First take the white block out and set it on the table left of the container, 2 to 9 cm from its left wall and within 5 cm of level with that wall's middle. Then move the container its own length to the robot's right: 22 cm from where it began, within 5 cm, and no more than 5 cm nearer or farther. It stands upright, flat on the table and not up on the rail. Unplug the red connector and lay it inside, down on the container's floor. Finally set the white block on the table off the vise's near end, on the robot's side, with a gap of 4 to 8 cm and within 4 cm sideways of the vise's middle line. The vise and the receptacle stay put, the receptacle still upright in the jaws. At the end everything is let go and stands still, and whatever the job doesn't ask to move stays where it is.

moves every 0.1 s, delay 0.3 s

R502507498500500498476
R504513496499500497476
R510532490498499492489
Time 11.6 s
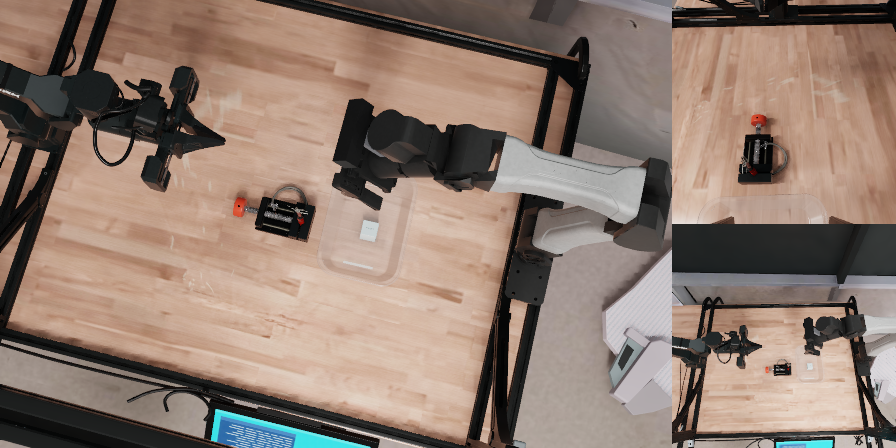C578 R508799334428567517525502597074

R515551484497499487510
R522570478496499482500
R525577477496499479500
R525577478497500480500
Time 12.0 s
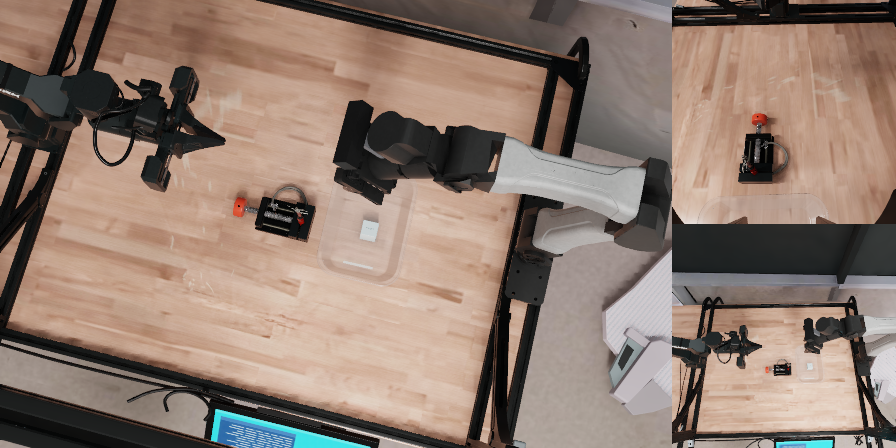C578 R508801332429569516524502597052

R522575480497501480500
R519565483498501483500
R516556487499502486500
R512540492500502490500
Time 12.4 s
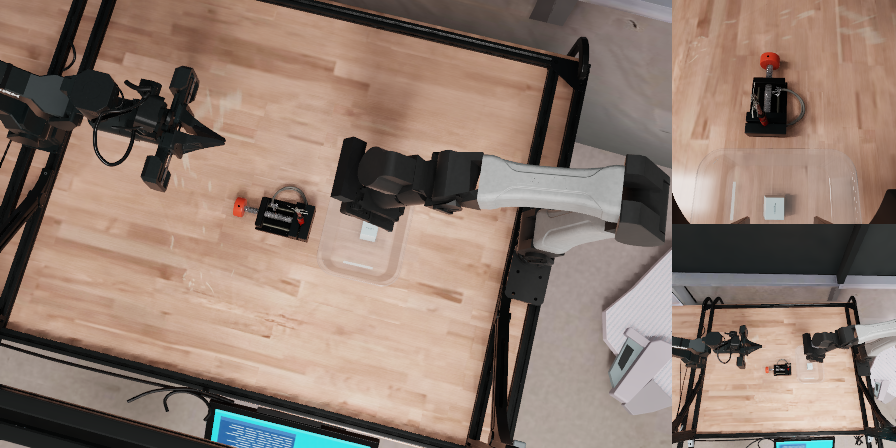C578 R516823324443582510521502598050

R509529495500502493500
R506519498500502495500
R506514499500501497500
R507513499501501496500
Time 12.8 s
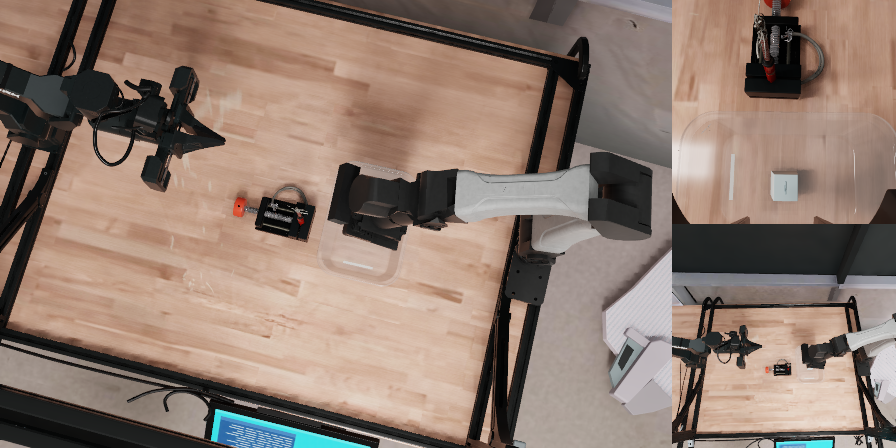C578 R520837320455589508521501598050

R509513499501500496500
R509513499500500495500
R510513499500501495500
R509511499500501495500
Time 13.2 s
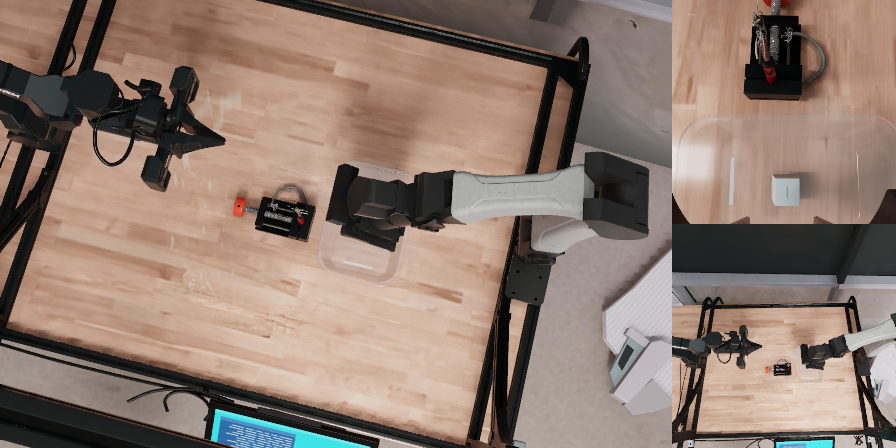C578 R519838320454589508521502598050

R506507499501500497500
R503503500
hold
hold
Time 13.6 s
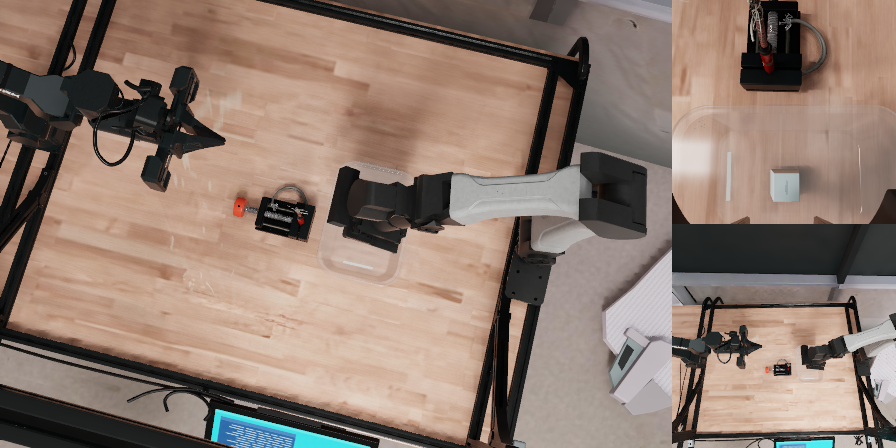C578 R521841320457590509522501598050

hold
R499508501
R496515502
R493525503
R488530504
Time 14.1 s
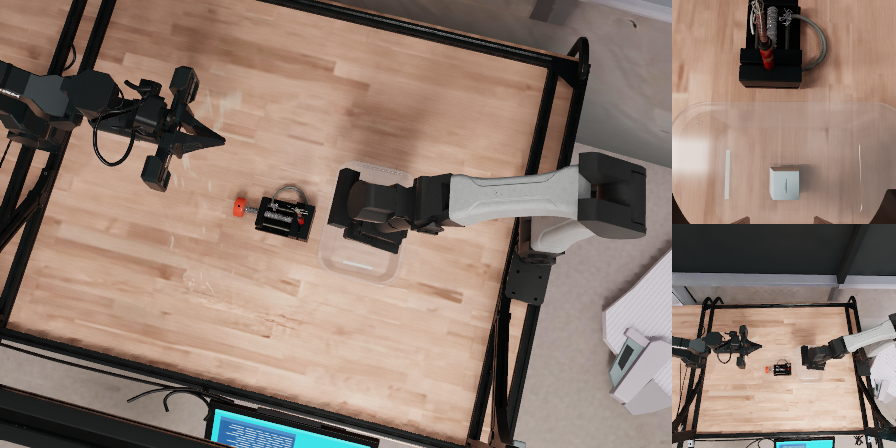C578 R521841319458590509522500598050

R485527504
R483522504500500504500
R483512504500500505500
R484506505500500505500
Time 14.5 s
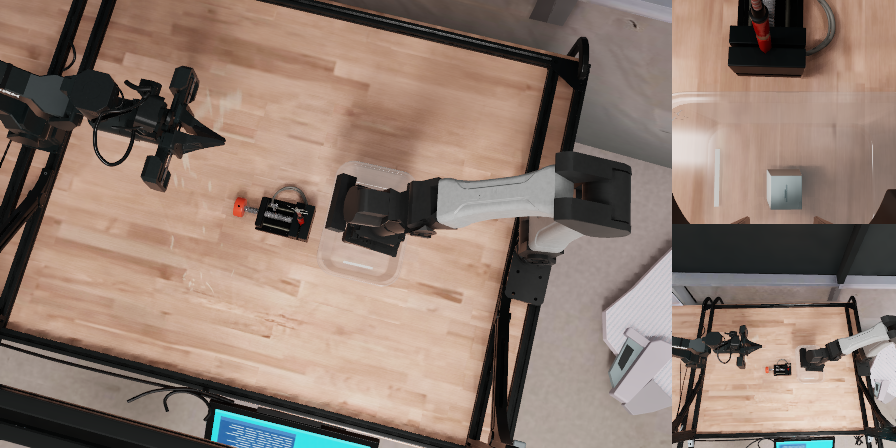C578 R522850319462592509522499598050

R488501504500500505500
R491500504500500504500
R494499503
R496499503
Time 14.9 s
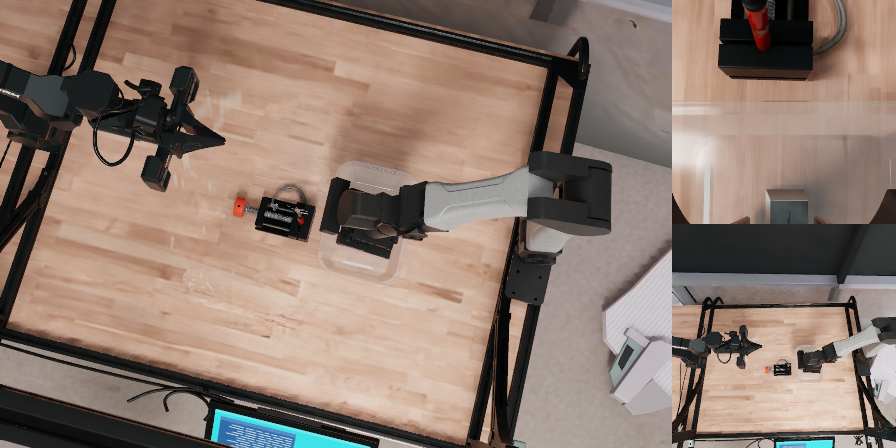C578 R519856320461592509522500598050

R497499503
R497500503
R497499502
R498500501
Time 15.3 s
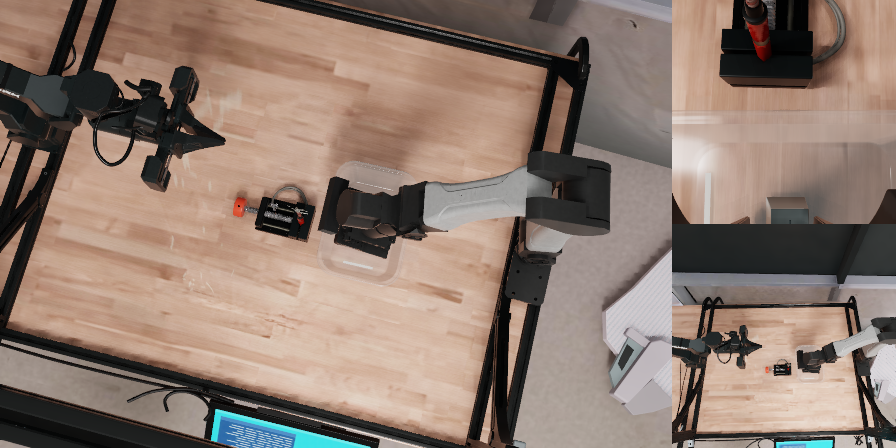C578 R518856320459591509522500598050

hold
hold
hold
hold
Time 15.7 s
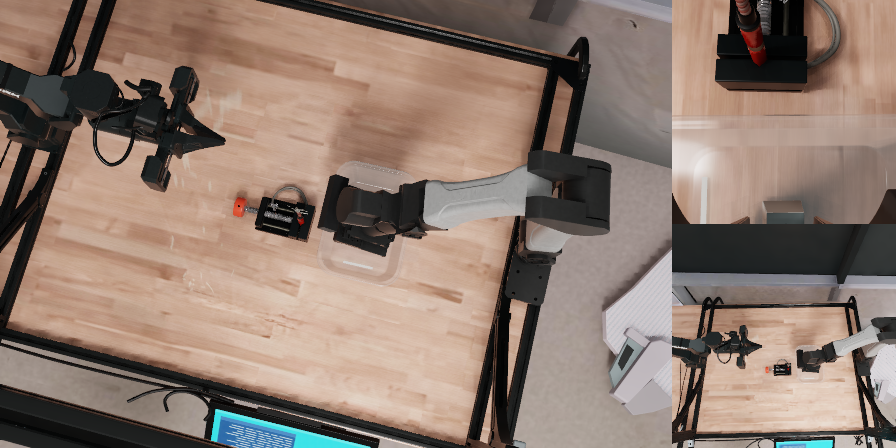C578 R517855321458590510522500598050

hold
R500500500500500500460
R500500500500500500460
R501500500500500499464
R501500500500500500474
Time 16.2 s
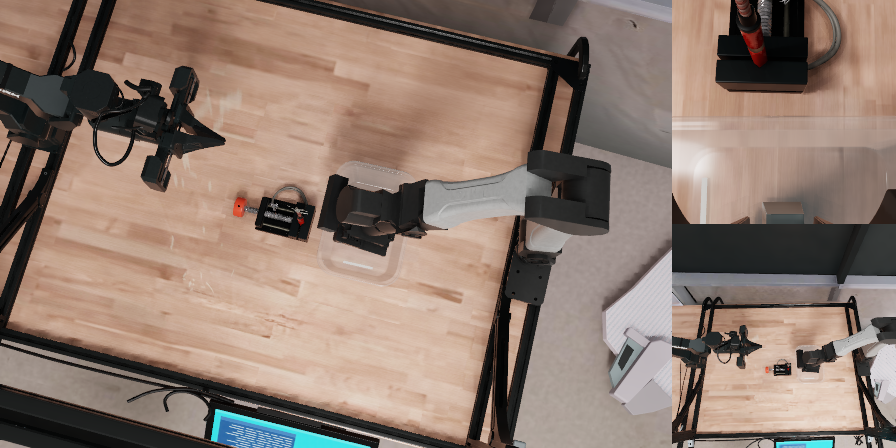C578 R517856321458590509522500598043

R501500500500500500474
R500500500500500500474
R501491500
R501483500
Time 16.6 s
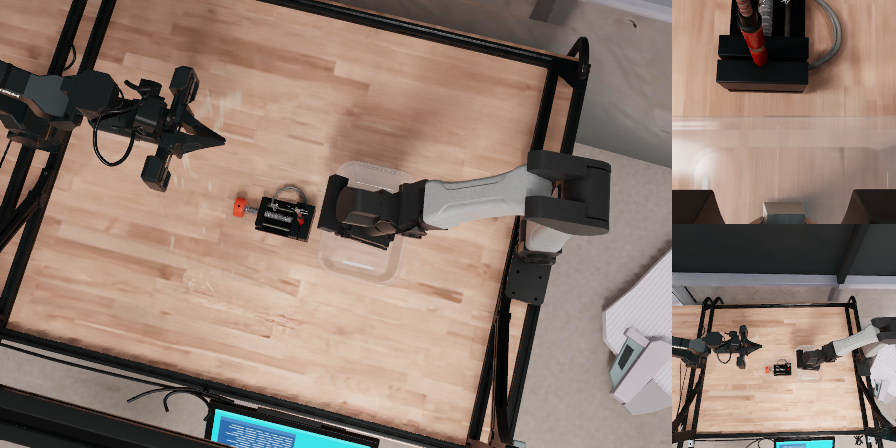C578 R517856321458590509522500598027

R501459499
R499435499
R490428479
R488436459
R493466435
R497488424499502494490
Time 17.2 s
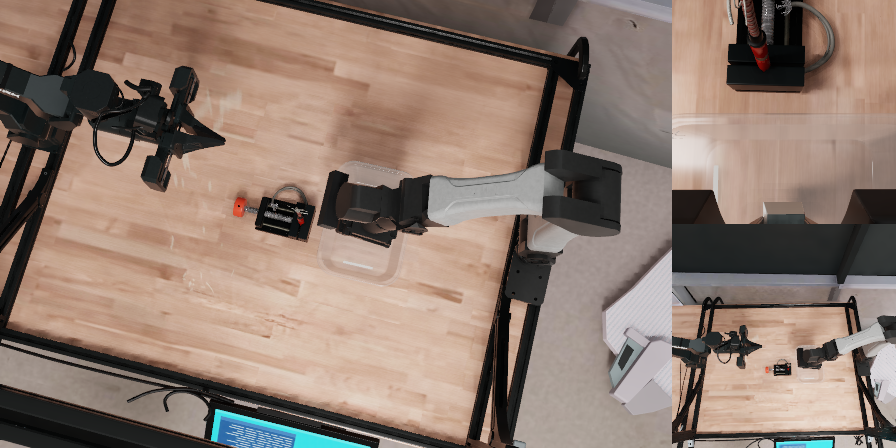C578 R517845321458591509522500598027

R495502427500505494490
R489505432501507496490
R488517452501508499490
R488529468500508502490
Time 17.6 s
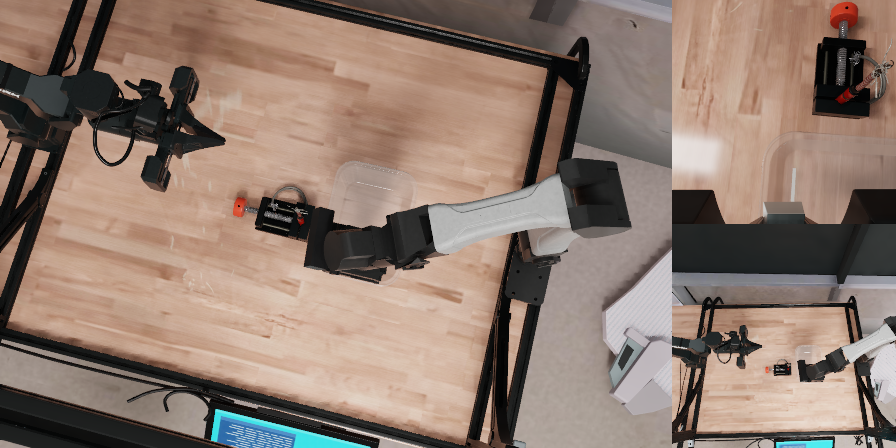C578 R511834299456590505514501599027

R493538487500508503490
R493541496501507503490
R493535498500505504490
R490526495500503506490
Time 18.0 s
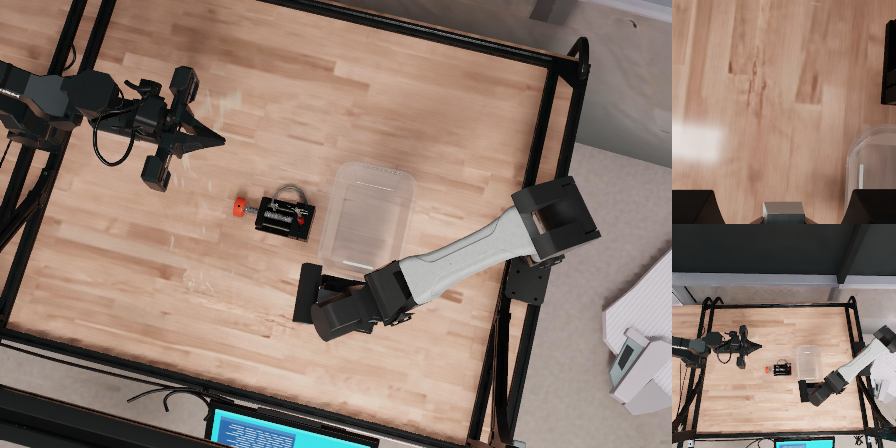C578 R509842283461592506516500599027

R488515494499502507490
R488508494499501506490
R490503494499501505490
R493500495500501504490
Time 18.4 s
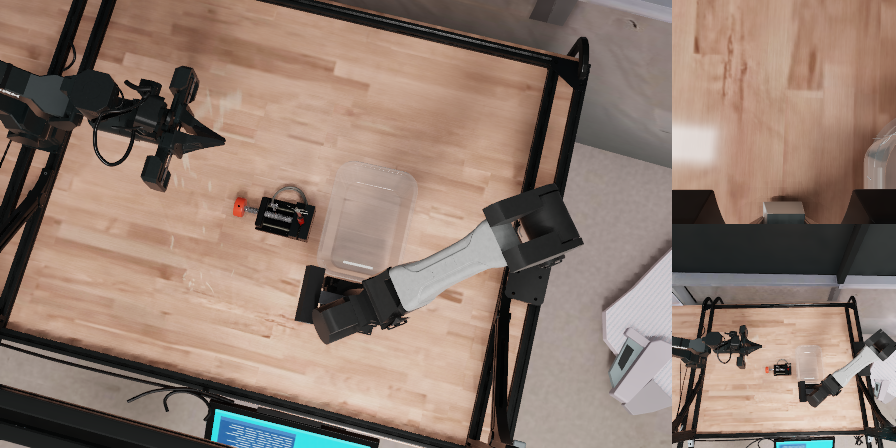C578 R511855284463592509520498598027

R496501496
R498501497
R499501498
R499500498
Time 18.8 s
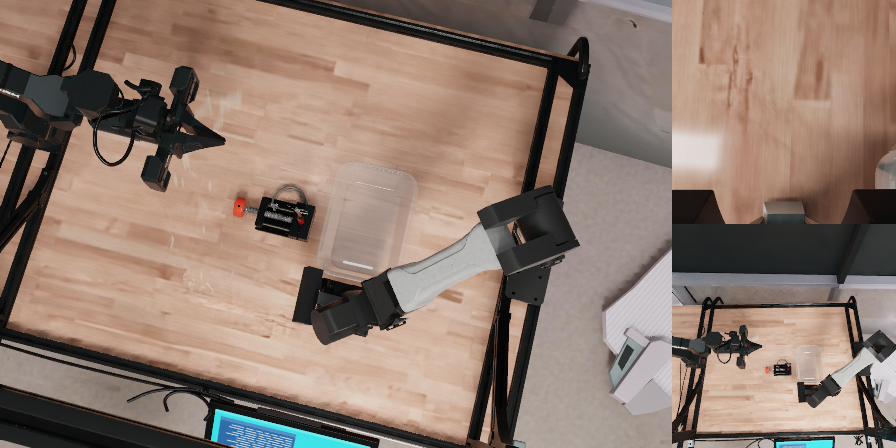C578 R508856283460591508520500598027

R500500498
hold
hold
hold
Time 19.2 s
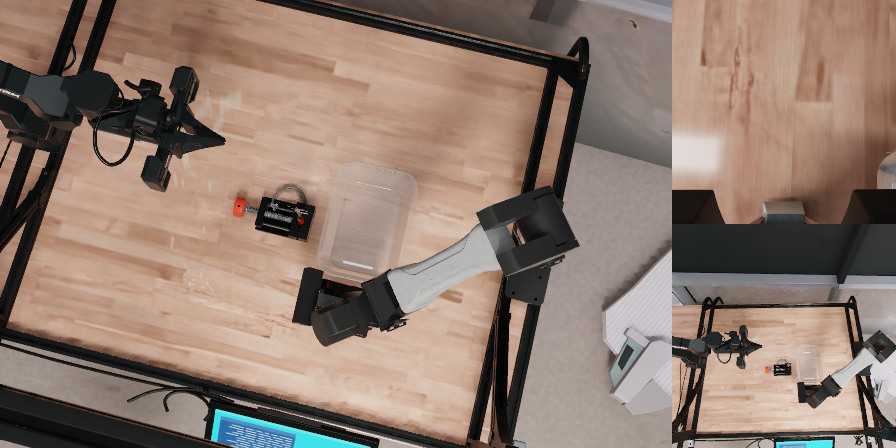C578 R508856283459591509520500598027

hold
hold
R500500500500500500518
R500500500500500500518
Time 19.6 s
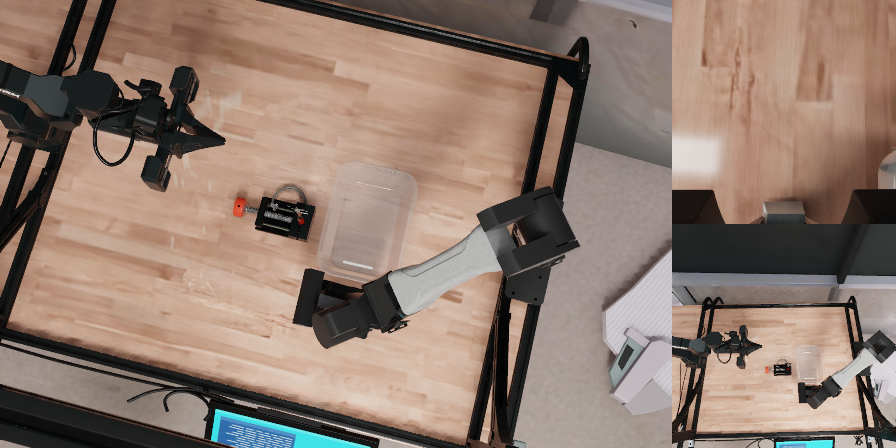C578 R508856283459591509521499598027

R500500500500500500518
hold
hold
hold
hold
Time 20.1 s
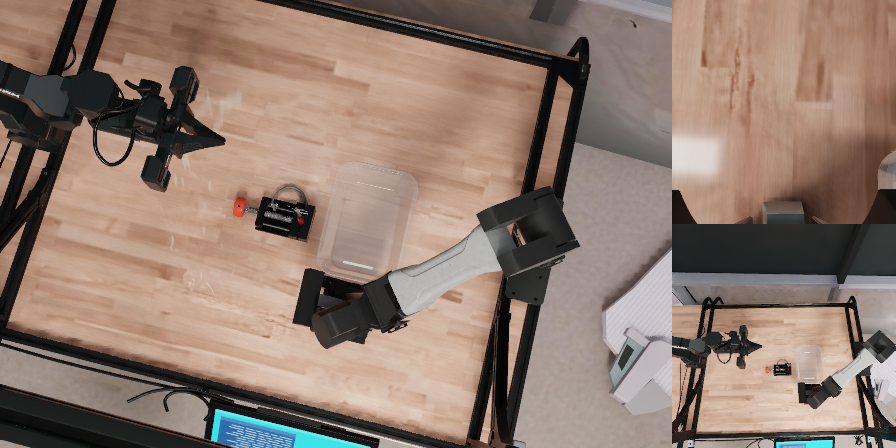C578 R508856283458590510521499598045

R500491500
R500482500
R503459505503500502500
R503436510506500505500
R505433523514499512500
R509443536523498517500
R514469538524498513500
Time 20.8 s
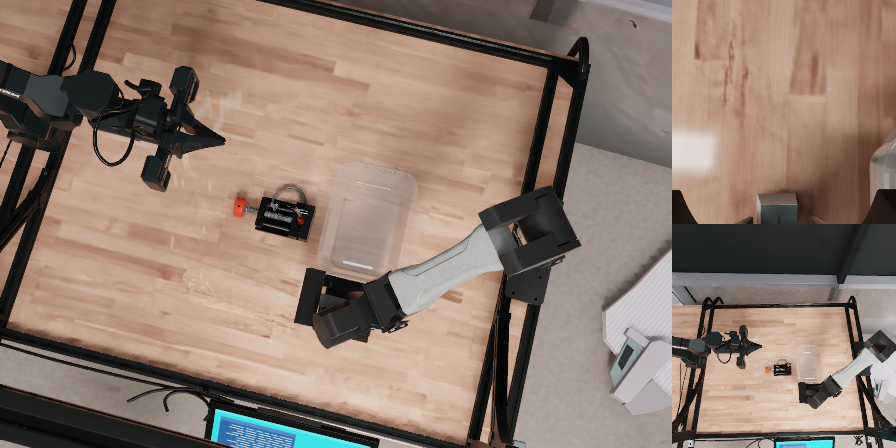C578 R510853284461591512521497598044

R517490537523498507500
R508496525515499503500
R500492514508499504500
R495487505503499505500
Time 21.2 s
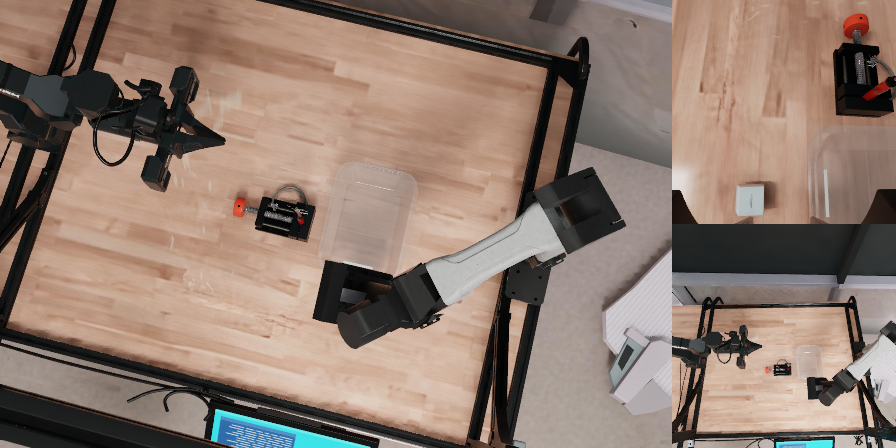C578 R512838291447581525521484597044

R495488502501499504500
R497489501501499503500
R497489501500499503500
R497491500500499503500
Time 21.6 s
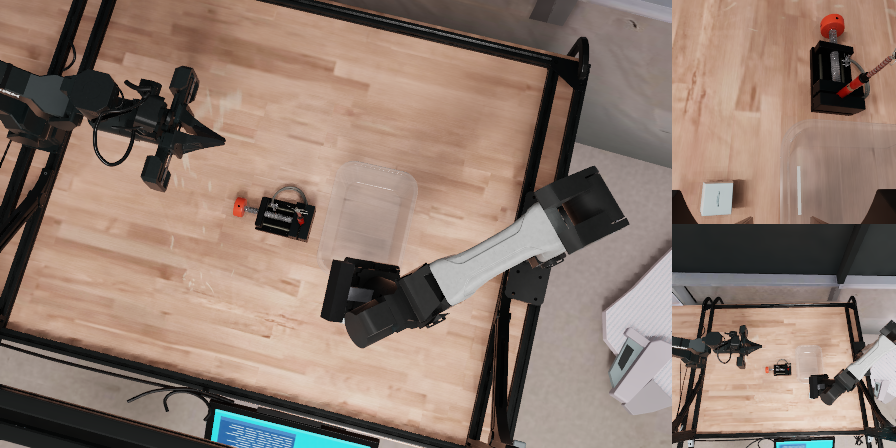C578 R514839295447578532521475595044

R498493500
R499497500
hold
hold
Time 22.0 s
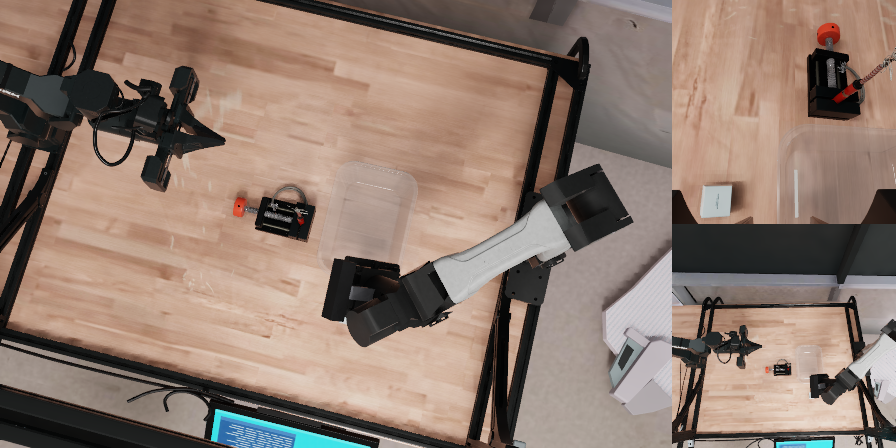C578 R513837296445577532521475595044

hold
R497508502
R495516504
R494527507
R495537511
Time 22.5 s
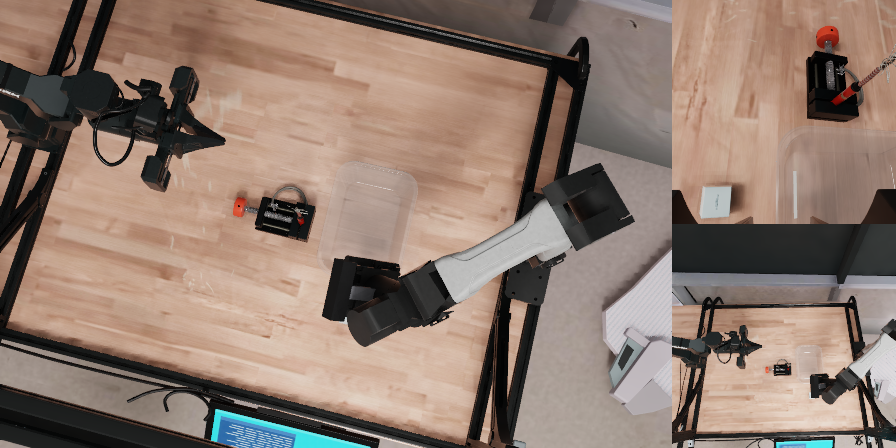C578 R513837296444576532520475595044

R496536511
R496529508
R495517502
R496511500
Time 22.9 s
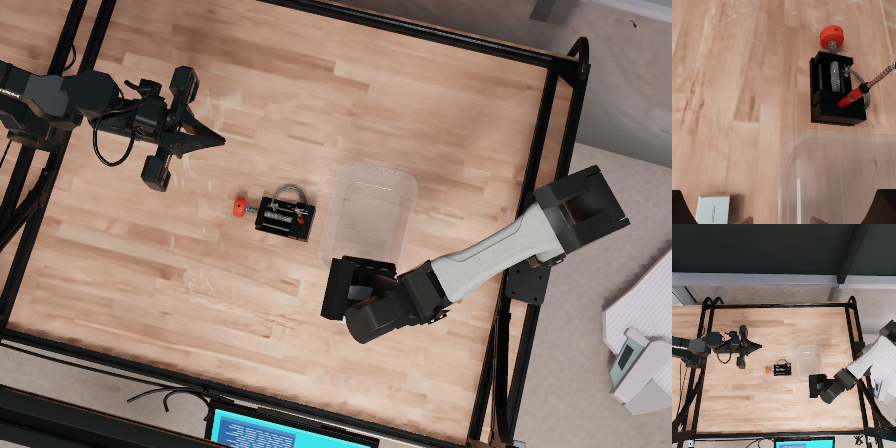C578 R512842297443575533521475595044

R499510500
R502511502499500497500
R504512502499500496500
R504512503499500496500
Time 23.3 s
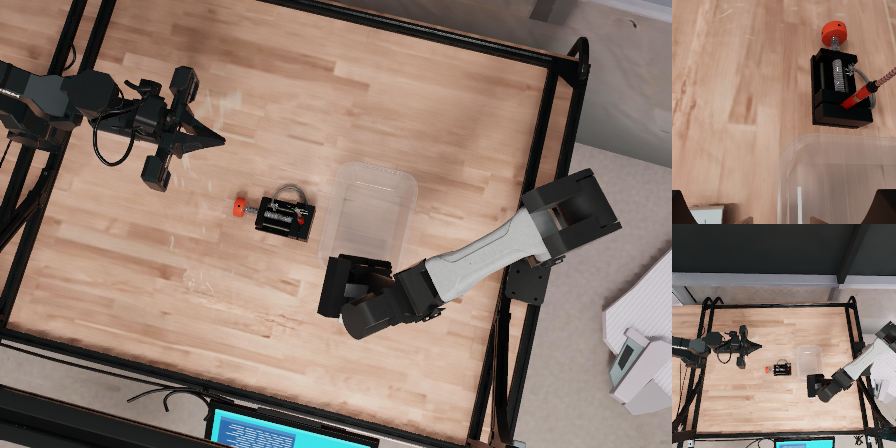C578 R510845298441574532521475595044

R505510502500500496500
R504507502
R502503500
R502501500
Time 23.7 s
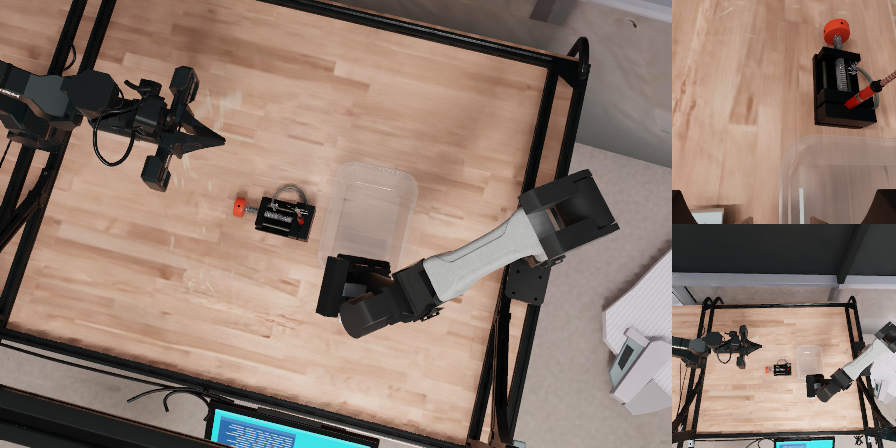C578 R510847298442575532520475595044

hold
hold
R501500501500500500460
R501500501500500500460
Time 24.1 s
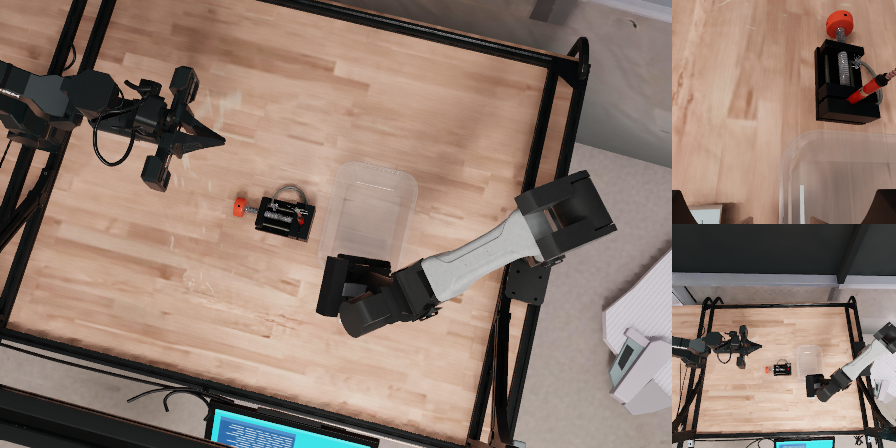C578 R510848298443576532520475595044

R501500501500500500470
R500499500500500500492
R499499500500500500494
R499499500500500500494
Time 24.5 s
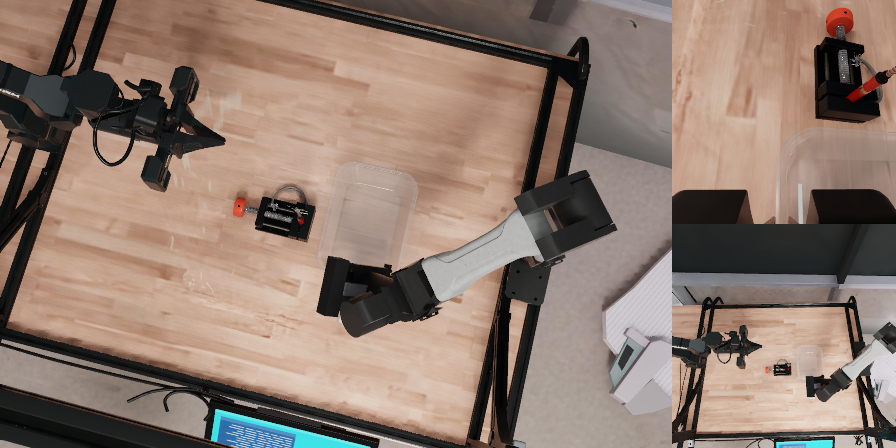C578 R511848298444576532520475595008

R499499500500500500494
R500493504
R501487507
R506483528
R511480546
R516483564
R518490570501497501494
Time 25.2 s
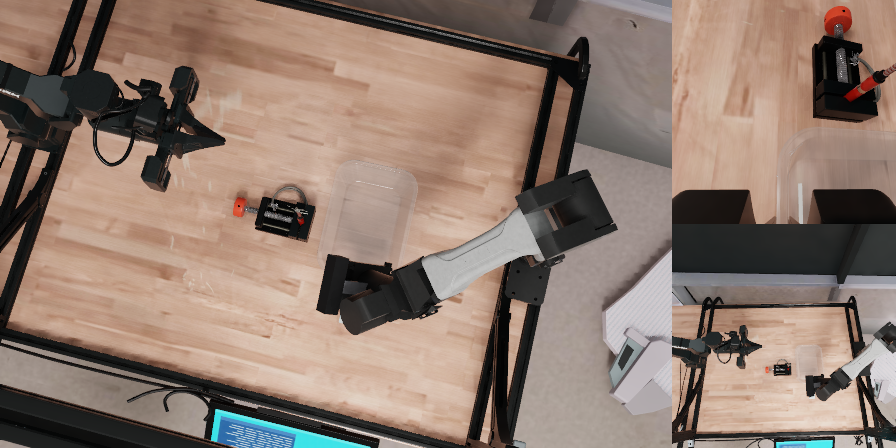C578 R511848300445577532520475595007

R516495566502495501494
R511495561502493502494
R505493553502491503494
R501492548502490504494
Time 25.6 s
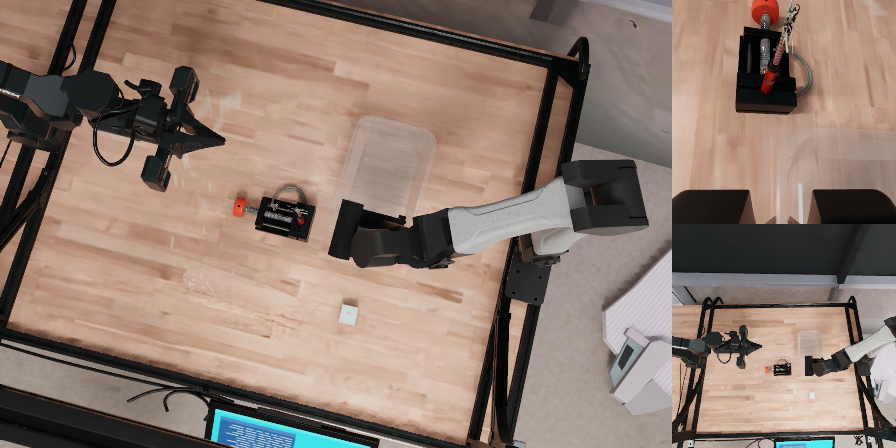C578 R518844322448578535526476594007

R499494540502490504494
R499497535502491504494
R497502525502492504494
R496506520502493504494
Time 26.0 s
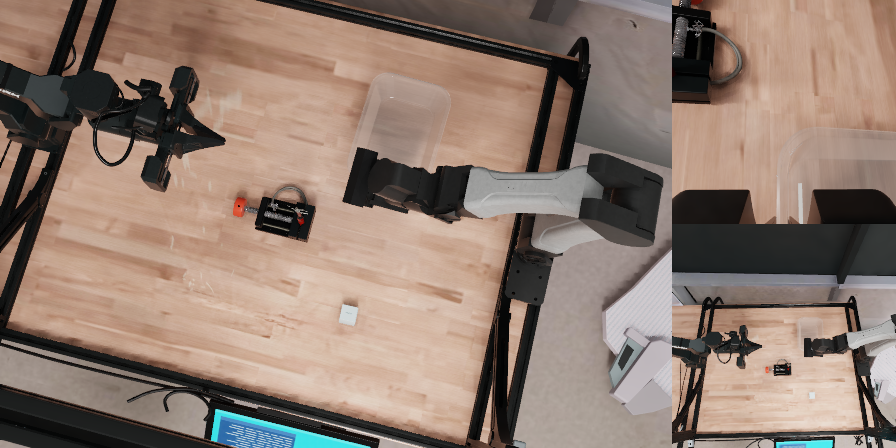C578 R524845342449579534526476594007

R494508511502494503494
R493507506502495503494
R492502503502497503494
R493500501501498503494
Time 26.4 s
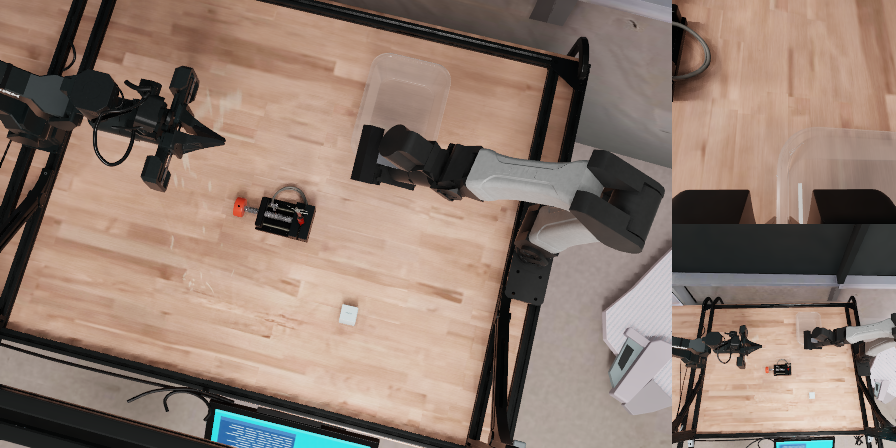C578 R525847350447578532522477595007

R495499501
R496499500
R497500501
R497500501
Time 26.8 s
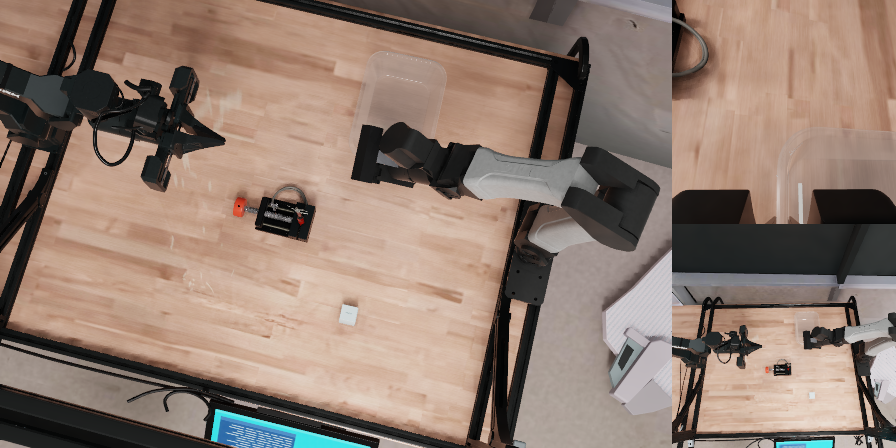C578 R525848351445577532520476595007

R498499501
hold
hold
hold
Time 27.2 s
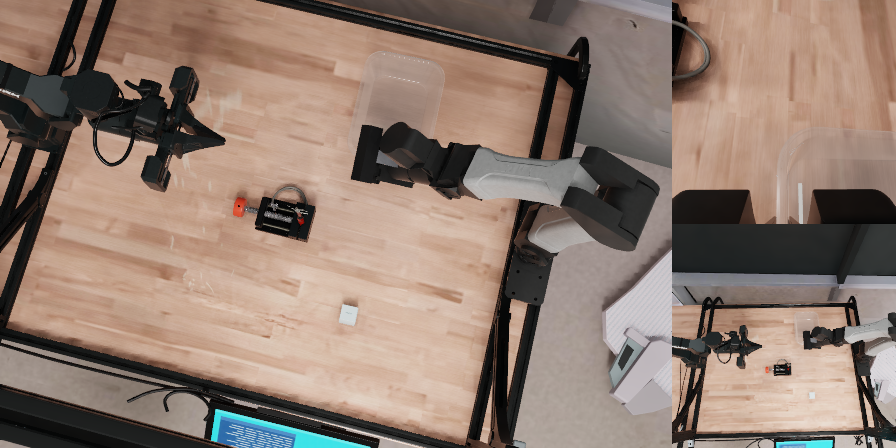C578 R524848351444577531520476595007

hold
R500500500501500500528
R500500500500500500528
R500500500500500500524
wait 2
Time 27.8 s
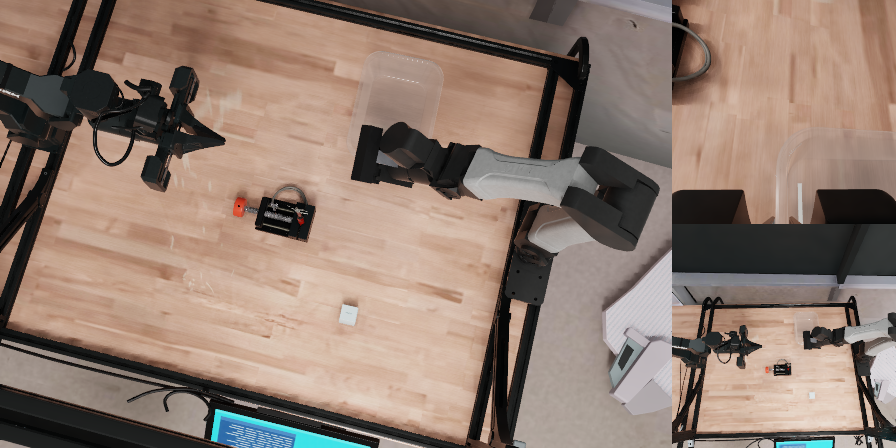C578 R524848351443576531520476595021

hold
hold
hold
R501492497
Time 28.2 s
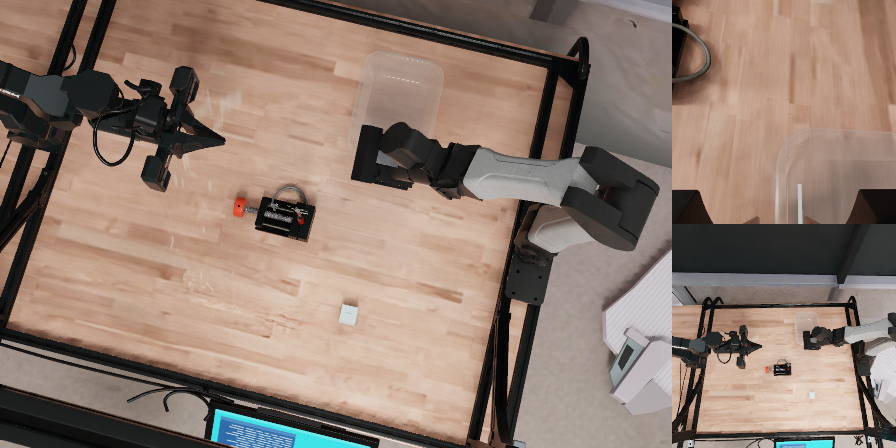C578 R524848352443576531520476595035

R502484495500499502500
R498464483500497508500
R492447473500495514500
R474455455496492523500
R460472441492490528500
R449493437488490531500
R445502439486491533500
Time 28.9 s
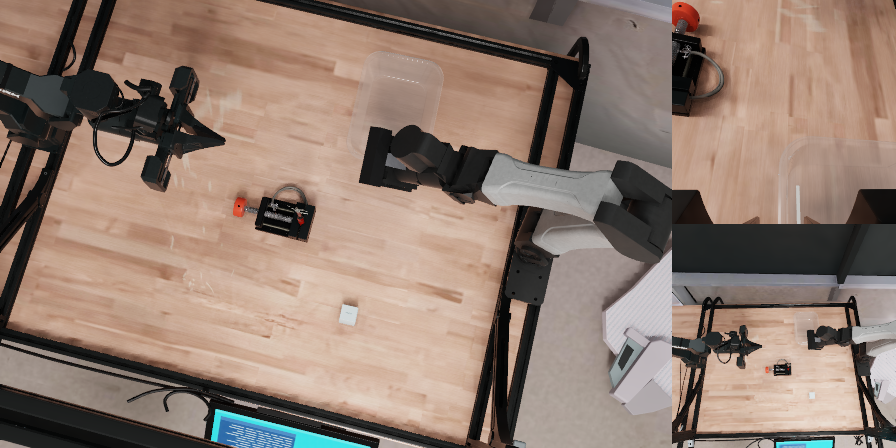C578 R522837347435569531519475595035

R441501458488494533500
R437493473490497534500
R444482487493499531500
R455475493495500528500
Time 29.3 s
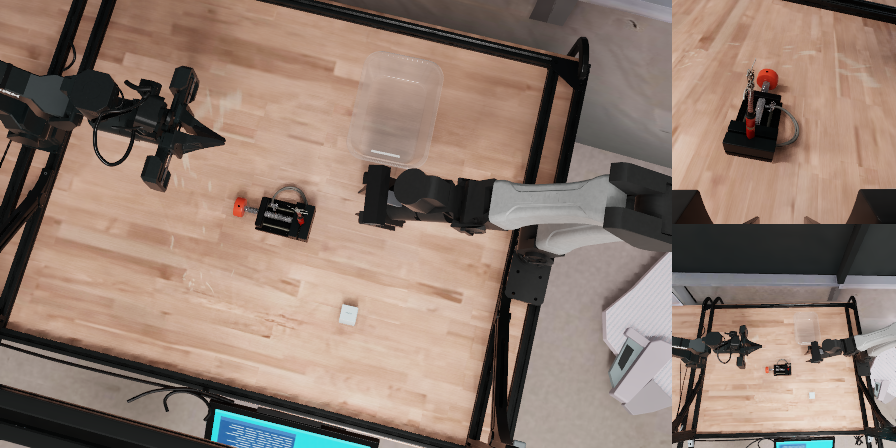C578 R511840328417554514510488599035

R469469496497500522500
R480474496497499516500
R489482495498499509500
R494490495498499505500
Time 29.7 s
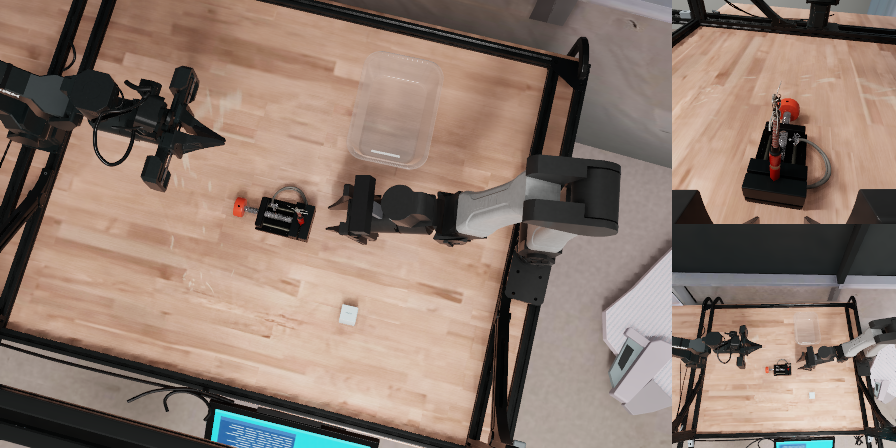C578 R498844324408538511511496599035

R496495496498500503500
R497496496
R498497496
R499500497
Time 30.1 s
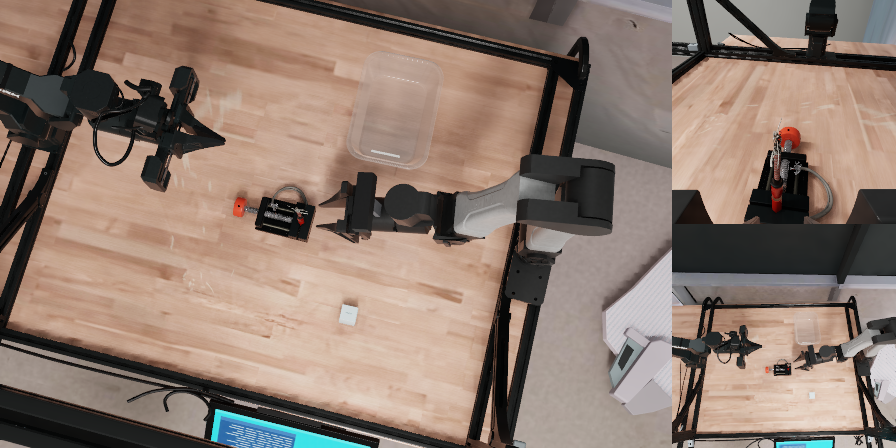C578 R495839324405529511511498599035

hold
hold
hold
hold
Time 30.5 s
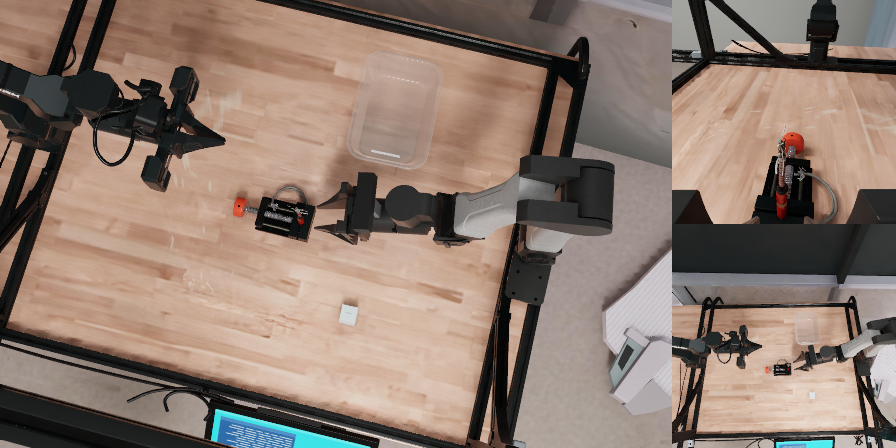C578 R494838323404527510510500599035

hold
R492502501
R485504502
R476505502
R470500503
R473494503501499503500
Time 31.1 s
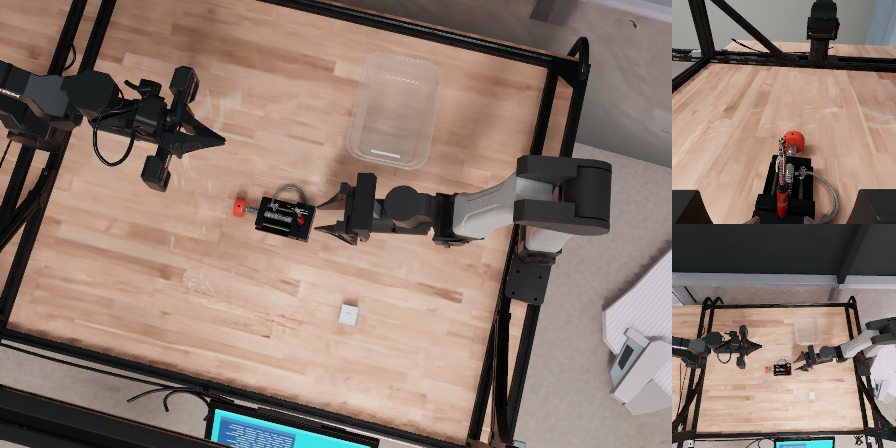C578 R494839323405528510510500599035

R479492503501500504500
R487492502501500503500
R491494502
R494494501
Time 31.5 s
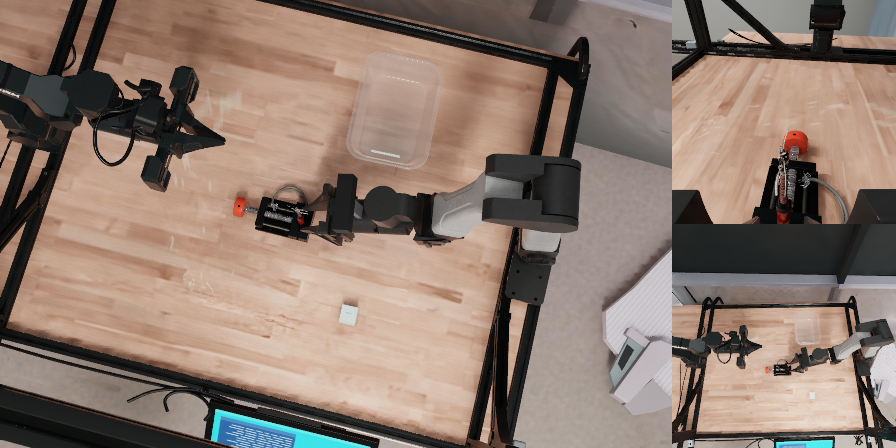C578 R487843323405530510510500599035

R494494501
R494494501
R494493501
R495495501
R497497501
hold
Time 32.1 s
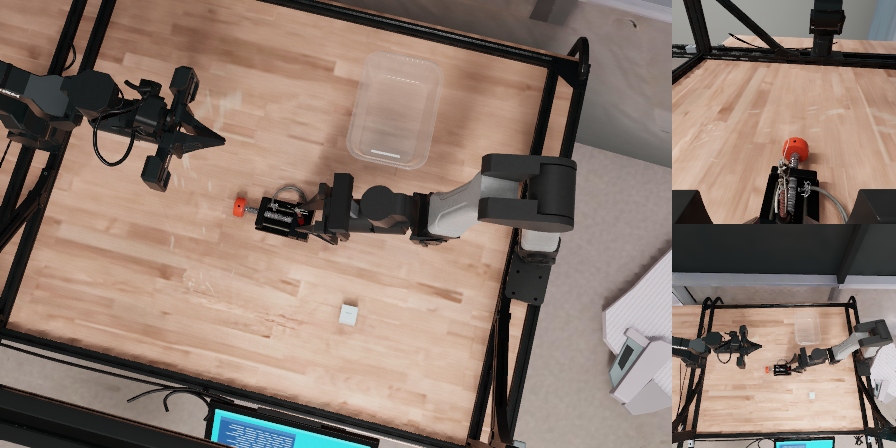C578 R485842324405529510510500599035

hold
hold
R501501500500500500466
R501501500500500500466
R501501501500500500481
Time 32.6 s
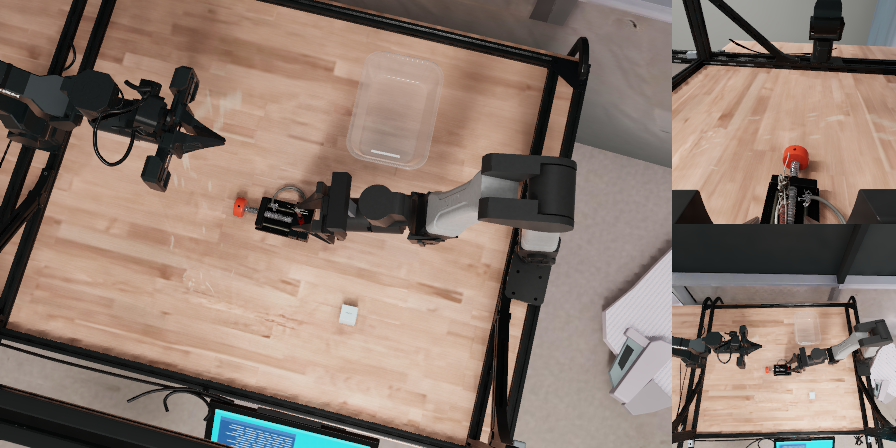C578 R484841324404527510510500599035

R501501500500499500492
R501501500500500499492
R501501500500500499492
R503498500
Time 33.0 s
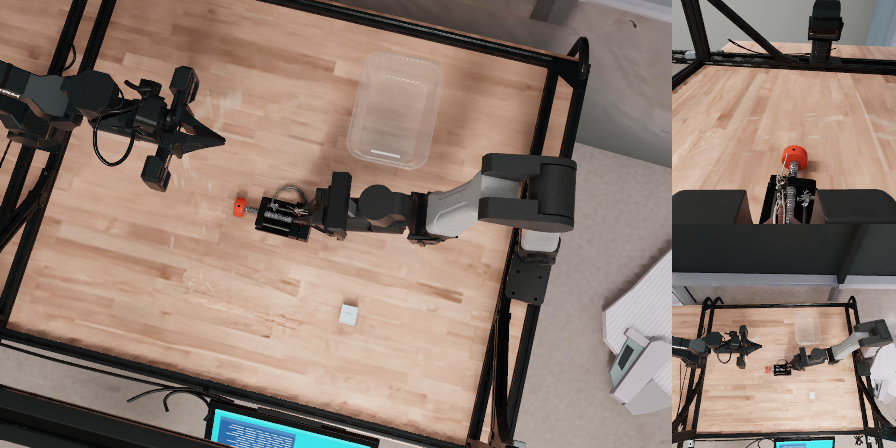C578 R484841324404527510511500599009

R505495500
R506473500
R507452499
R507449502500502499492
R508452505500504499492
R515482512498511489492
R524509518496517478492
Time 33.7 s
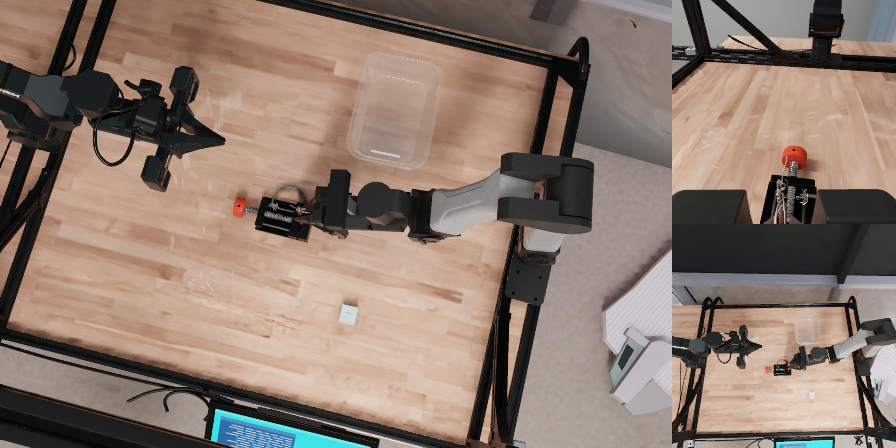C578 R485834324405529510510500599009

R527518519495518477492
R526516517495517480492
R520510511497512487492
R514505507498509492492
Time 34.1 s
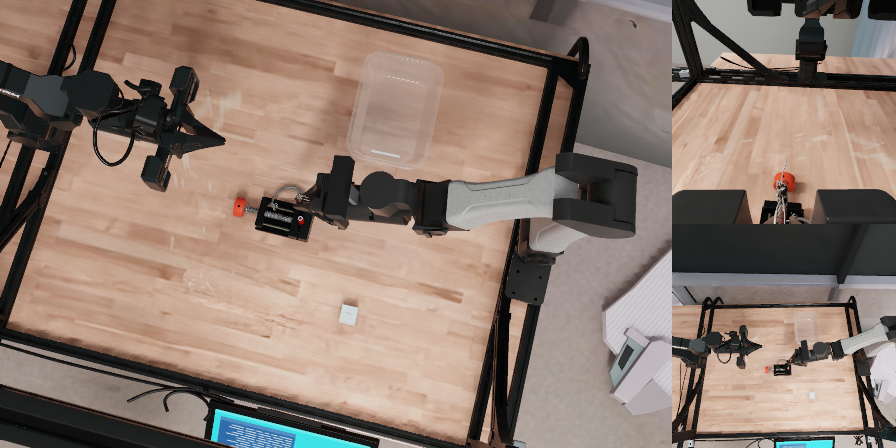C578 R486823327407533517518500598009

R509500505499506497492
R505494503499504500492
R502491502500503502492
R501490502500503502492
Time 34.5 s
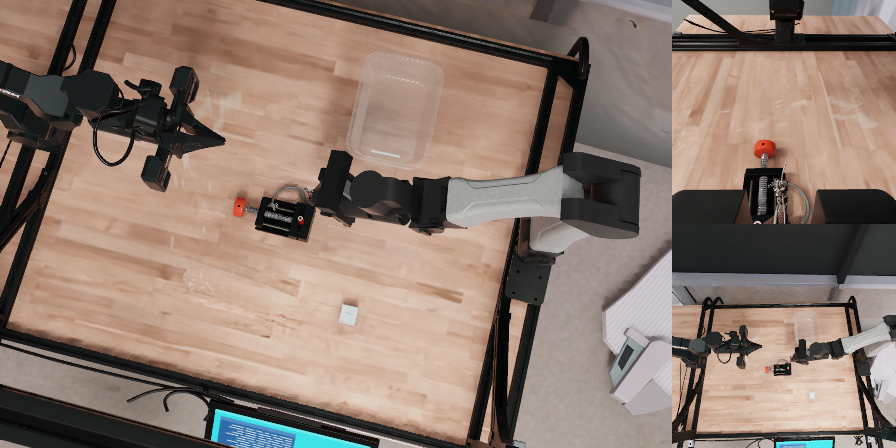C578 R491828329415547524527499596009

R500491502500503502492
R500494501
R500498500
hold
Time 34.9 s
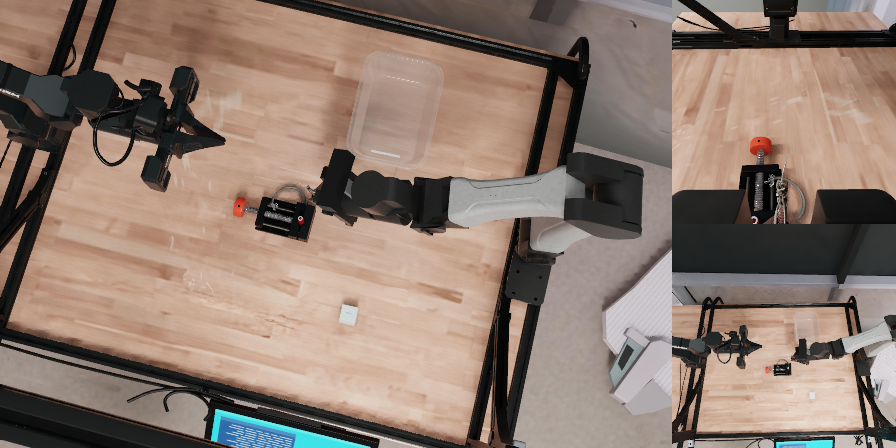C578 R492827330416547526529499596009

hold
hold
R504502504498503496492
R509503509497508493492
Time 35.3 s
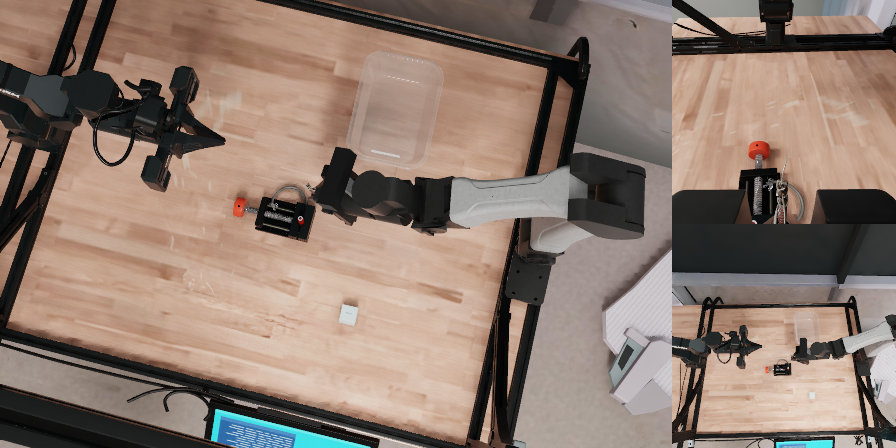C578 R492826330416546528531499595009

R519504520493517485492
R528507530490525479492
R537512537486531474492
R545522540482535470492
R553533538478535467492
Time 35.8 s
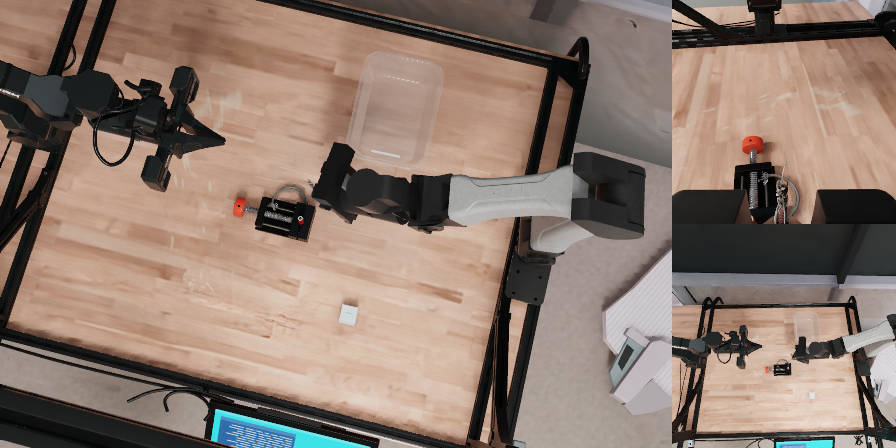C578 R493824332421552532538500593009

R557536533474535467492
R558533530472534470492
R555528526470534474492
R552524522467533478492
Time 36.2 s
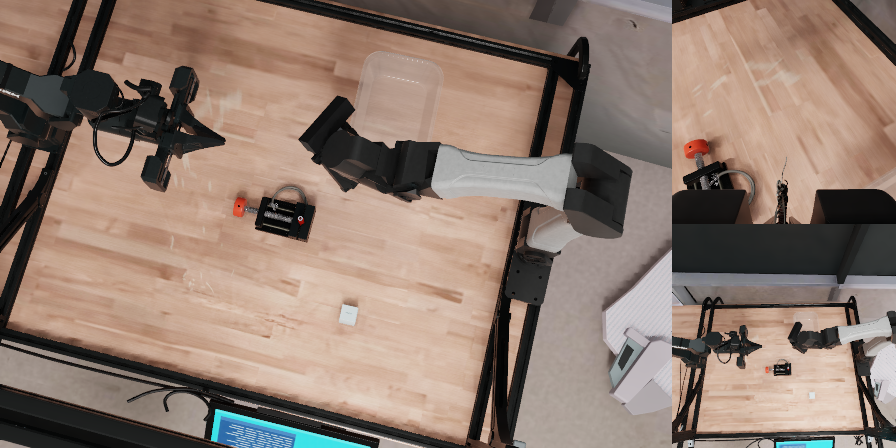C578 R501823346447572544567503574009

R548522519465532482492
R545524516463532486492
R542526514462532489492
R534538508464529493492
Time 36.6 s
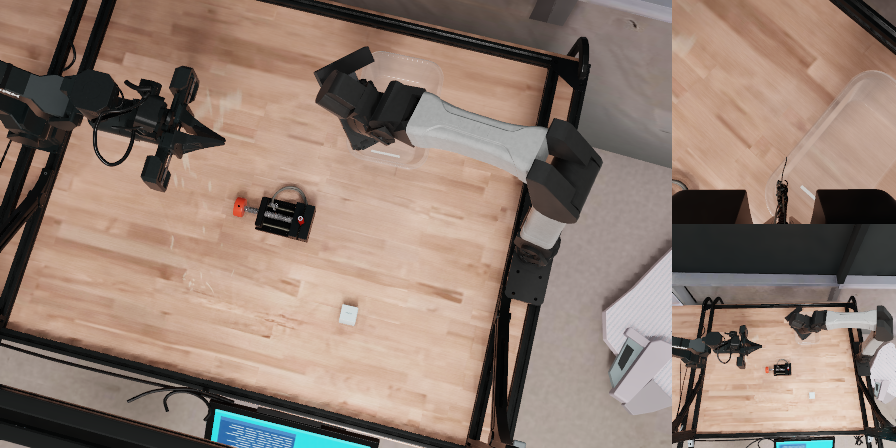C578 R514828359481591536590501544009

R526548504467526496492
R514552496475518499492
R504551492481512501492
R499545492488508502492
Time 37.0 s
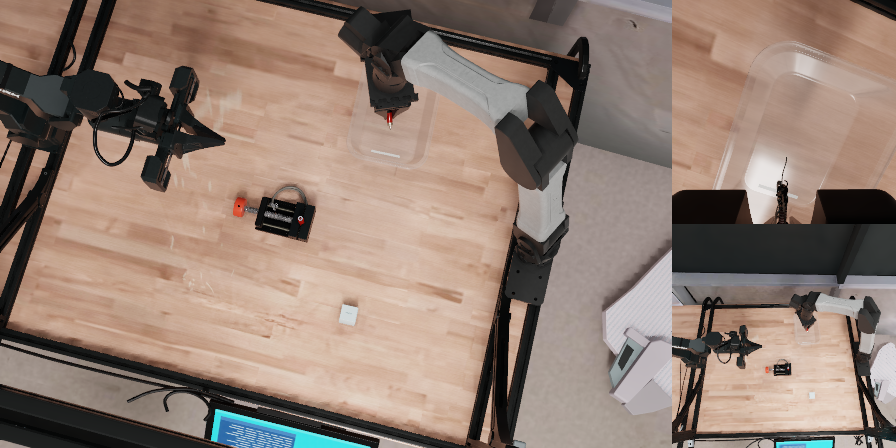C578 R527835369500600509599499510009

R496540494491506502492
R497532497494504502492
R498526499496503502492
R500520498496503502492
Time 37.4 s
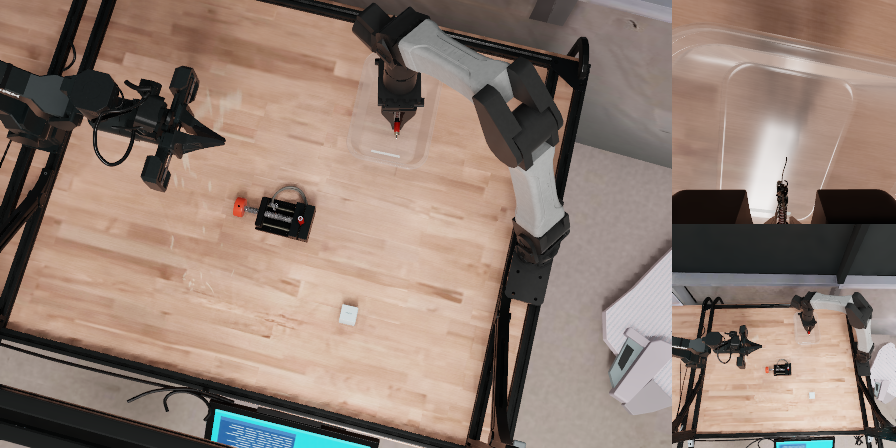C578 R530848368502600492600498497009

R501516498496503501492
R503515498496502501492
R504514497496502500492
R505514497496502500492
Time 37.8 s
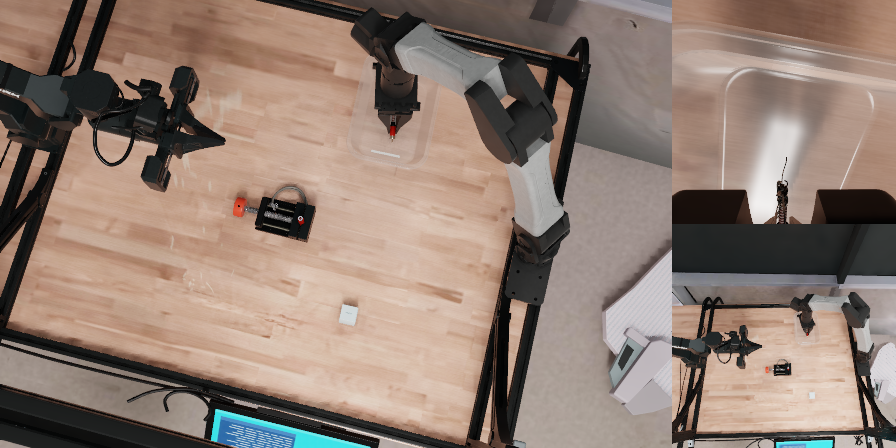C578 R528852368500600490600500496009

R505514496496502499492
R505512496496501499492
R502507498
hold
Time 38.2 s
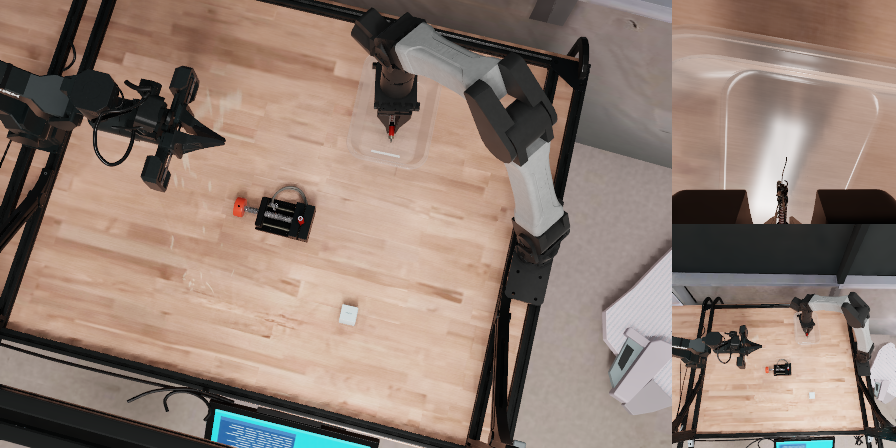C578 R528853368499599490600500495009

hold
hold
hold
hold
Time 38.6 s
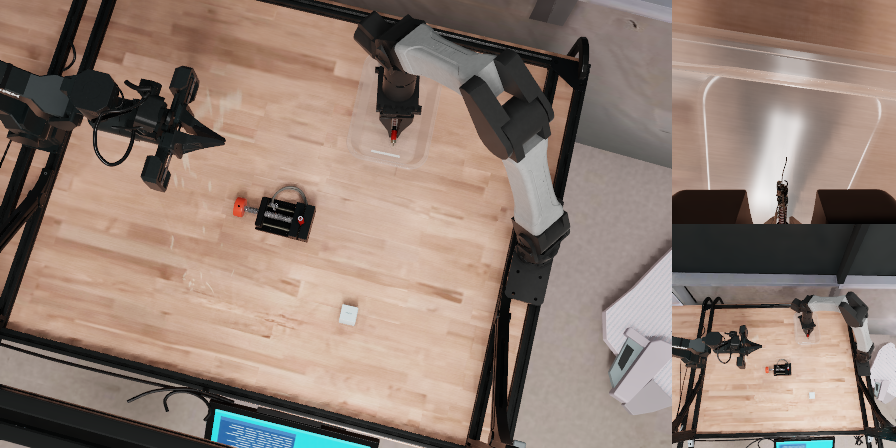C578 R529856367500599487600499494009

R500499500500500500516
R500499500500500500516
R500499501500500500515
hold
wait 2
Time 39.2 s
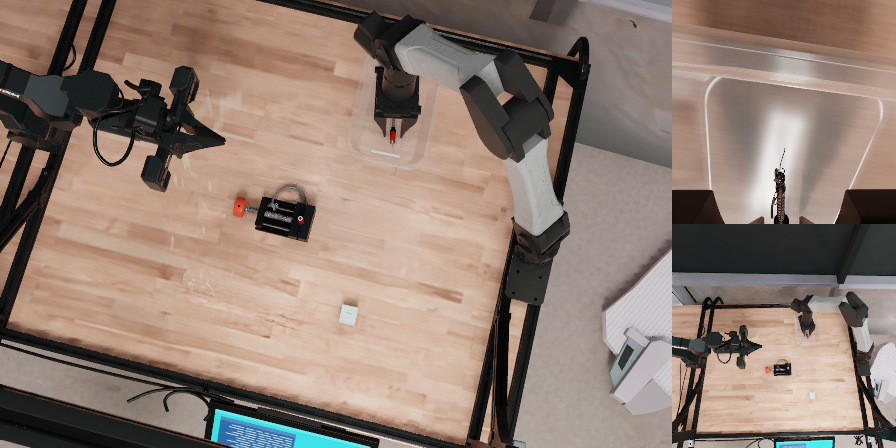C578 R529856367500599487600499494026

hold
R500491500502500500500
R500482501
R499459500506499500500
R498436499510498500500
R492429480514488501527
R487434458517478501527
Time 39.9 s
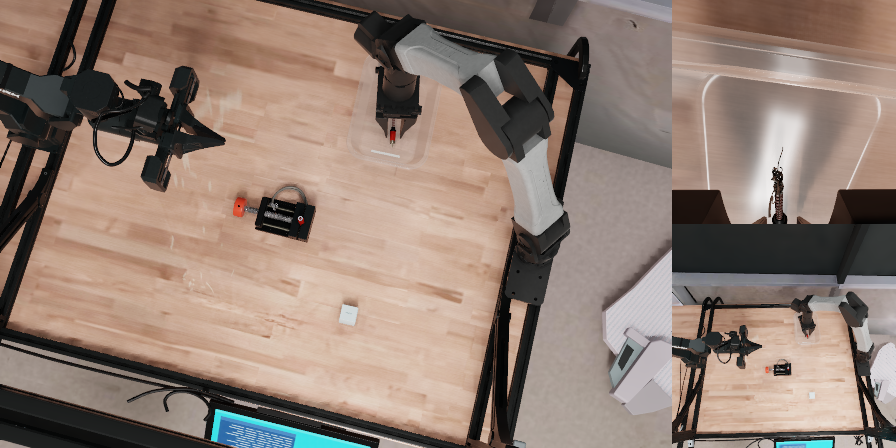C578 R529855367500599486600499494023

R485460432515467500515
R487483420512461499500
R492500419511460499500
R489505426513460502500
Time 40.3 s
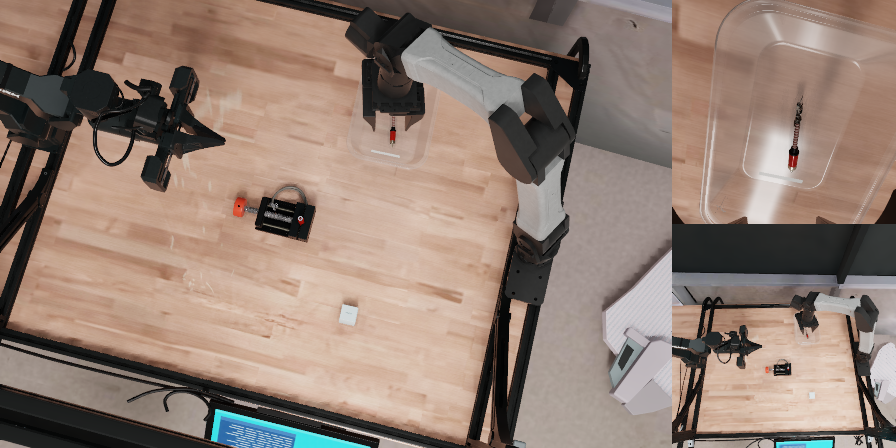C578 R525835361497600500600503507052

R485505431514462507500
R481504432515462511500
R480506431514464514500
R480508431513465515500
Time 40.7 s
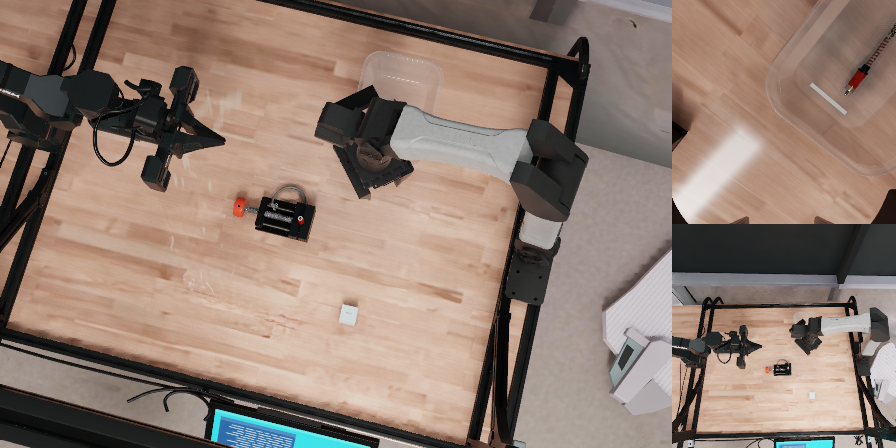C578 R522834331497600507586499551051

R480510431511467517500
R480510432509468518500
R480508440507472518500
R481506448505476517500
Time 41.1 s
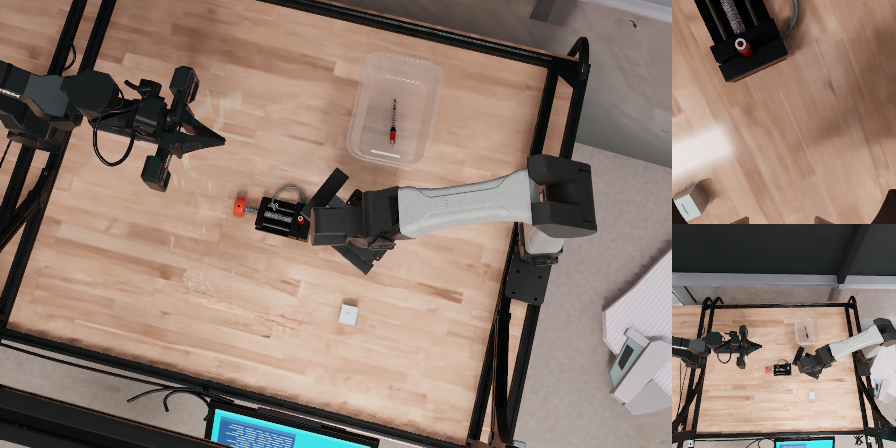C578 R518838306483598513557499582051

R483504465504484513500
R487506478504489509500
R492506491503494506500
R495504497503497504500
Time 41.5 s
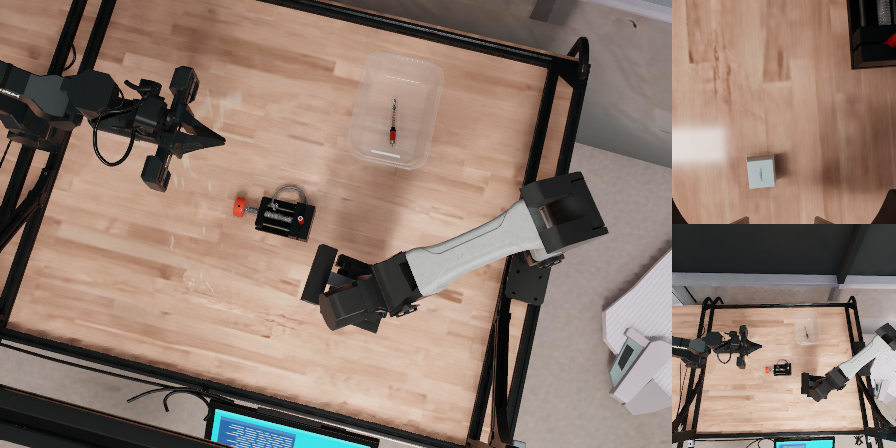C578 R515840285465593509528501596051

R498503499502498502500
R500503500502498501500
R501503500502498501500
R501503499502498501500
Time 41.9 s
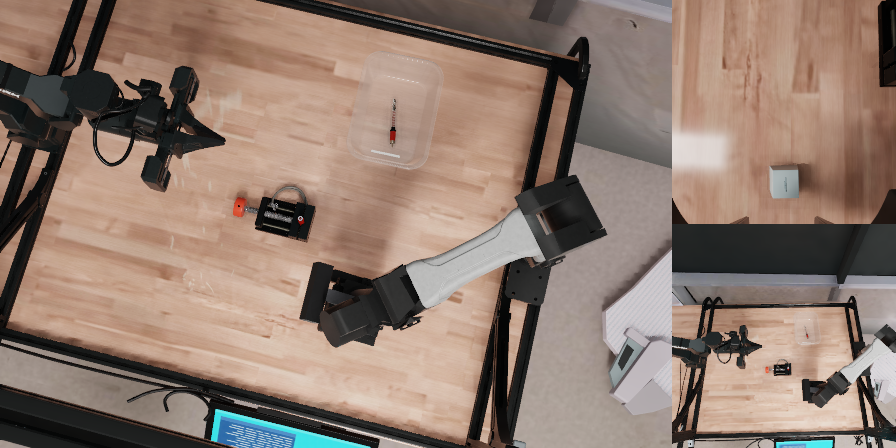C578 R512841282460591508523502597051

R502503500
R502502500
hold
hold
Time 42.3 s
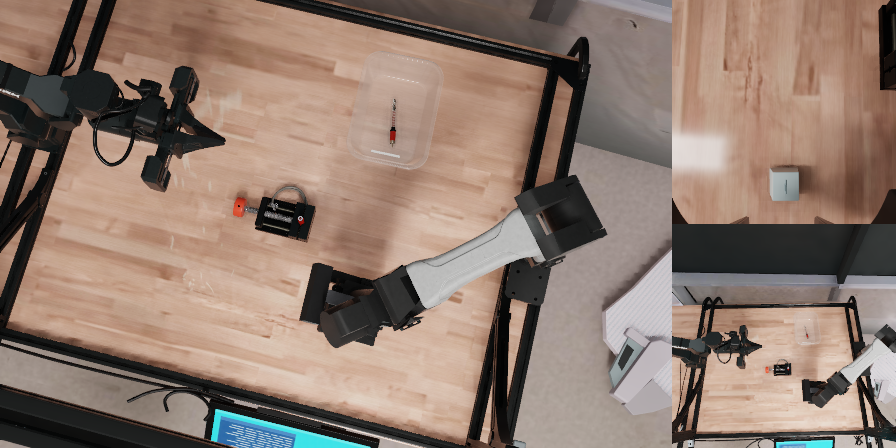C578 R512842281459591508522501598051

hold
hold
hold
R498507500
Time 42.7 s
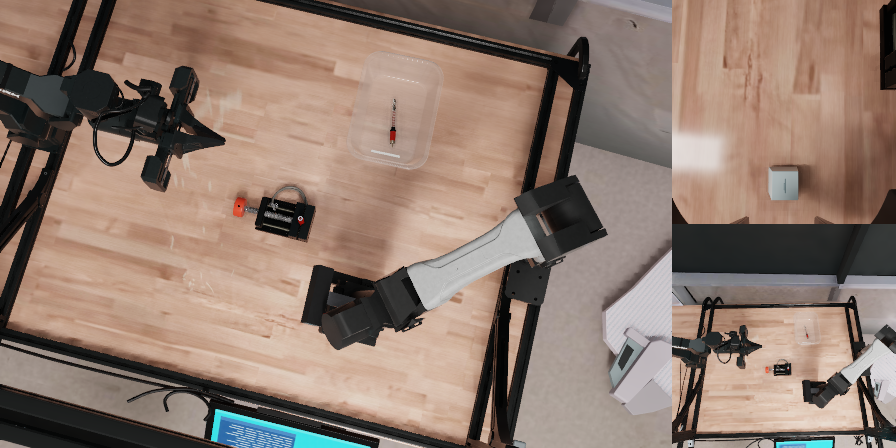C578 R512842282459591509521500598051

R496513501
R493524502
R490532503
R489531503
R487526503499500501500
R487515502499500503500
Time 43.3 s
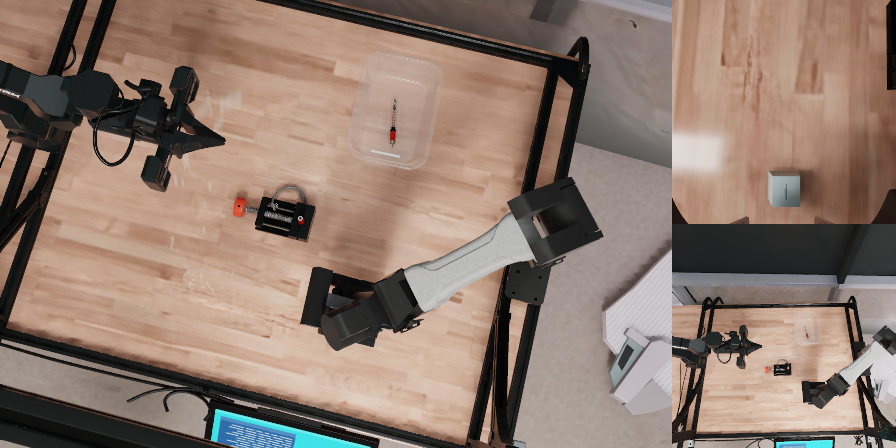C578 R512847281459591509520500598051

R488509501498500503500
R491504501
R494503501
R496503502
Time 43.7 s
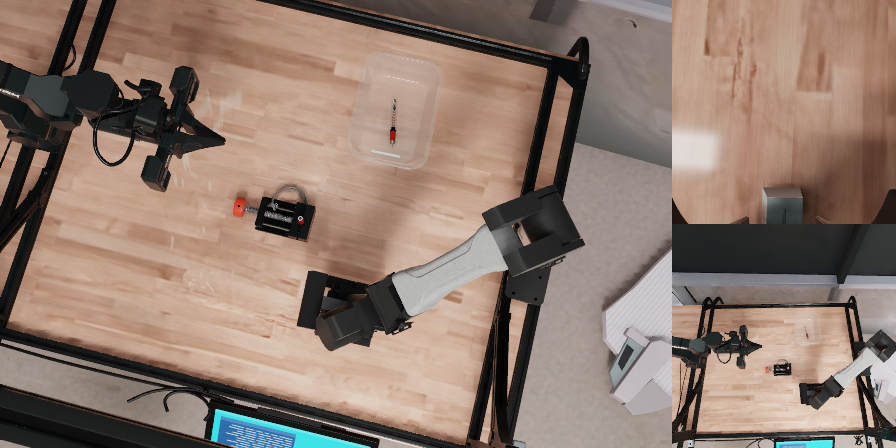C578 R510855282460591510519498598051

R498503502
R499503503
R499502503
R500502502
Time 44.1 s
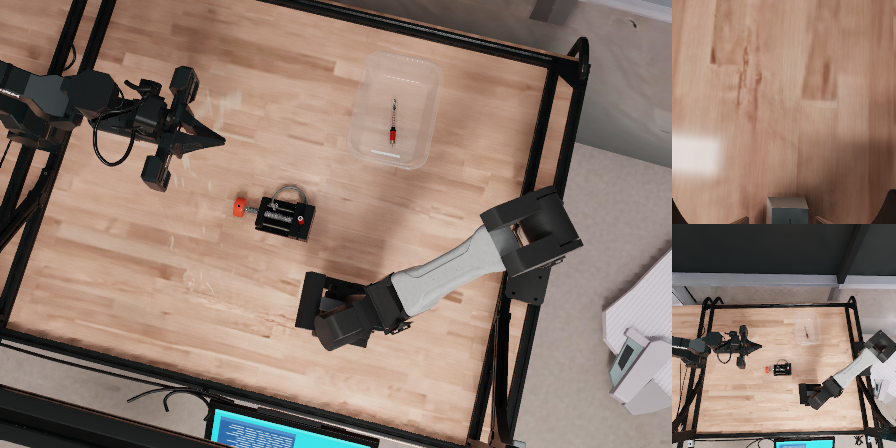C578 R508855282457590509519499598051

hold
hold
hold
hold
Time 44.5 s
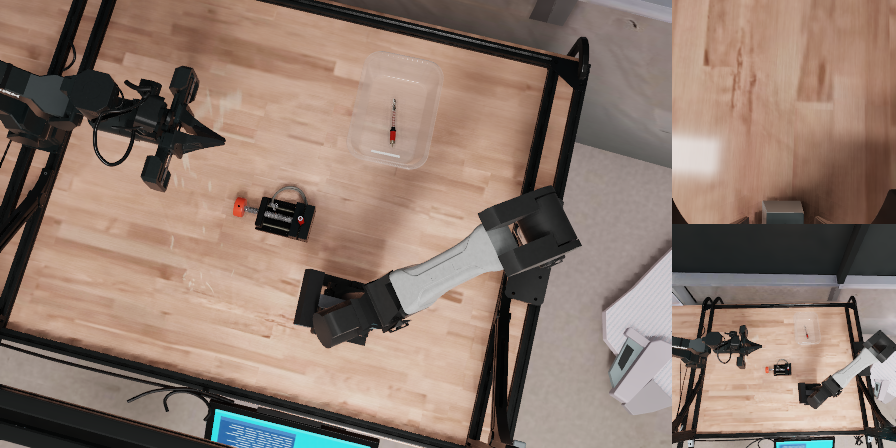C578 R508856283458590509520499598051

hold
R500500500500500500460
R500500500500500500460
R500500500500500500464
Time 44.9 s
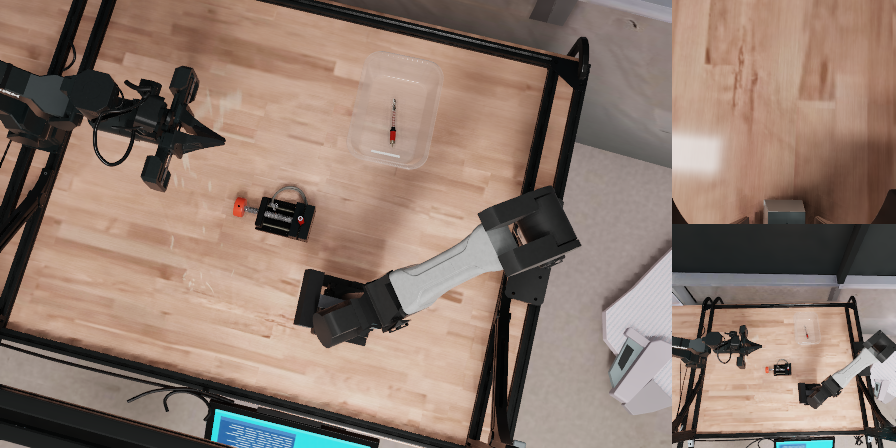C578 R508856282458591508519500598051

R500500500500500500474
R500500501500500500474
R500500500500500500474
R500492502
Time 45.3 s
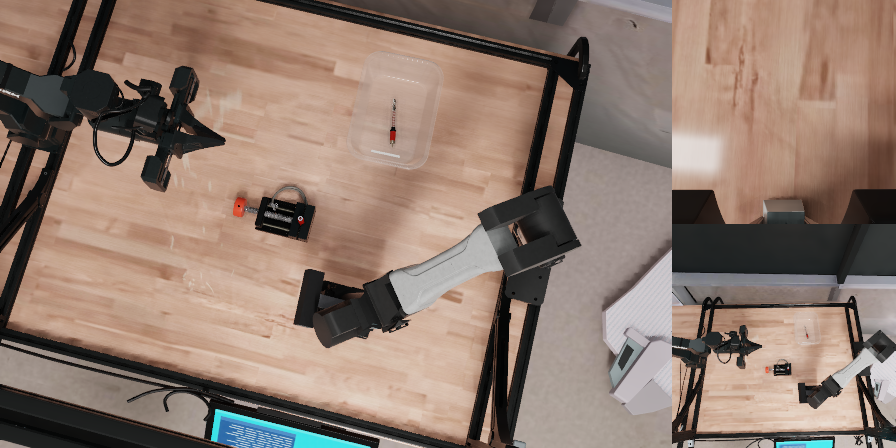C578 R508856282458591508519500598027

R500485503
R501475522
R501466540501501500490
R500467558
R502476565
R506490561501498500490
R509499554502496499490
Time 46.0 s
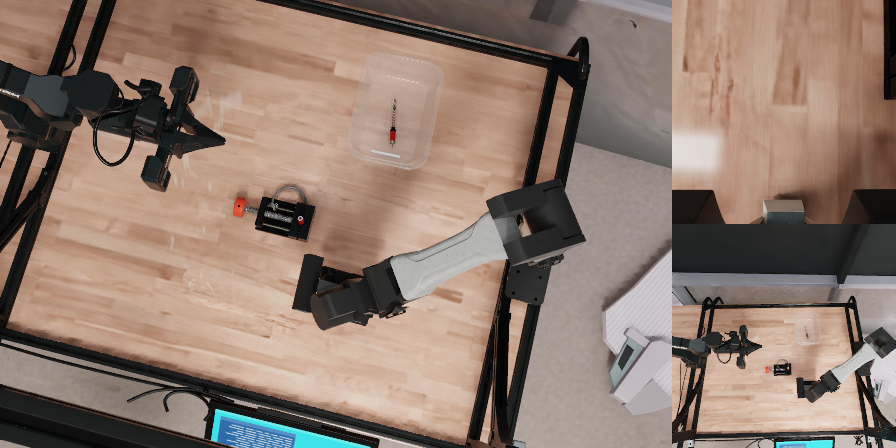C578 R508852290460591509522500598027

R505505541501495500490
R500506532500494503490
R495509520500494504490
R493512512500495504490
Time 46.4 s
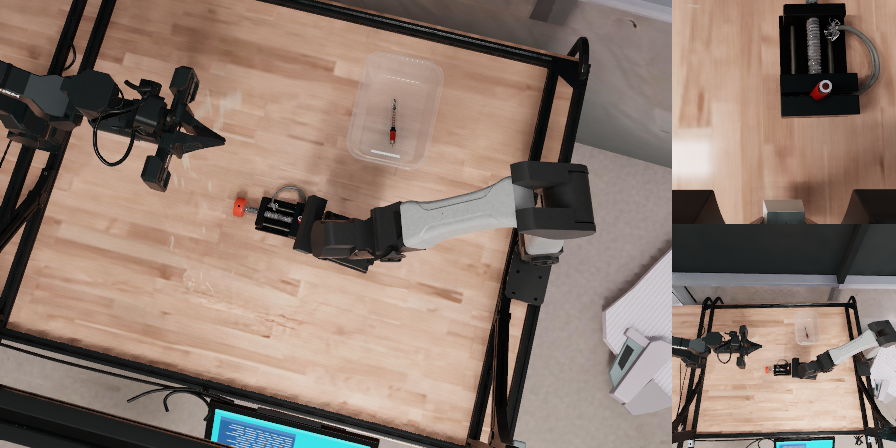C578 R510850312462592512527499596027

R492511503500496504490
R494510500500497503490
R495504500500498503490
R495500500500499503490
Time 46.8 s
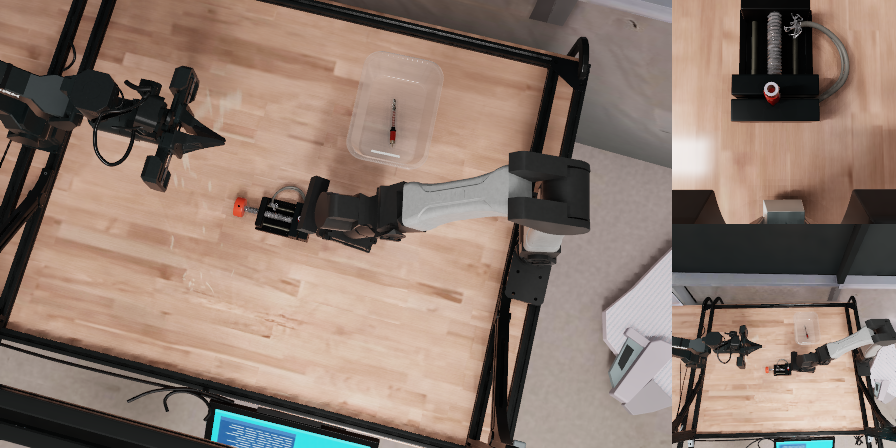C578 R510854319461591511524499597027

R497500500
hold
hold
hold
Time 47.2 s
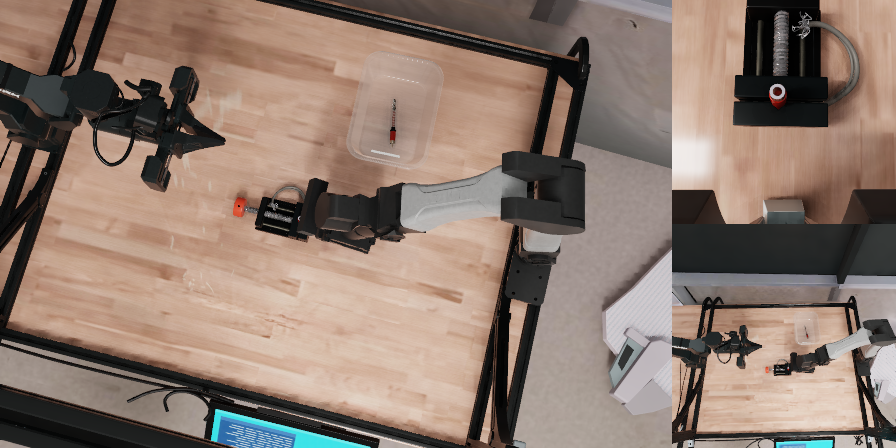C578 R509856319459591509522500598027

hold
hold
R500500500500500500520
R500500500501500500520
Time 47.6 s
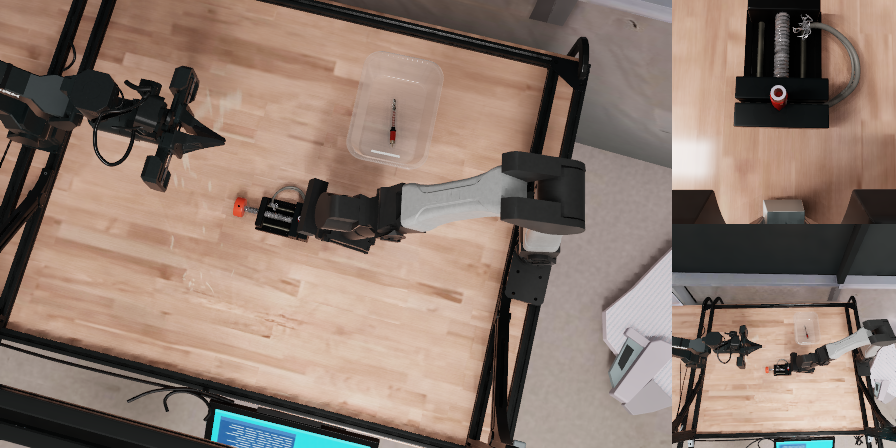C578 R509856319459591509522500598027

R500500500500500500520
hold
hold
hold
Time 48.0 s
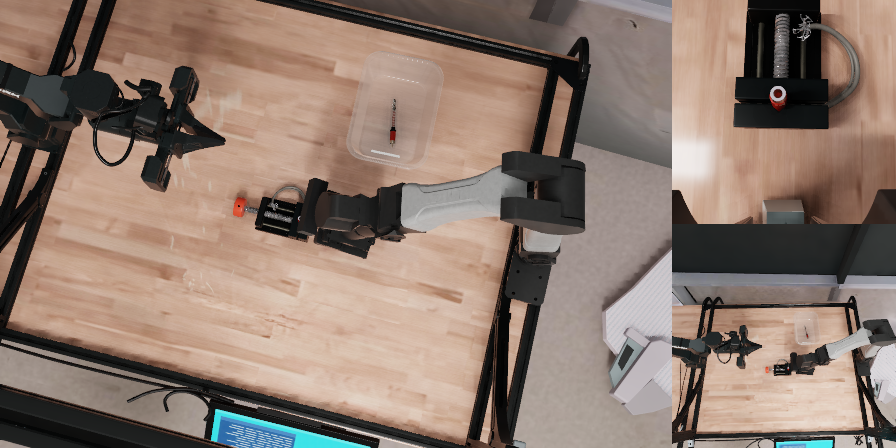C578 R509856319458590509522500598046

hold
R500492500
R500484500
R506466499
R510446497
R517443495
R526451492500500501500
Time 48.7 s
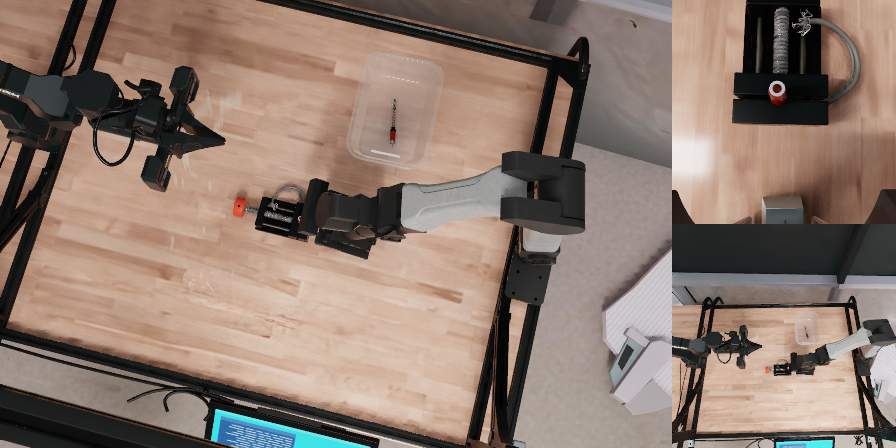C578 R510856319460591509522500598046

R531473492
R531489492500501495500
R523498494500501495500
R517501497500501496500
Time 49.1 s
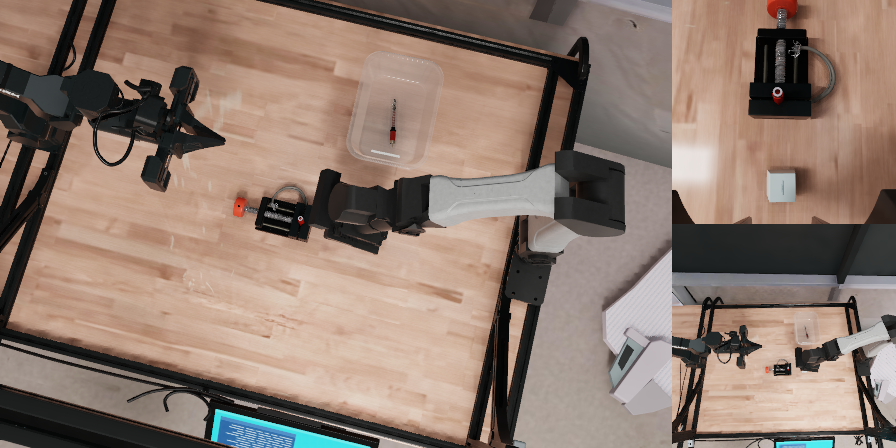C578 R513840319455589509522501598046

R510499498
R506497498
R505497499
R504496498
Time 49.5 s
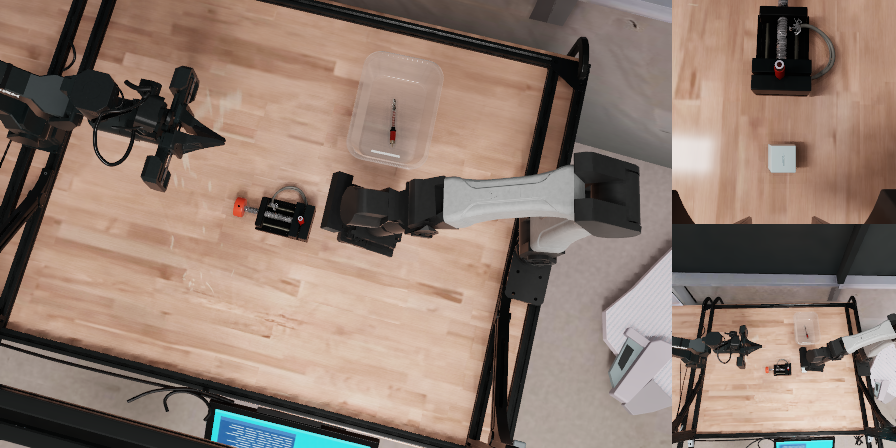C578 R519839317458590509521500598046

R504497499
R503498499
hold
hold
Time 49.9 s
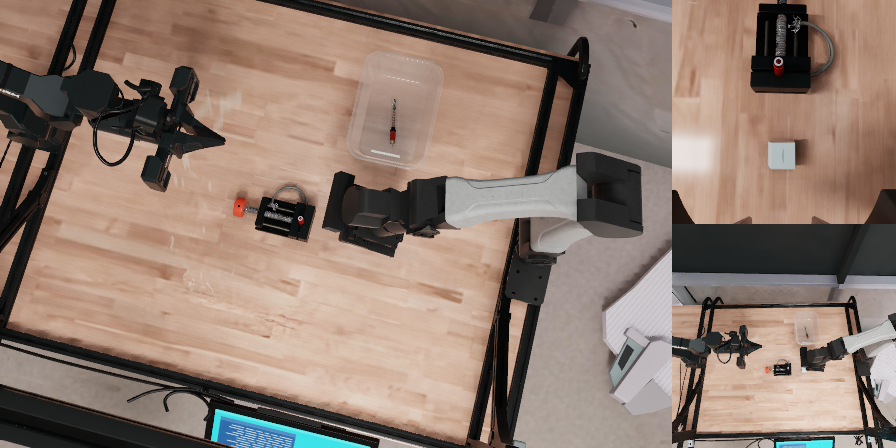C578 R520839317459591509522500598046

hold
hold
hold
hold
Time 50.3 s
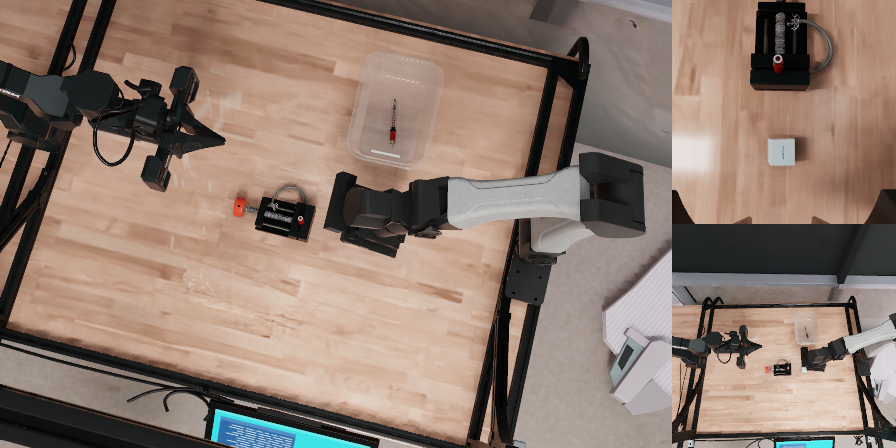C578 R520838317459591509522500597046

hold
hold
hold
hold
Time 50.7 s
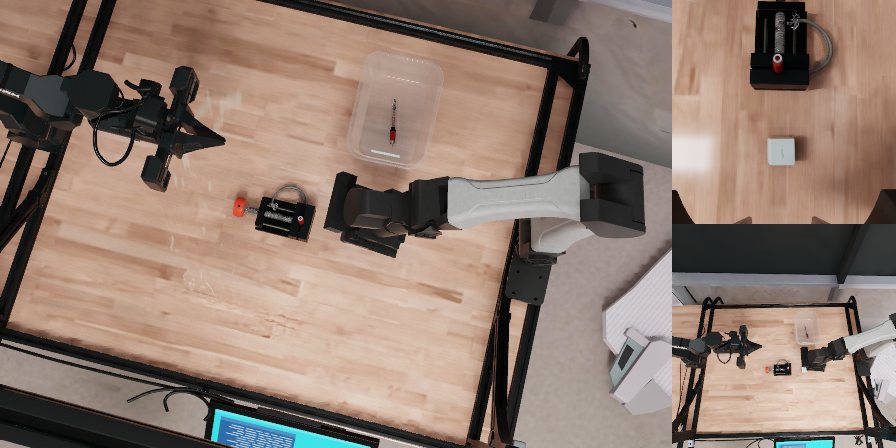C578 R520838317459591509522500597046

hold
hold
hold
hold
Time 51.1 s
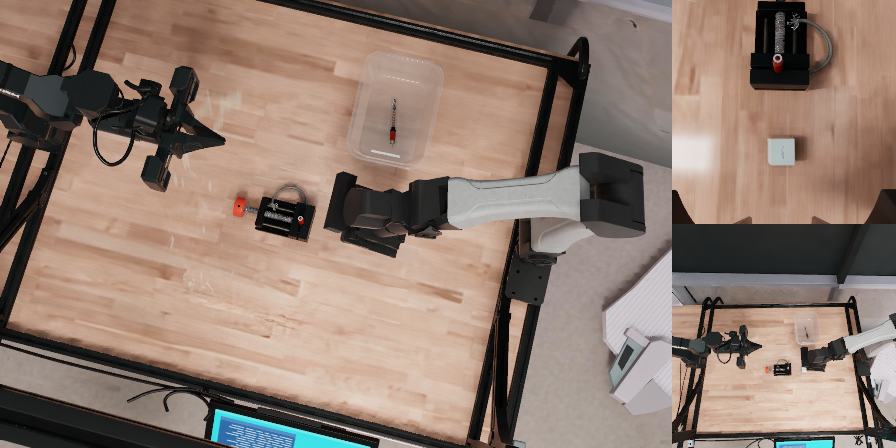C578 R520838317459591509522500597046

hold
hold
hold
hold
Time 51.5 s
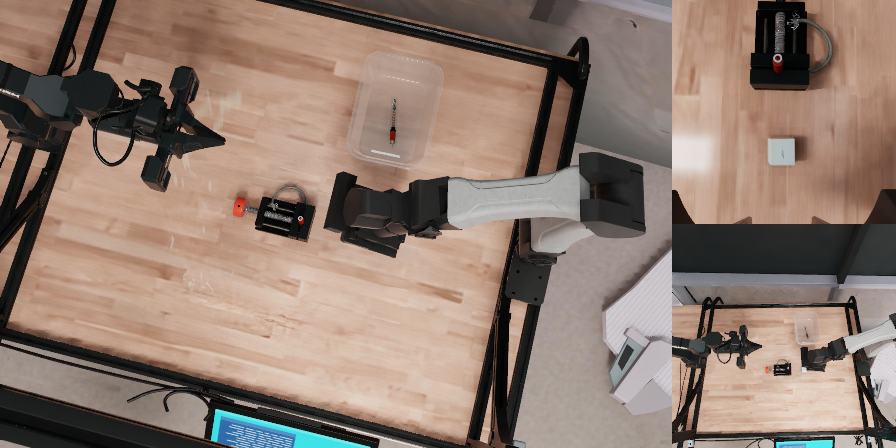C578 R520838317459591509522500597046

done
